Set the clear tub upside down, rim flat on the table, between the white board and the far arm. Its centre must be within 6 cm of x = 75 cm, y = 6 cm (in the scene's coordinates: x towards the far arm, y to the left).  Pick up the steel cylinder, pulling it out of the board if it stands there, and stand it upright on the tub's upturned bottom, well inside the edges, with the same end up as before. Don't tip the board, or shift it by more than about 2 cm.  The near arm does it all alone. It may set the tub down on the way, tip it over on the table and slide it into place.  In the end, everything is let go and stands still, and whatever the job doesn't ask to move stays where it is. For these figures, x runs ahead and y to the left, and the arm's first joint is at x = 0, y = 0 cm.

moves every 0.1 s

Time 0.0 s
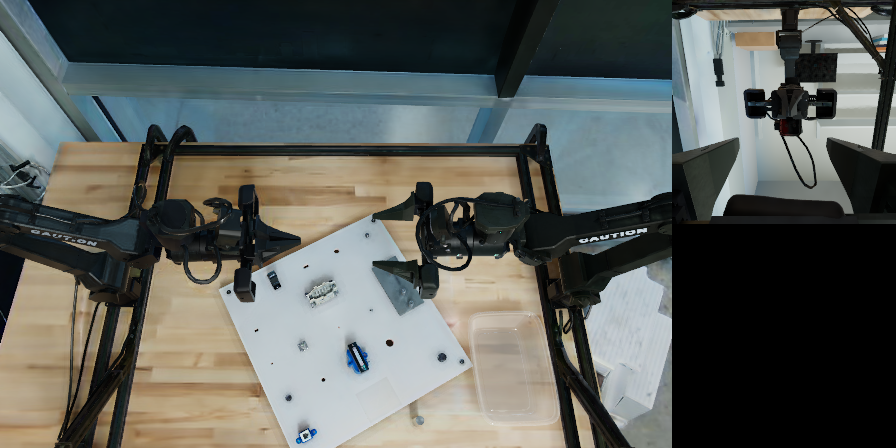C564 R517685336400507501499500400080

R505508493500500495500
R509515485501501489500
R514521479501501485492
R517523477501501484492
R514518482501501488494
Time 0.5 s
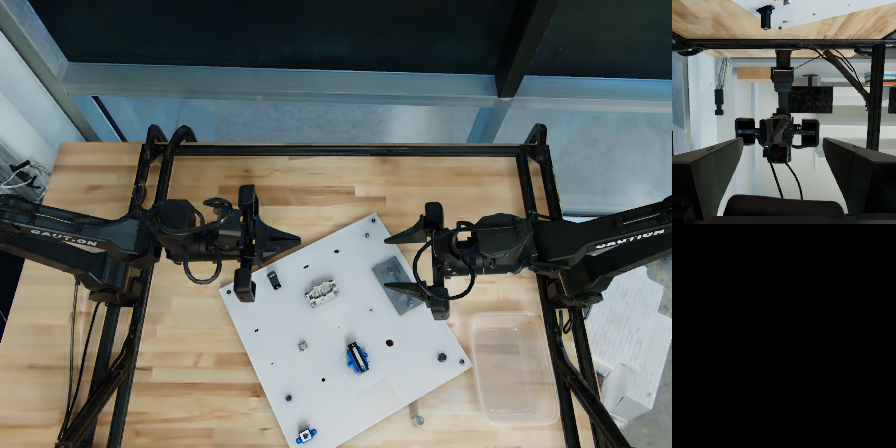C564 R523693328404527502498502400073

R513518482501501487493
R515520480501501485494
R514516481501501488500
R515518482502501487494
R517520479501501485495
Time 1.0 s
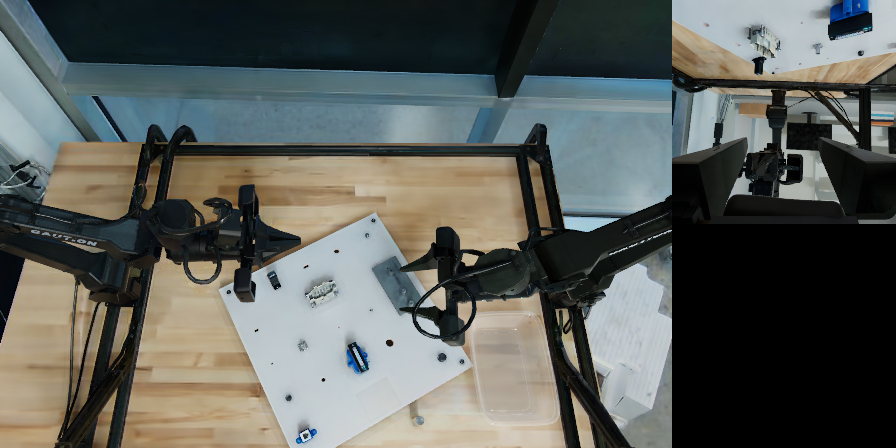C564 R530701320411545505497505400065

R514518481501501487500
R514518482501501487494
R517519479502501485494
R515517481502501487500
R515515482502501488494
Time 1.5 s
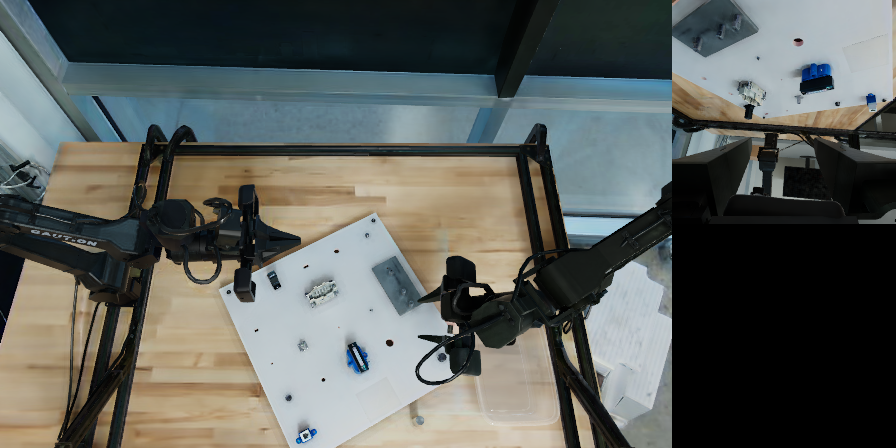C564 R539711310425566507497508400057

R517517478502501486494
R516515480502501487500
R517514480502501487494
R519515477502501486495
R518514478502501488500
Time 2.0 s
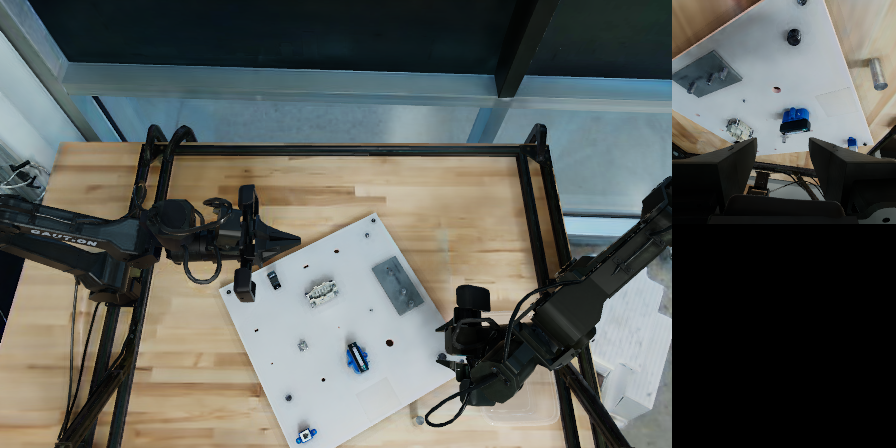C564 R547718300442580512498513401047

R519513478502502488494
R522514476503502486494
R523514475503501486500
R522512475502501487495
R523512475502501487500
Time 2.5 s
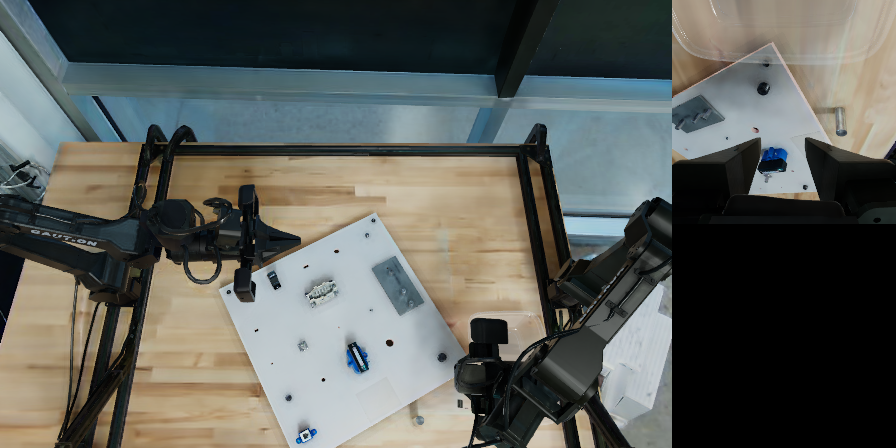C564 R559725287463591518499519402039

R525512474503502487500
R526511474503502487500
R526511474503502487500
R526511476503502487500
R516506485502501492500
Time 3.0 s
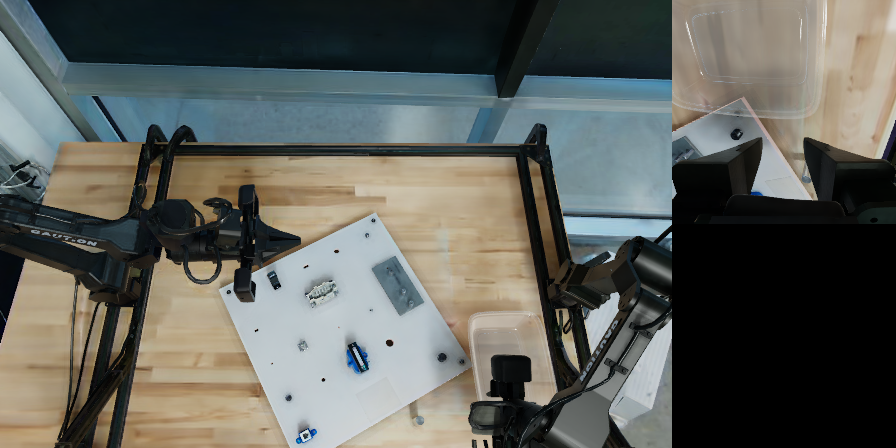C564 R572731275484596524499524403037

R514506487502501492500
R514507487503501492500
R516507486503501491500
R514505489502501492500
R510504491501501494500
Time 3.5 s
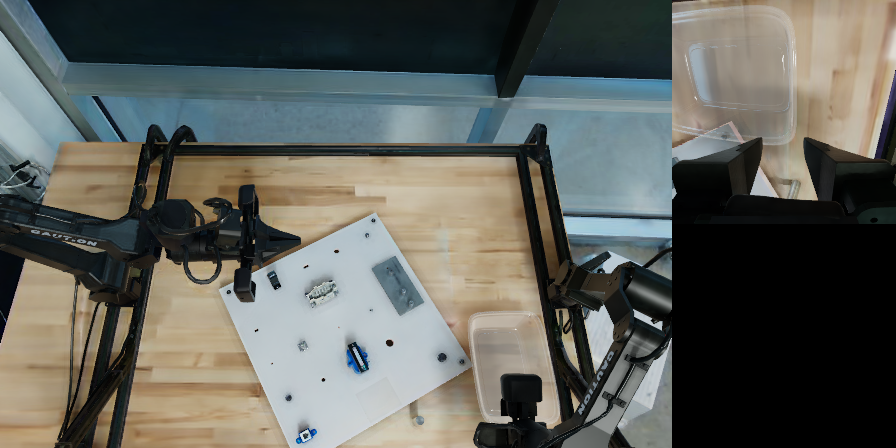C564 R578733269497596528501528404037

R508505494502501494500
R507505496502501494500
R506505497502501494500
R506504497502500495500
R505503497502500495500
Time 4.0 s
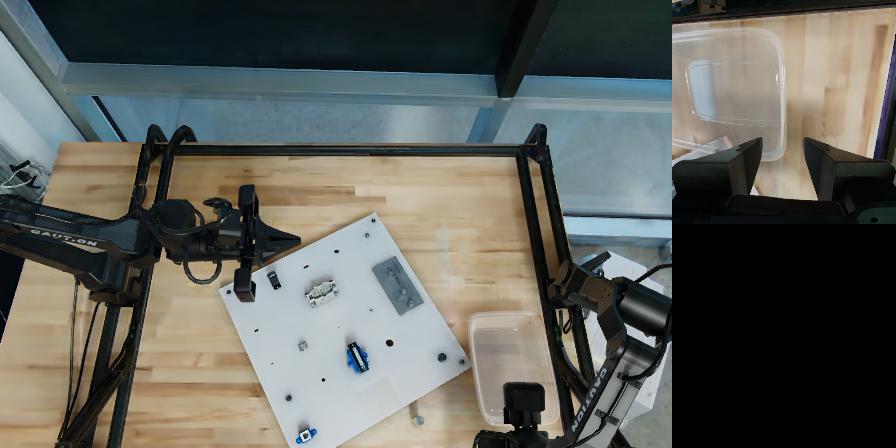C564 R582735267506595531502531405037

R505503497502500495500
R504503498502501495500
R503502499501500497500
hold
hold
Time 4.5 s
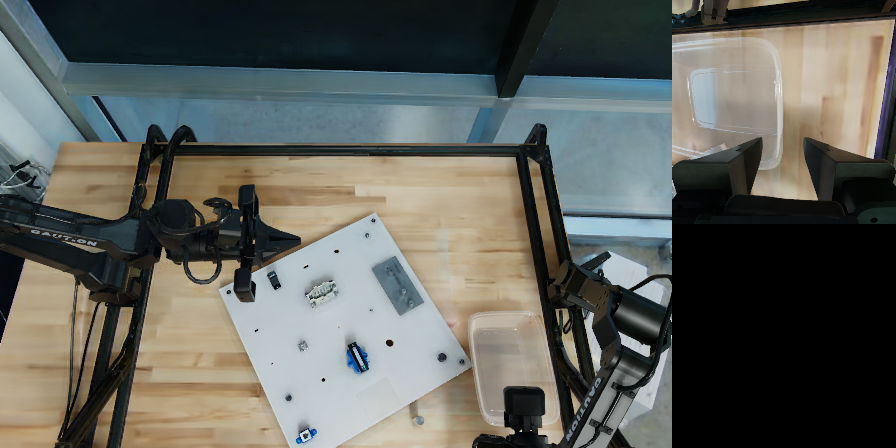C564 R583736267512594533503533405037

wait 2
R501506502500502495500
R502510504500504491500
R504515506500505487500
R504517506500505486500
R504518507501505485500
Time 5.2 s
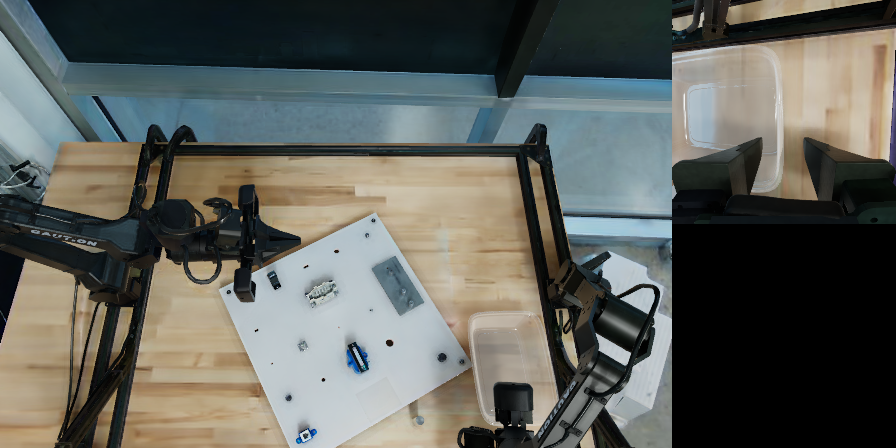C564 R585742269530590531502532405037

R503519506501505485500
R503516506500504487500
R502513505500504489500
R502507502500502494463
R500502500500501498463
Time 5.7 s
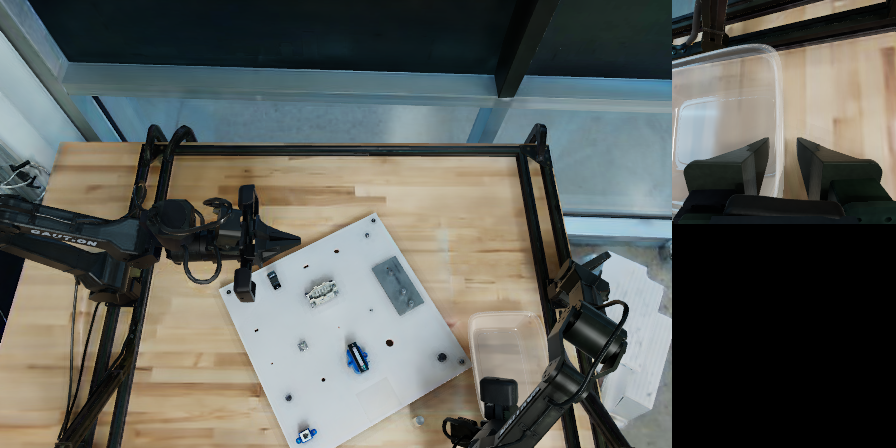C564 R586748271548583529501533406024

R500499499499500500476
R499500499499500500495
R500500500
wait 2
R499494500500500505496
R499487500500500509496
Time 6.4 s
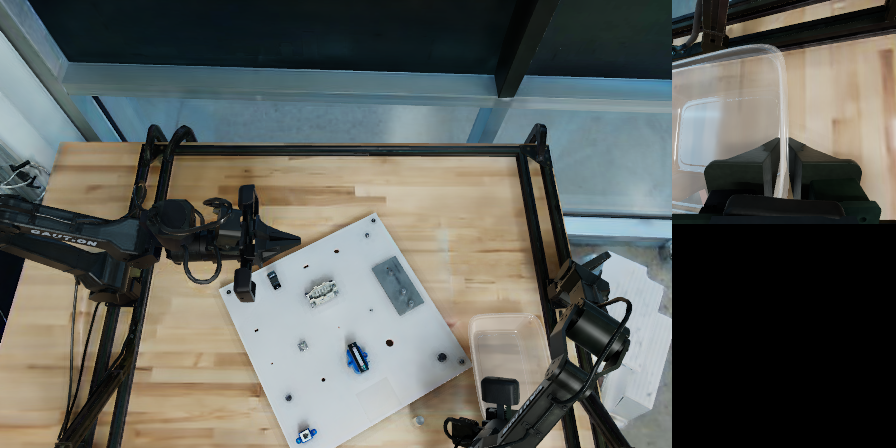C564 R586747271545585529501532405004

R499481500499500513496
R498478500499501515497
R496477500500501516497
R495477500500500516497
R493479501500500516497
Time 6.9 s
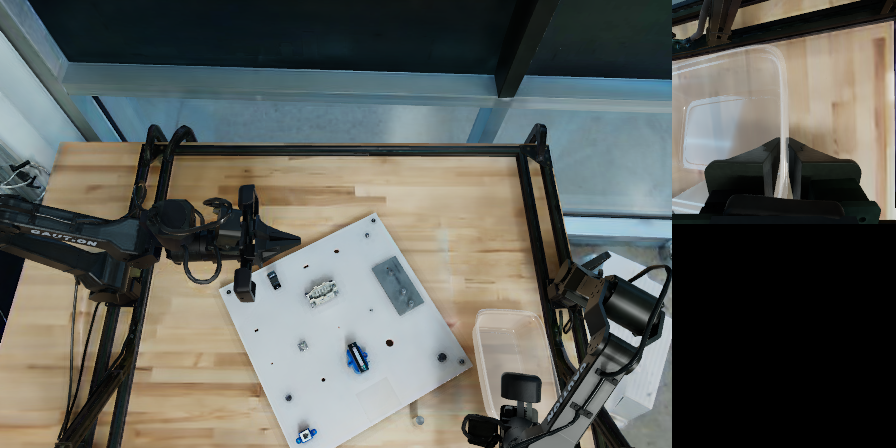C564 R584736271522593528492530405004

R492479501499501516497
R495487501500501510497
R498495500500500503497
hold
hold
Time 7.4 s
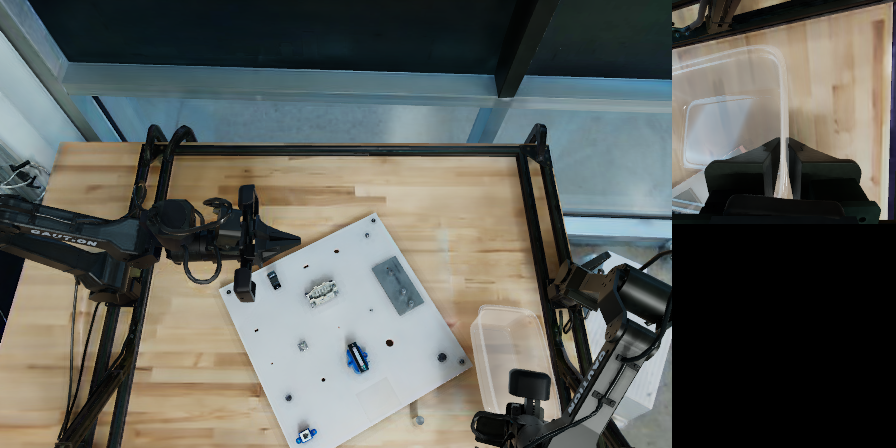C564 R582732271511595528489529405004

hold
hold
R494494501499498507497
R488488502497497513497
R478484506496496516497
R470482509495496516497
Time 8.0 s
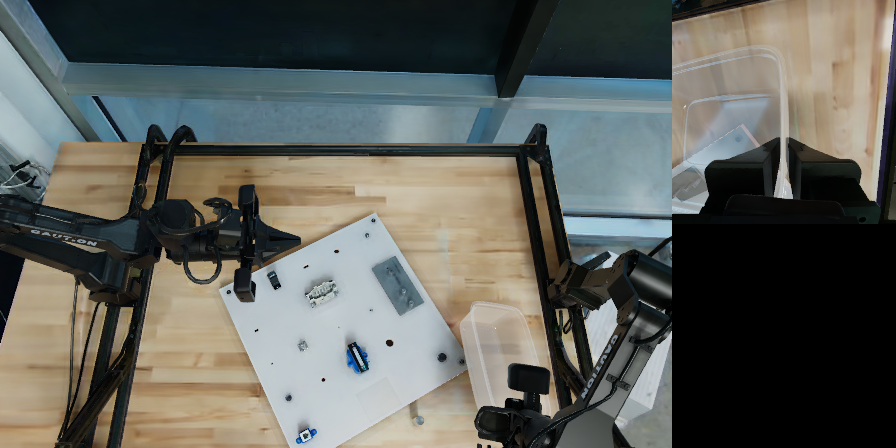C564 R578728272497597525488524404004

R477488507497497511497
R476489507497497509497
R472487507496496511497
R467485509496496512497
R467486508496496512497
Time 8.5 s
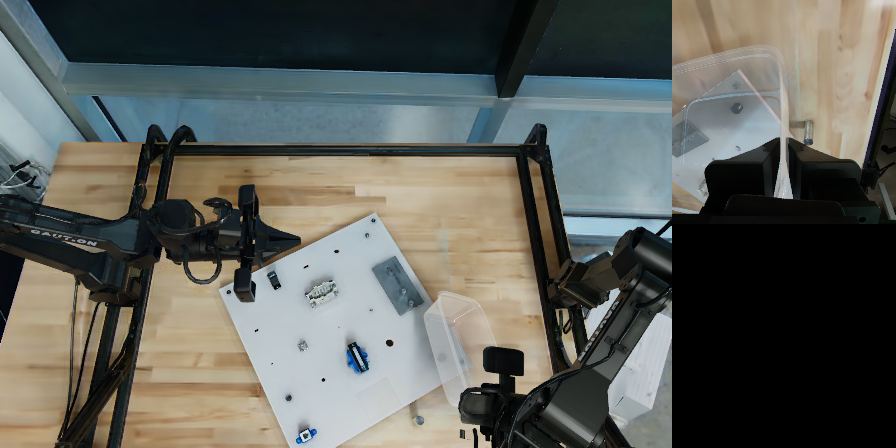C564 R563722276477596517491515402004

R467487507496497511497
R465486508496497511497
R479492505498498507497
R478492504497498507497
R472490504497497509497
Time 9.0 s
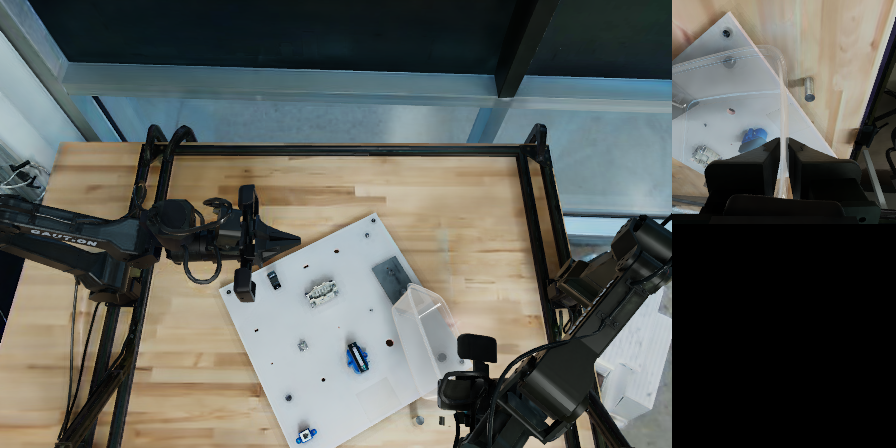C564 R548716278461592508494507400004

R464486506496497512497
R478492504498498507497
R478494503498498507497
R471491503496497510497
R465489504496496512497
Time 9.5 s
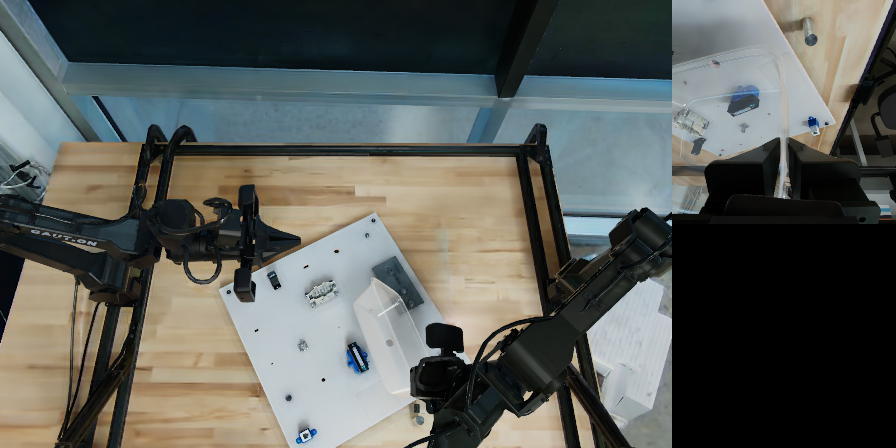C564 R532712280446584501499500400004

R464489504496496513497
R463490503496497513497
R468492503497497512497
R467494504497497512497
R465495504497496513497
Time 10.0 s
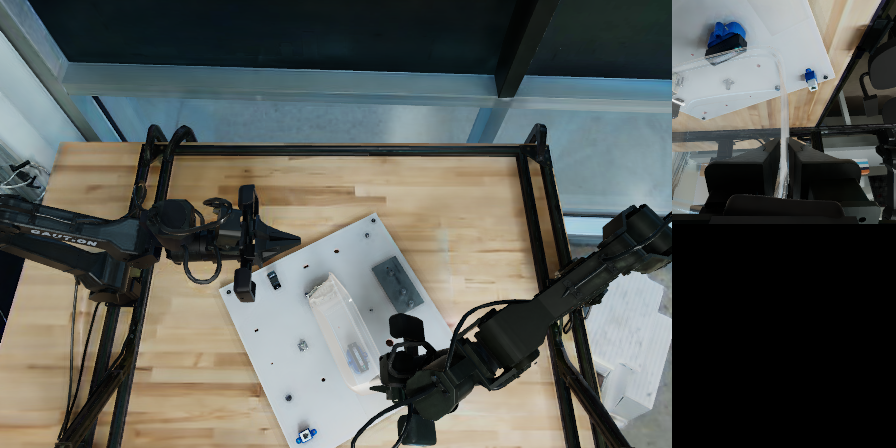C564 R515708281429570491506493400004

R470496503498497512497
R470498504498497512497
R466499503497496514497
R471500504498497511497
R471501503498497512497
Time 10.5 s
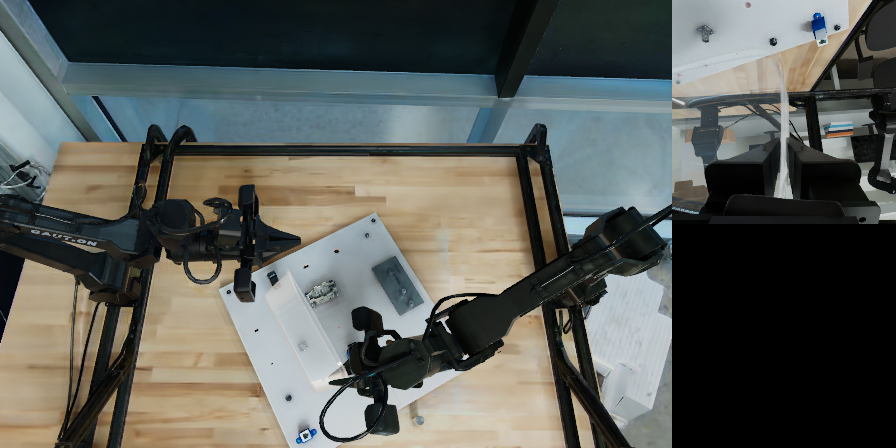C564 R499707283417553484513491401004

R468503505497497514497
R472504505498497512497
R473505506499496511497
R470509506498496512497
R471509506498496512497
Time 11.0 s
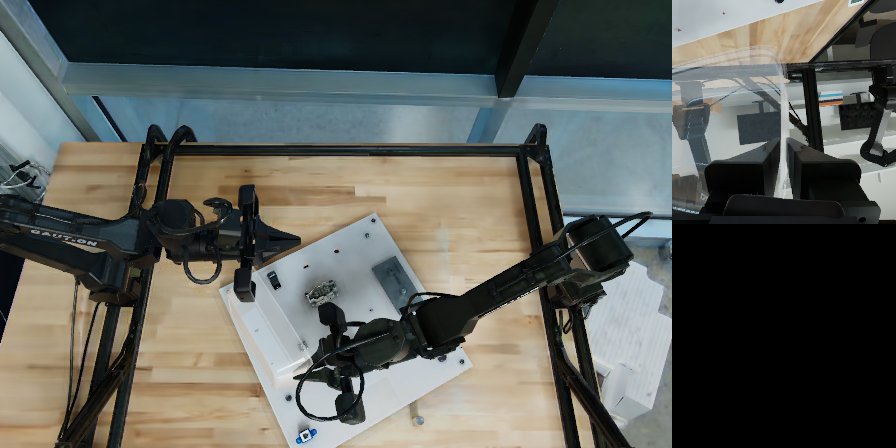C564 R483710286409534477521490403004

R471511507498497511497
R471513508499497510497
R471513508499496510497
R481508506499497507497
R485507504498498503497
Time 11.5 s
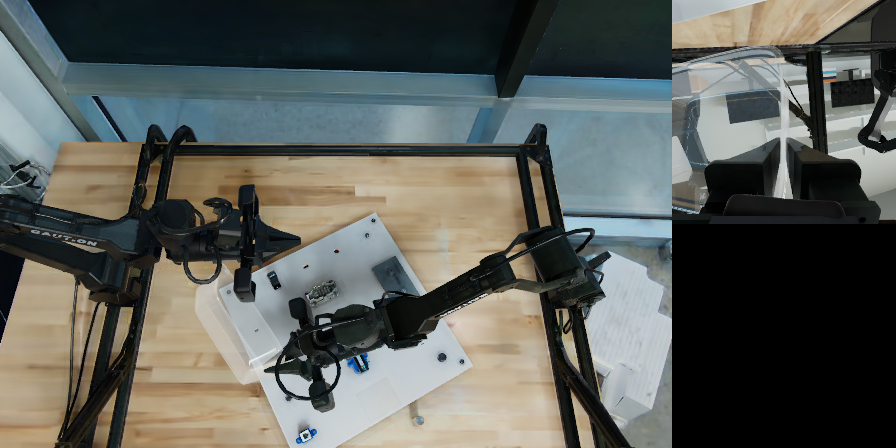C564 R471716289406520471528491404004

R486508503
R486508503499499501497
R489507503
R491504502499499501497
R493503502
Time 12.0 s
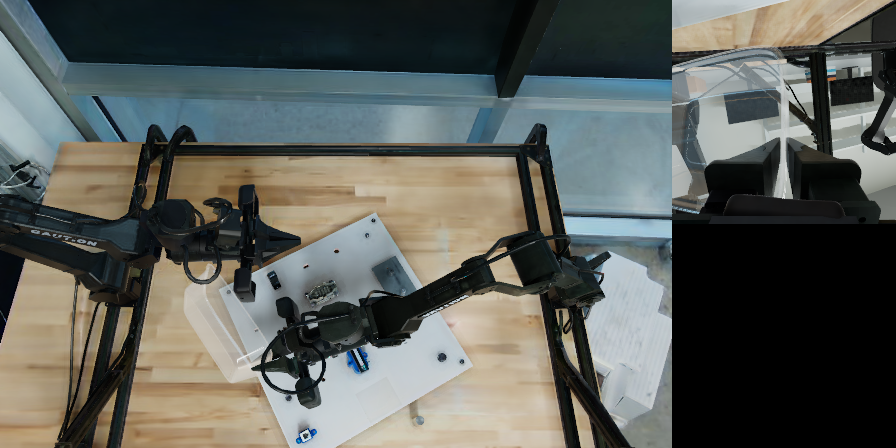C564 R466719290407519470529489405004

R494503501
R494502501499500500497
R495503502
R495503501499499500497
R496502500
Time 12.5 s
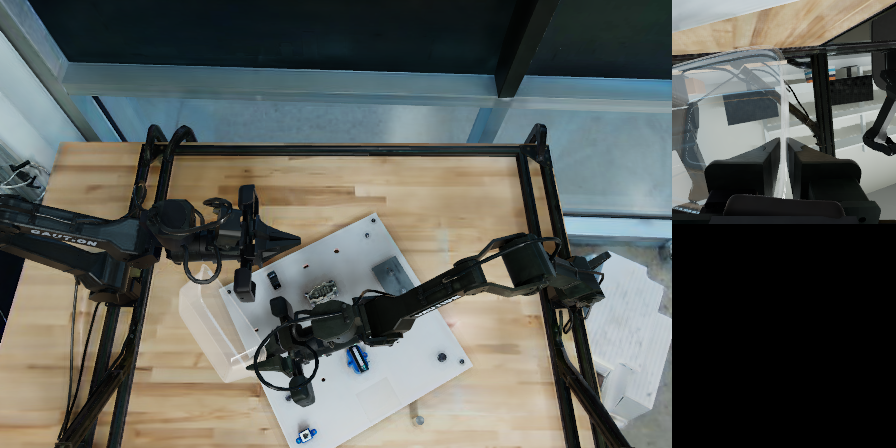C564 R463721291407518469530488405004

R498502500
hold
hold
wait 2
R486504497499499502497
R471508495497498504497
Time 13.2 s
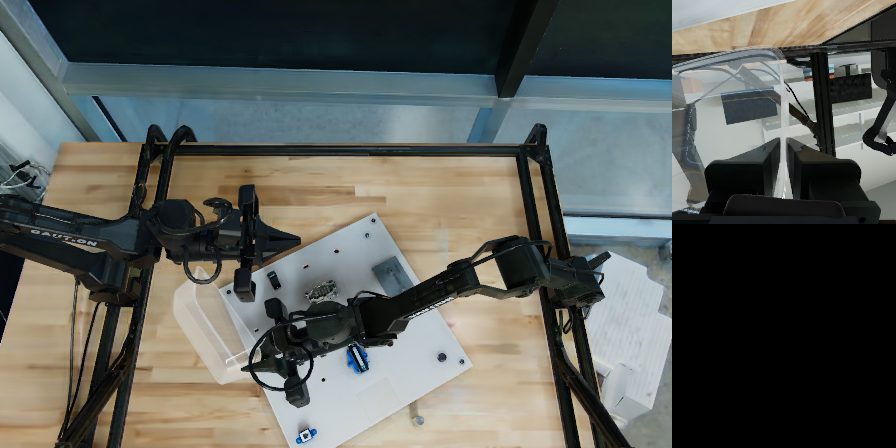C564 R459723290407516467531487406004

R473507494497498503497
R473508494498498503497
R469508493498498504497
R468509493497498504497
R470508493497498503497
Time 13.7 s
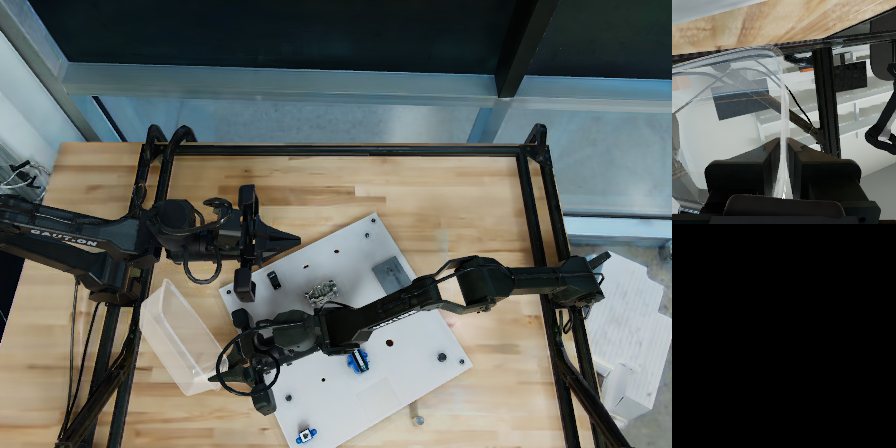C564 R444728287407509464535485407004

R469509494497499503497
R481508496
R494509499
R504511503500498498497
R508509506499497496497
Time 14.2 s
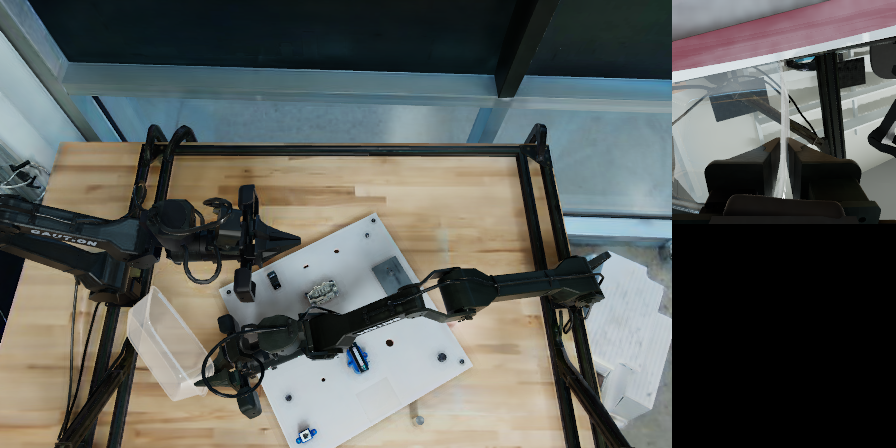C564 R439733286408508461537483409004

R509508507498496495497
R509509507498496495497
R509512509502500495514
R510515509506503494513
R512520514511506493538
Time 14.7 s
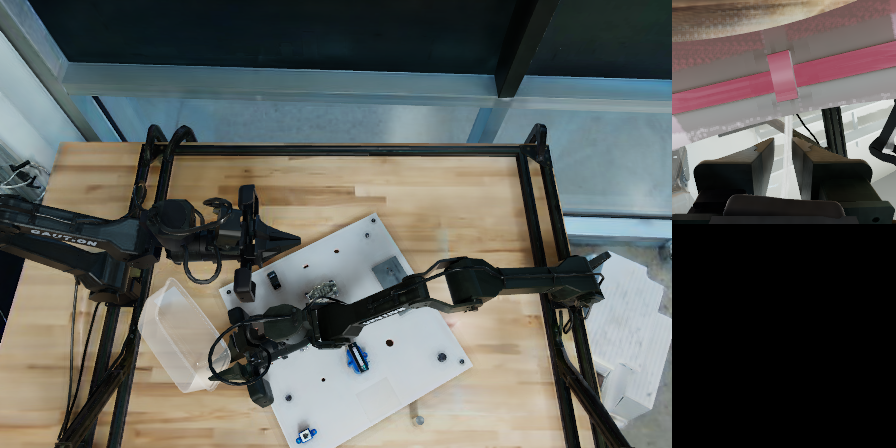C564 R444737290409517461536482408020

R514520516514507493530
R513518515514508492529
R512518515514509491514
R515513515511511490508
R518508518507513490500
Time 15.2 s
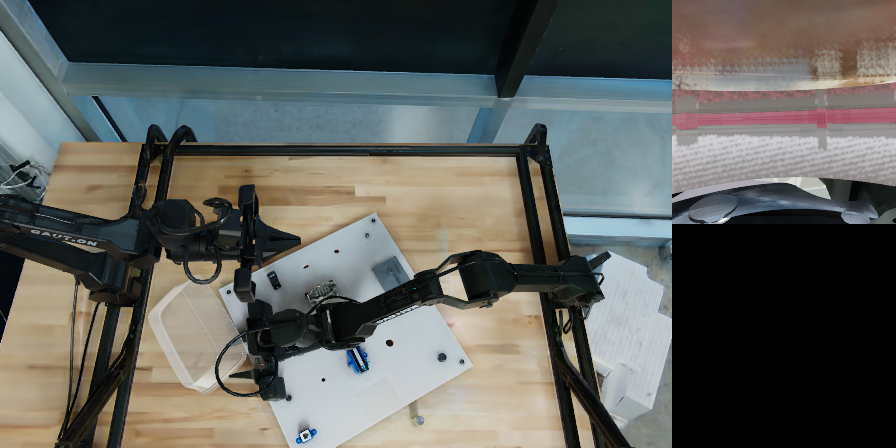C564 R451745299409537481521500402055

R518502518503515491500
R516498518501517492500
R523483508500514495500
R531470498500510497500
R521477495499505499500
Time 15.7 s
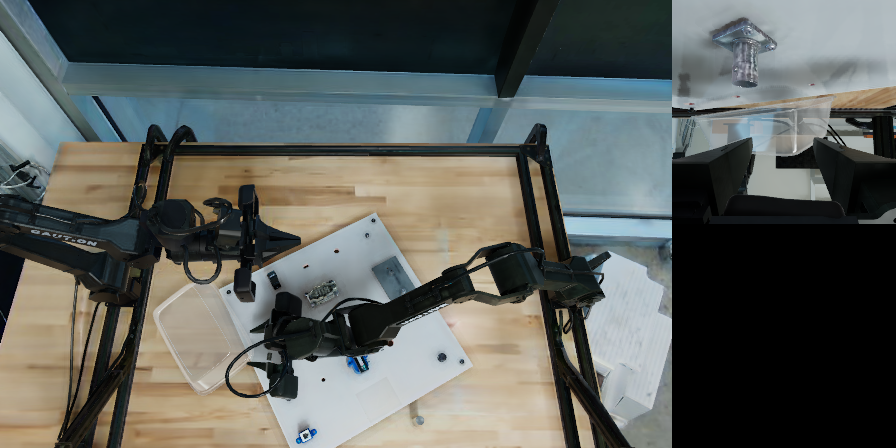C564 R462737303411546501499501400055

R507492497
R500502502
R500501501
hold
hold
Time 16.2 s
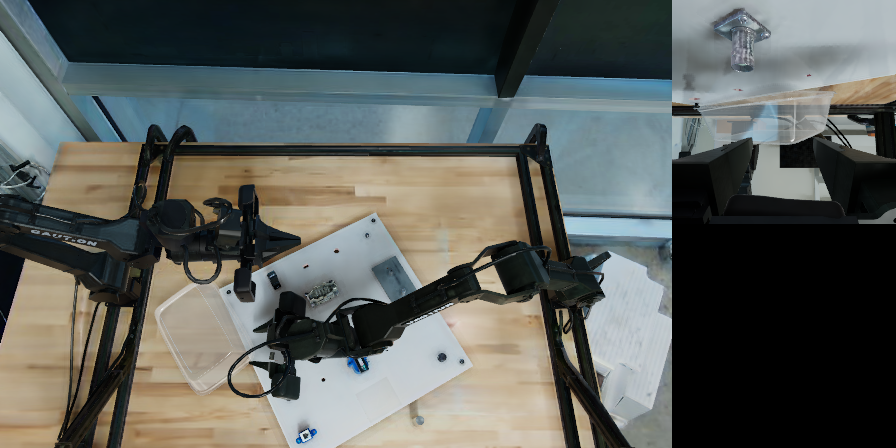C564 R463737303411546502498500400055

R491510498501499500517
R484519497501498500517
R487517497500498500511
R489511495500498500508
R487507493500498500507
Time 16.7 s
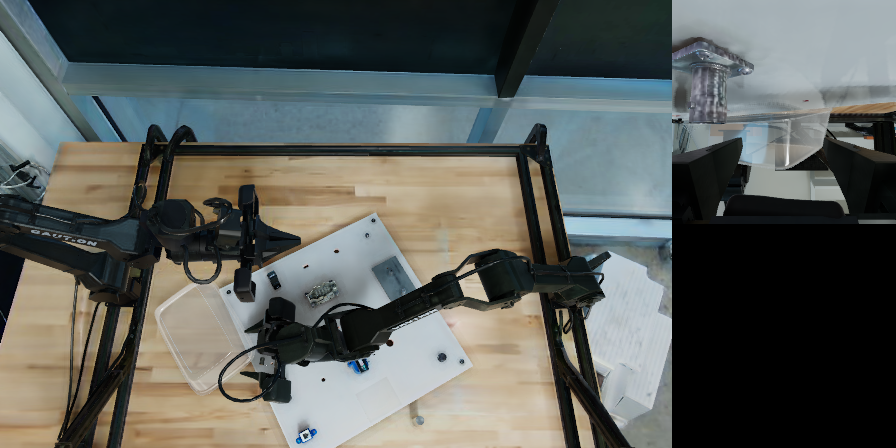C564 R457743301411546500500501400076

R491506495500499500505
R493503495
R492502493
R491500493
R495501495
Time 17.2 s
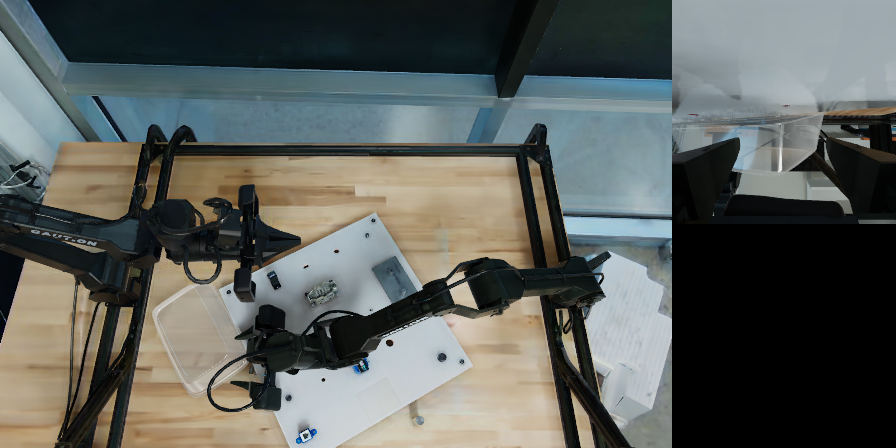C564 R453744298411546499501501400079

R496501497
R496501497
R495501497
R496501496
R496500495
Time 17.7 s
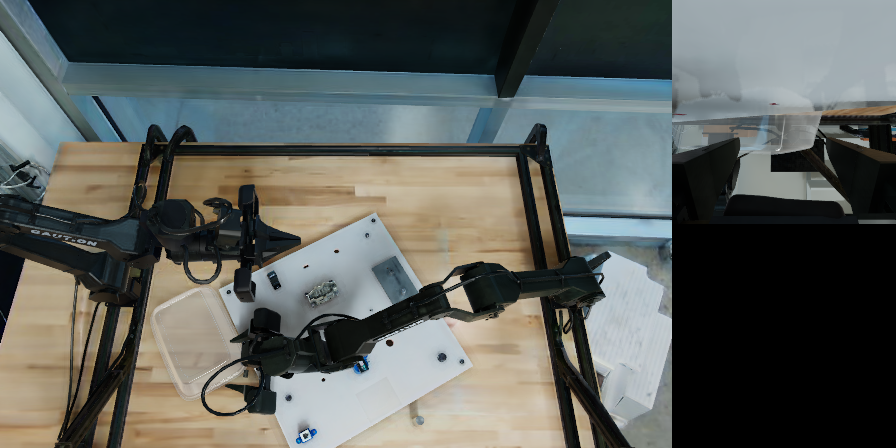C564 R450744297411546499501501400079

R496501497
R498501498
hold
hold
hold
R513494498500502502494
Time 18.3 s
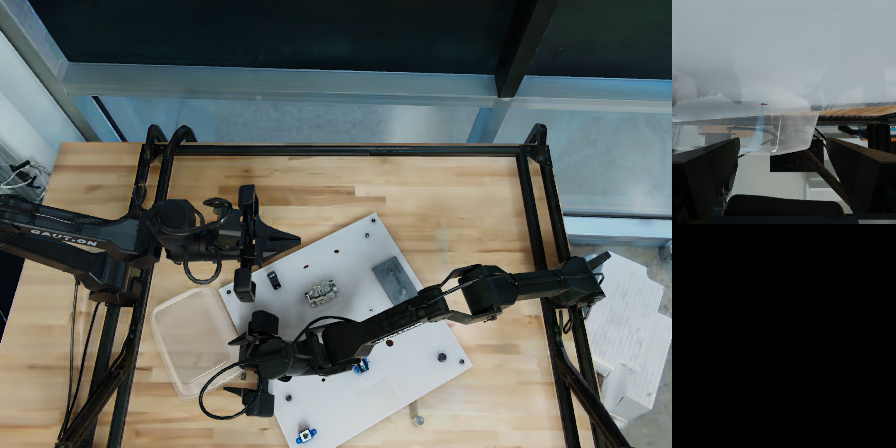C564 R451744296411546500501501400078

R527488494500503504494
R523490494500503504495
R523489491499503504492
R528491490499504503493
R532491488499505503500
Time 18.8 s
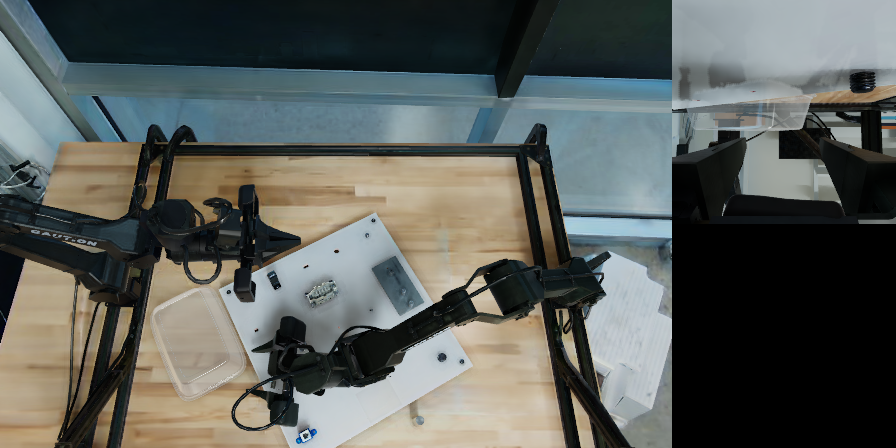C564 R462739293409540504495501400067

R533489486499504503494
R533491488499504503494
R533492487498504503500
R533493487498504502494
R535493488499505502494
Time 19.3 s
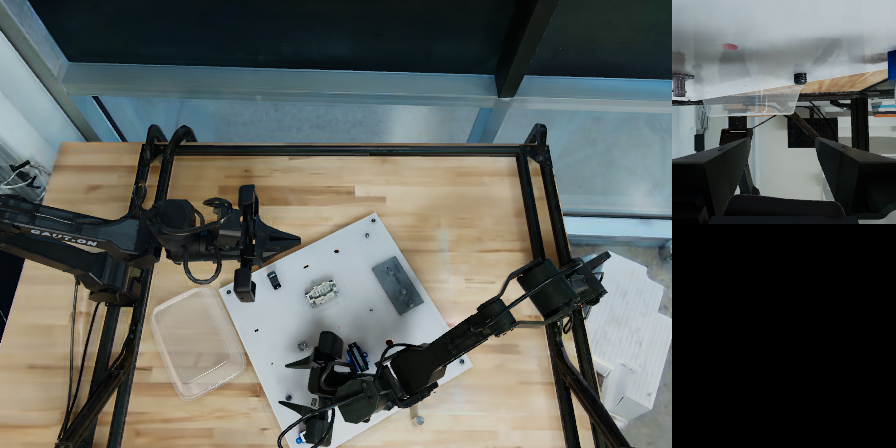C564 R480734286407536511488499401058

R534494489499504502500
R535495490499504502494
R536497490499503501494
R535496490499503501500
R535498490500503501494
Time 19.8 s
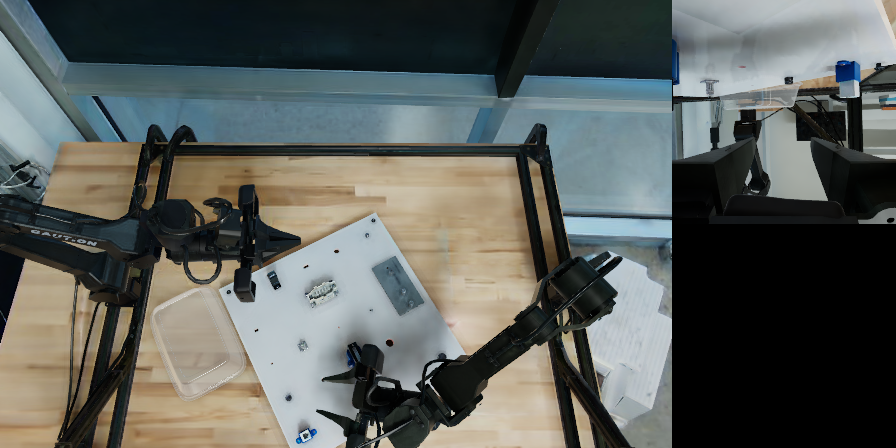C564 R497731281407533516482497402049

R536499491500503502494
R536501492
R535502492501502501493
R535503492501502501494
R535504493
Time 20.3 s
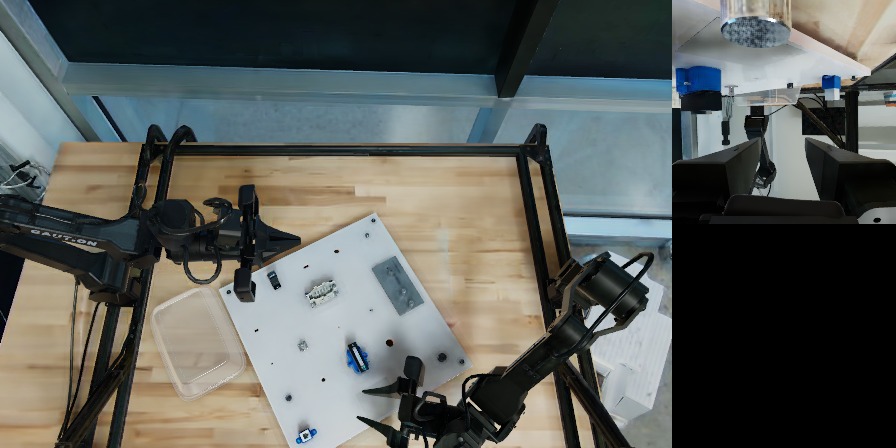C564 R514731277407530520478498402039

R536505493501501501500
R535507493
R532508494501501501500
R521505495
R516505497501500502500
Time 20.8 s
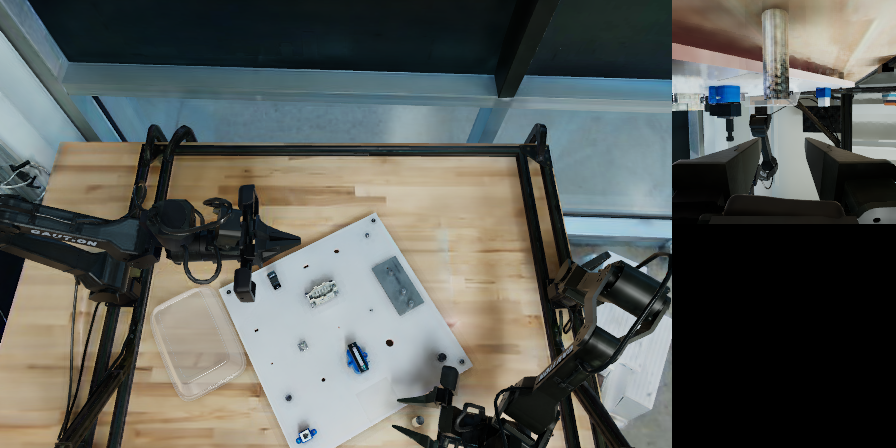C564 R528734274407529521478499403039

R515505497
R516507497502500502500
R513506497
R510505498
R507503498
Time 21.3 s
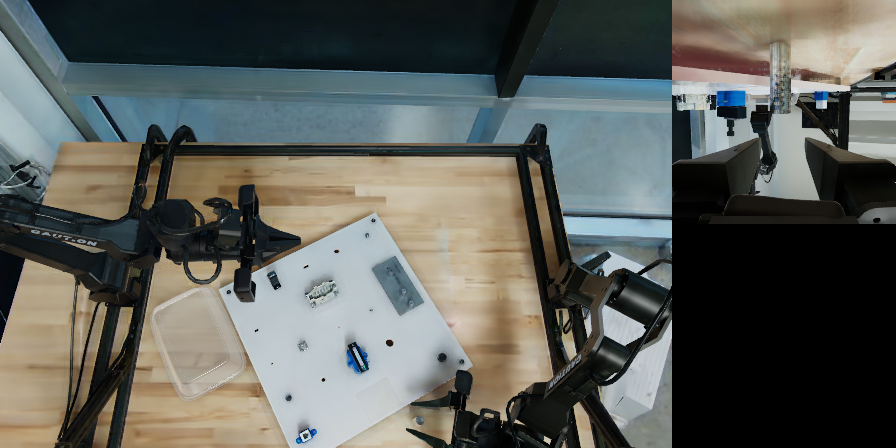C564 R535736272406526522478501402039

R506504500
R506503499501500501500
R506503499
R506503498
R505502499
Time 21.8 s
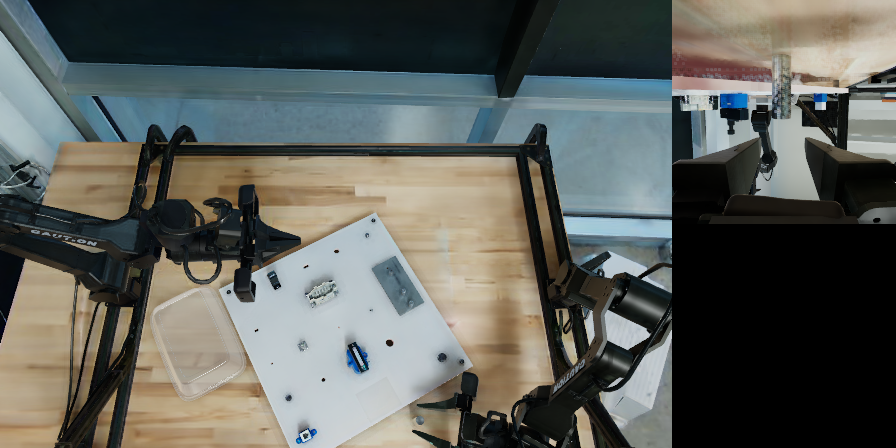C564 R538738272406524522478501403039

R503501499
hold
hold
hold
R500508500
R500517499
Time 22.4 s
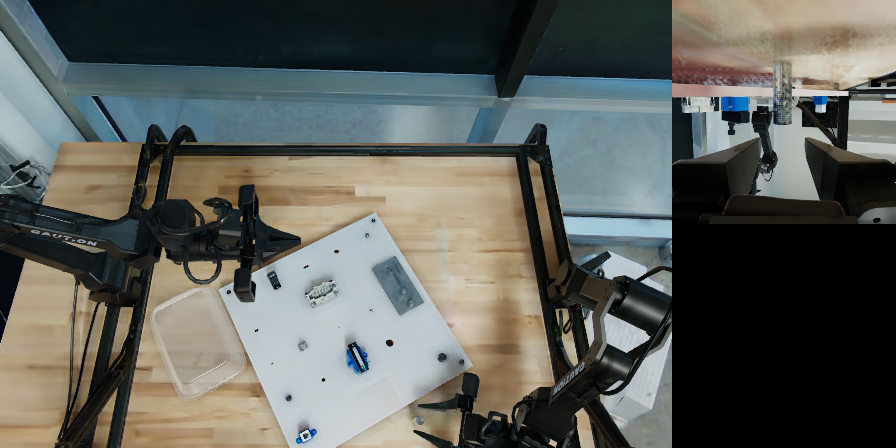C564 R538740272406524522478501403039

R500521500
R500521500
R500512500500500500461
R500504500500500500461
R500499500500500501473
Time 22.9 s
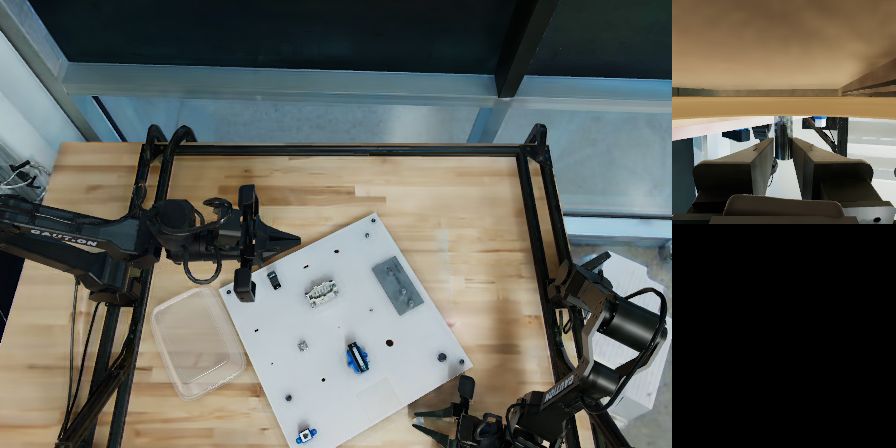C564 R538746272406524522478501403016

R500500500500500500485
R500501500500499500485
R500500500501499500485
R500488501
R499477501
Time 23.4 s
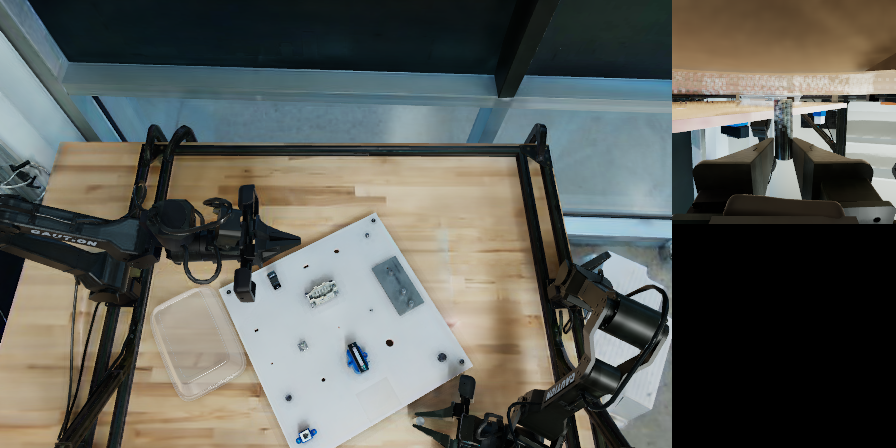C564 R538743272405524521478502402016

R495467502
R490463503
R479470506500498500490
R474480508
R475486508500497500490
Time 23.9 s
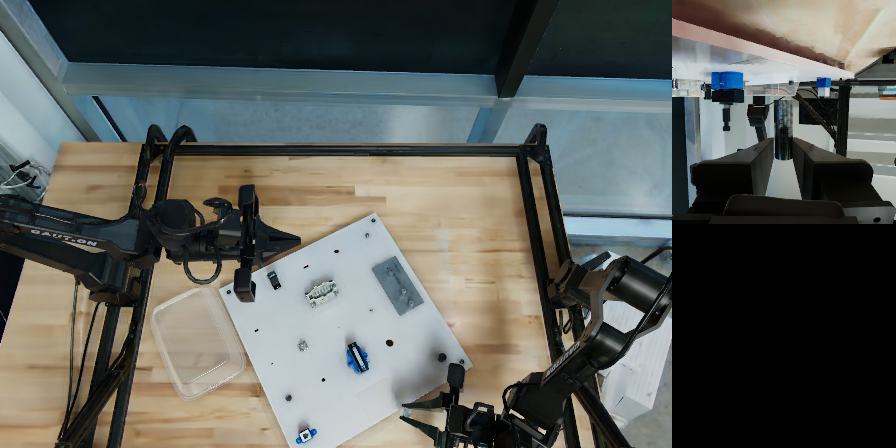C564 R529730275405524520480502402016

R486491504
R488495503500498501490
R487496504
R486497505501498500490
R489497503
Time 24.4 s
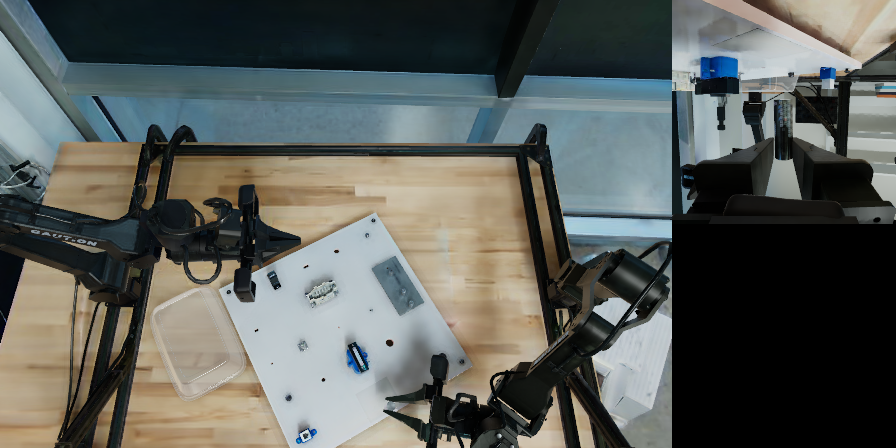C564 R523728277404524518482502402016

R492497502
R493498502500498500490
R494498502
R494498501
R494497501
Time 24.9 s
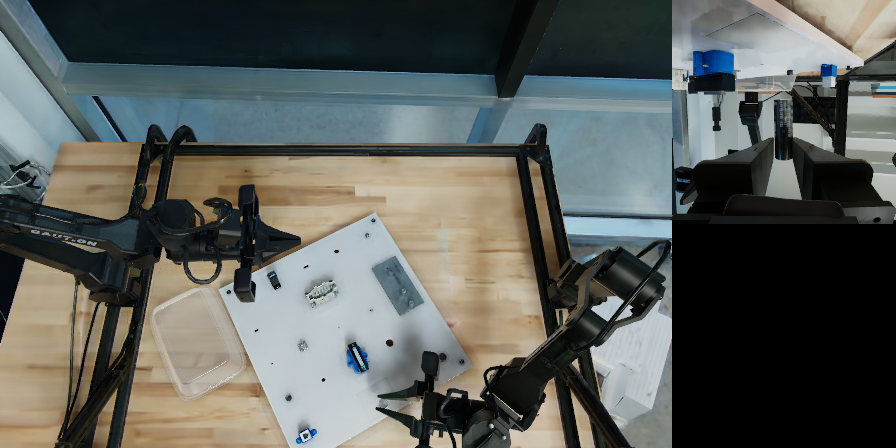C564 R519727277404524515485502401016

R494497502
R496499501
hold
hold
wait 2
R486500504500500499490
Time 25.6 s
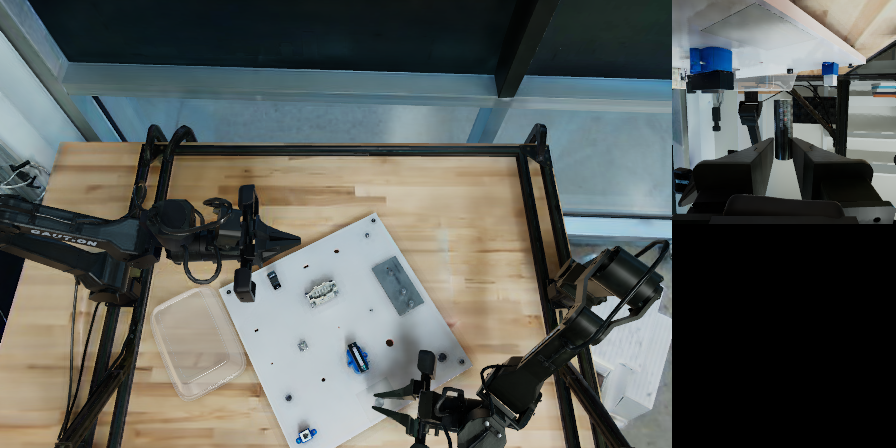C564 R517727278404524515485502401016

R472502509500501498490
R467502511500502498490
R468501511501501498490
R467498511501501498490
R465497513501501498490
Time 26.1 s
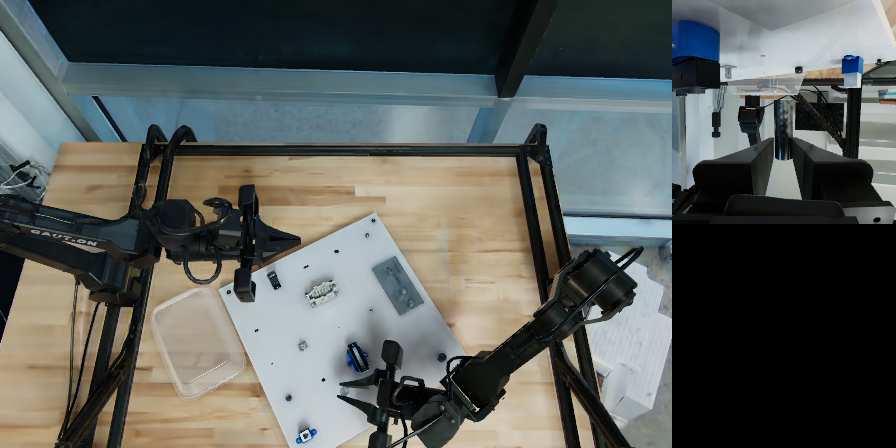C564 R503728283405527517483503401016

R476497509
R477494508
R473489509500500499490
R467485512500500498490
R477491509
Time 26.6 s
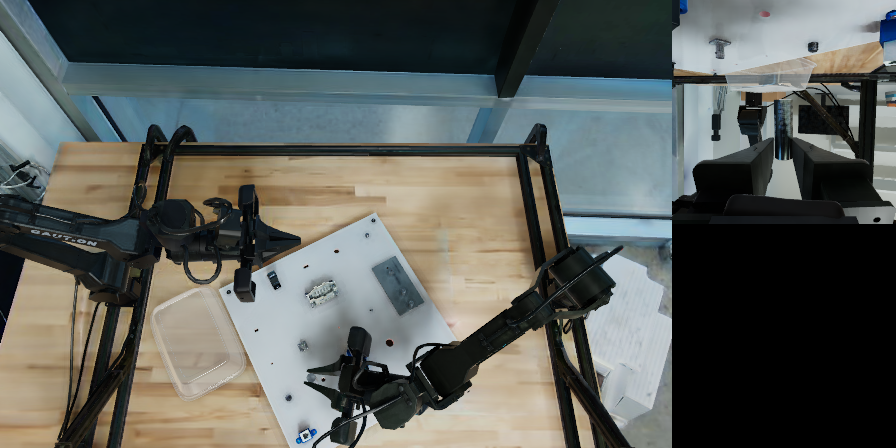C564 R489724288406530518482503402016

R479490507
R475486509
R469481511
R478488508
R478491508
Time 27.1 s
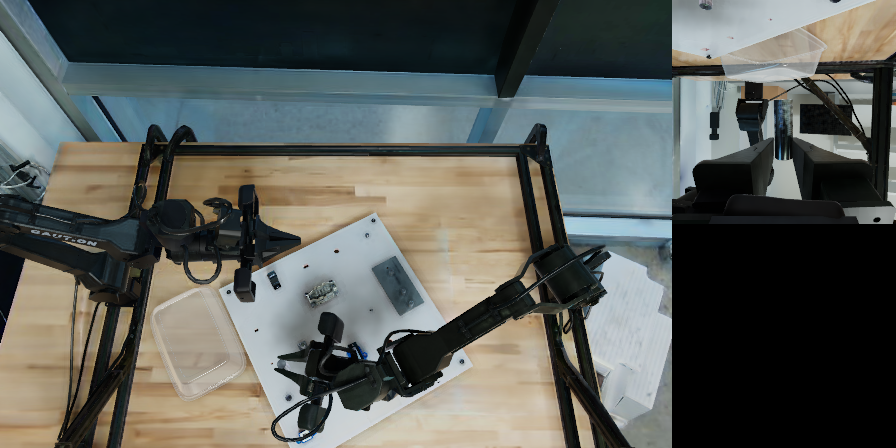C564 R476718292407531518482503402016

R472490509501499500490
R467487513
R477491510
R477499509500498501490
R471503510
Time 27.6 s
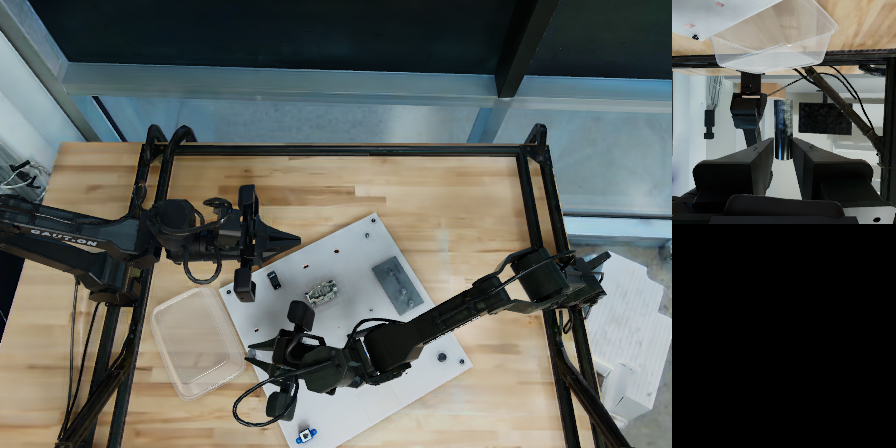C564 R462715297406530516484503401016

R465504513500498501490
R477503509
R479507507500498502490
R474514508500497503490
R471517510500498503490
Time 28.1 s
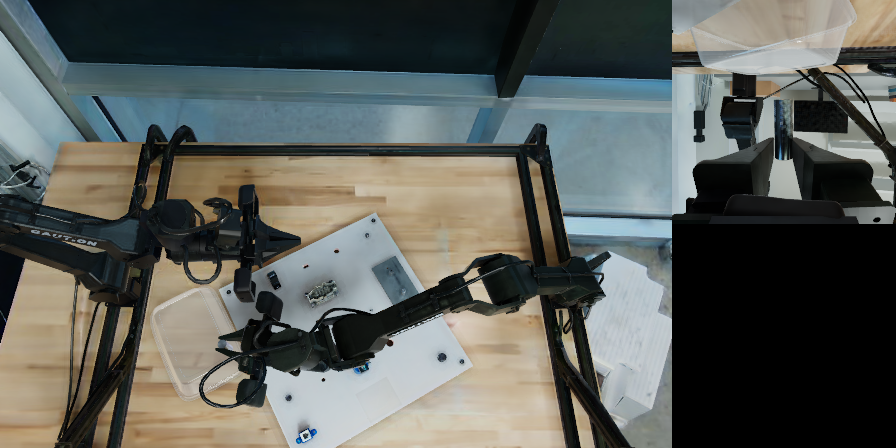C564 R449721302405528513487503401016

R480512508
R484508505500498502490
R485509503500498503490
R485510504500498503490
R488508504
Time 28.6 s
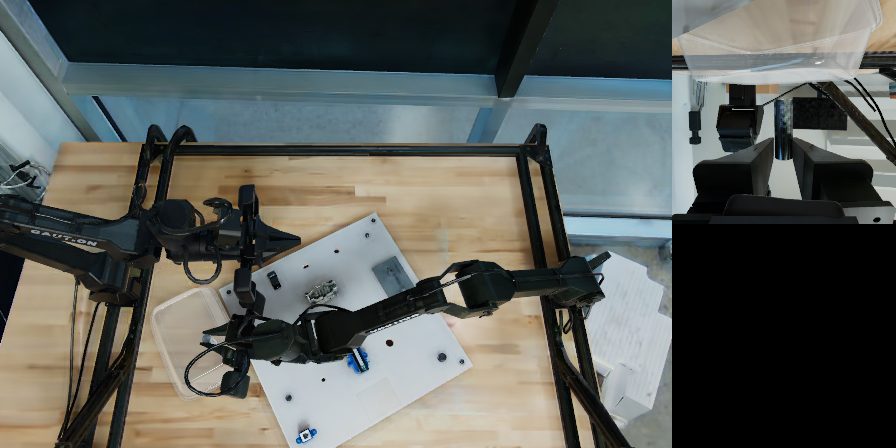C564 R440726305404524511489502401016

R491505503500499502490
R493504501
R494504501500499502490
R494502501
R495503502
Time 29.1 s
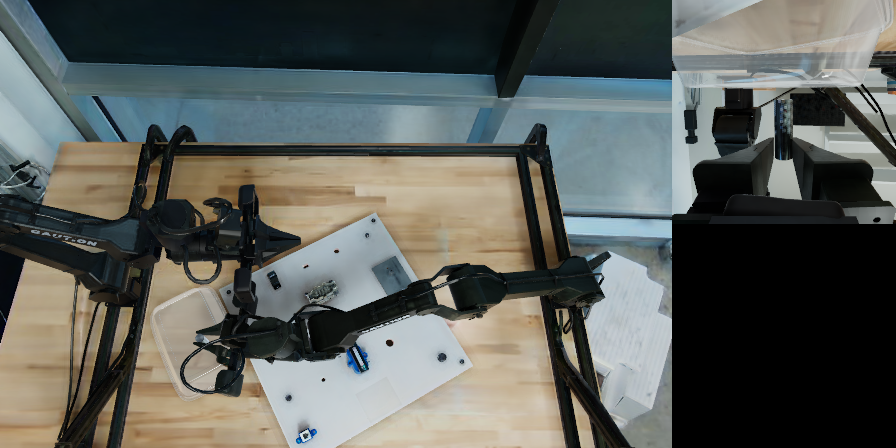C564 R437729306403521509491501400016

R495502501
R495502501500499501490
R497501501
hold
hold
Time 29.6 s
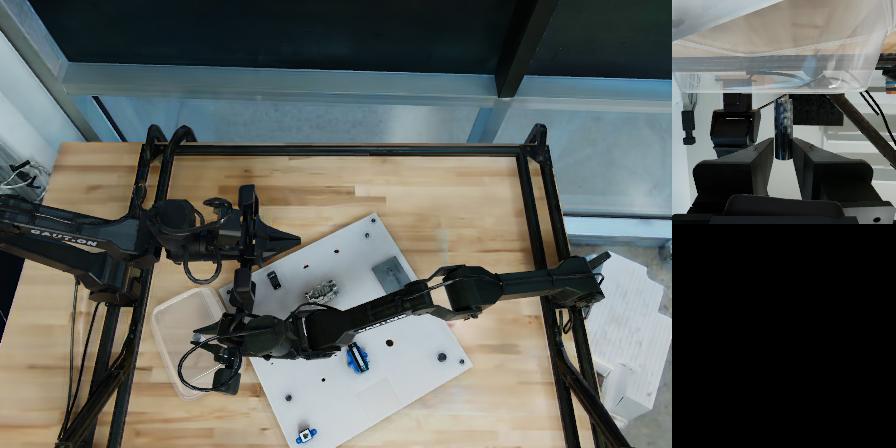C564 R435730306403521508492501400016

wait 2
R500502501
R499505500
R499506500
R499505500
R500504500
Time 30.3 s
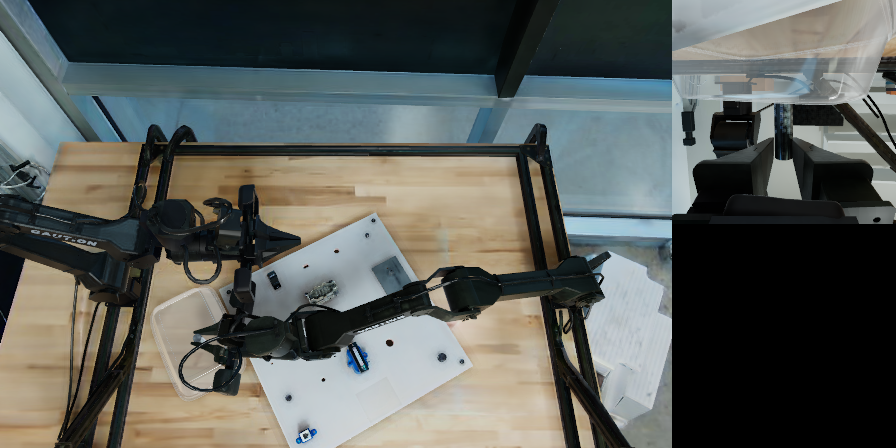C564 R435731306402521508492501400016

R500504500
R500504500500500500529
R500502500501500500529
R500503500501500500524
R500501499500500500506
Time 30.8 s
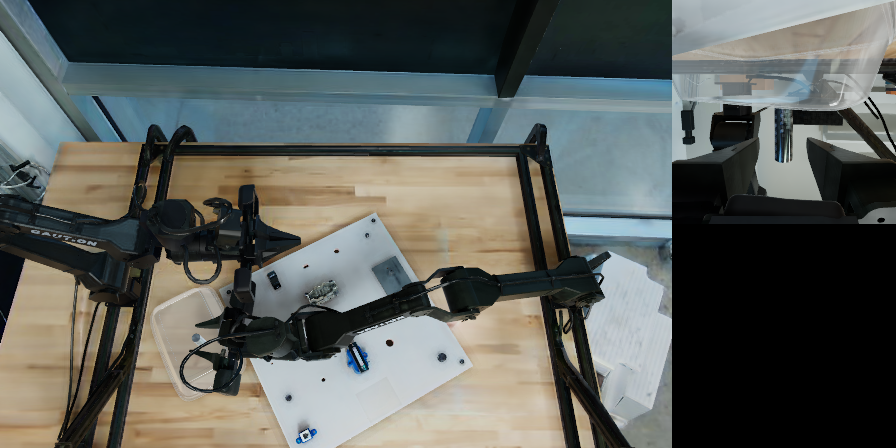C564 R435732306402520508492502400043

R500501501
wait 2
R509499499
R516497498
R525488497
R530479497
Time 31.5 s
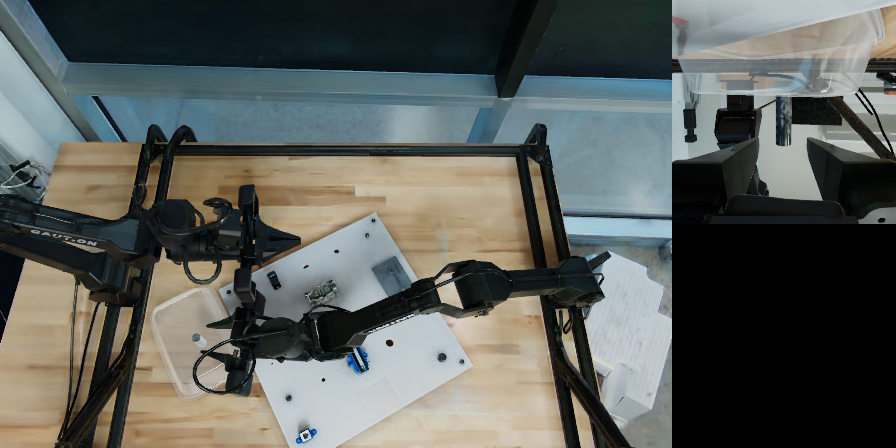C564 R441730306402521508492502400043

R530472497
R527470498
R516481498
R505495500
R500502500
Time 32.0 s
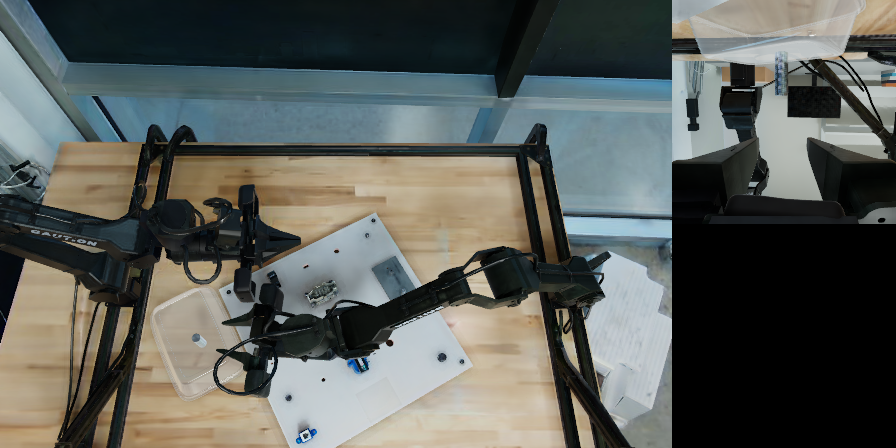C564 R451719304402519508492502400043

R500502501
hold
hold
hold
hold
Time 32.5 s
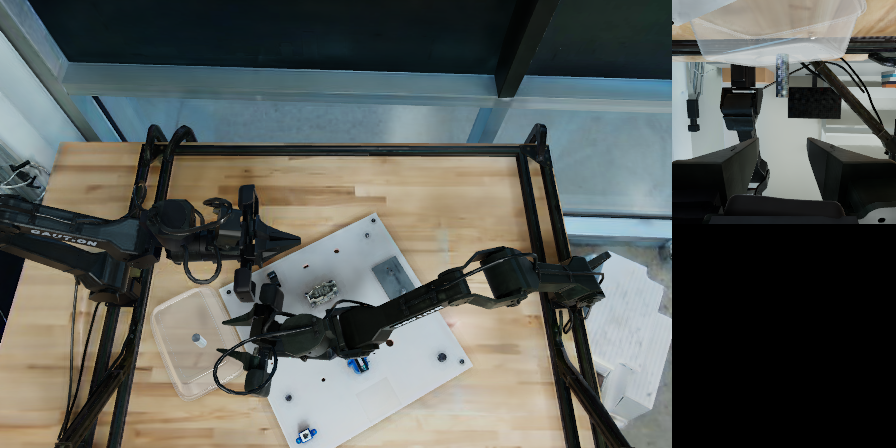C564 R451719304402520508492502400043

hold
hold
hold
hold
hold
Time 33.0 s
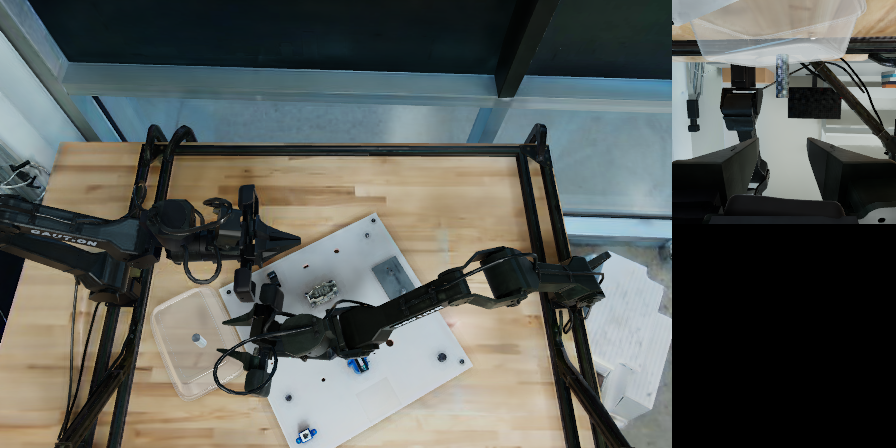C564 R451719304402520508492502400043

hold
hold
hold
hold
hold
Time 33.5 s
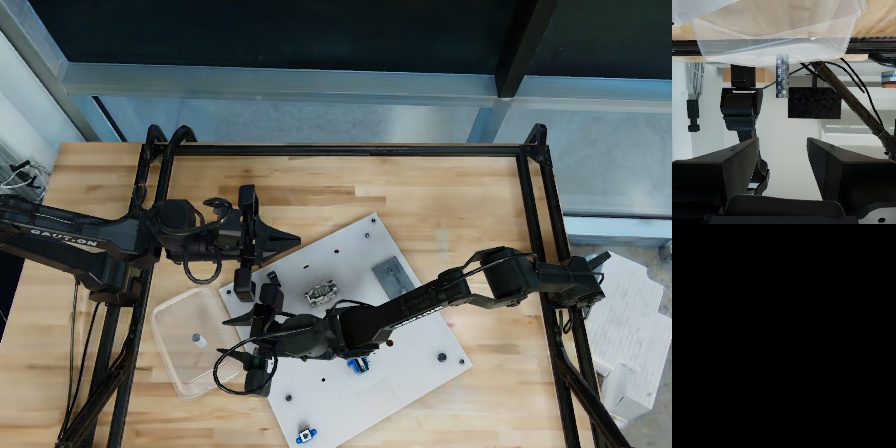C564 R451719304402520508492502400043

done
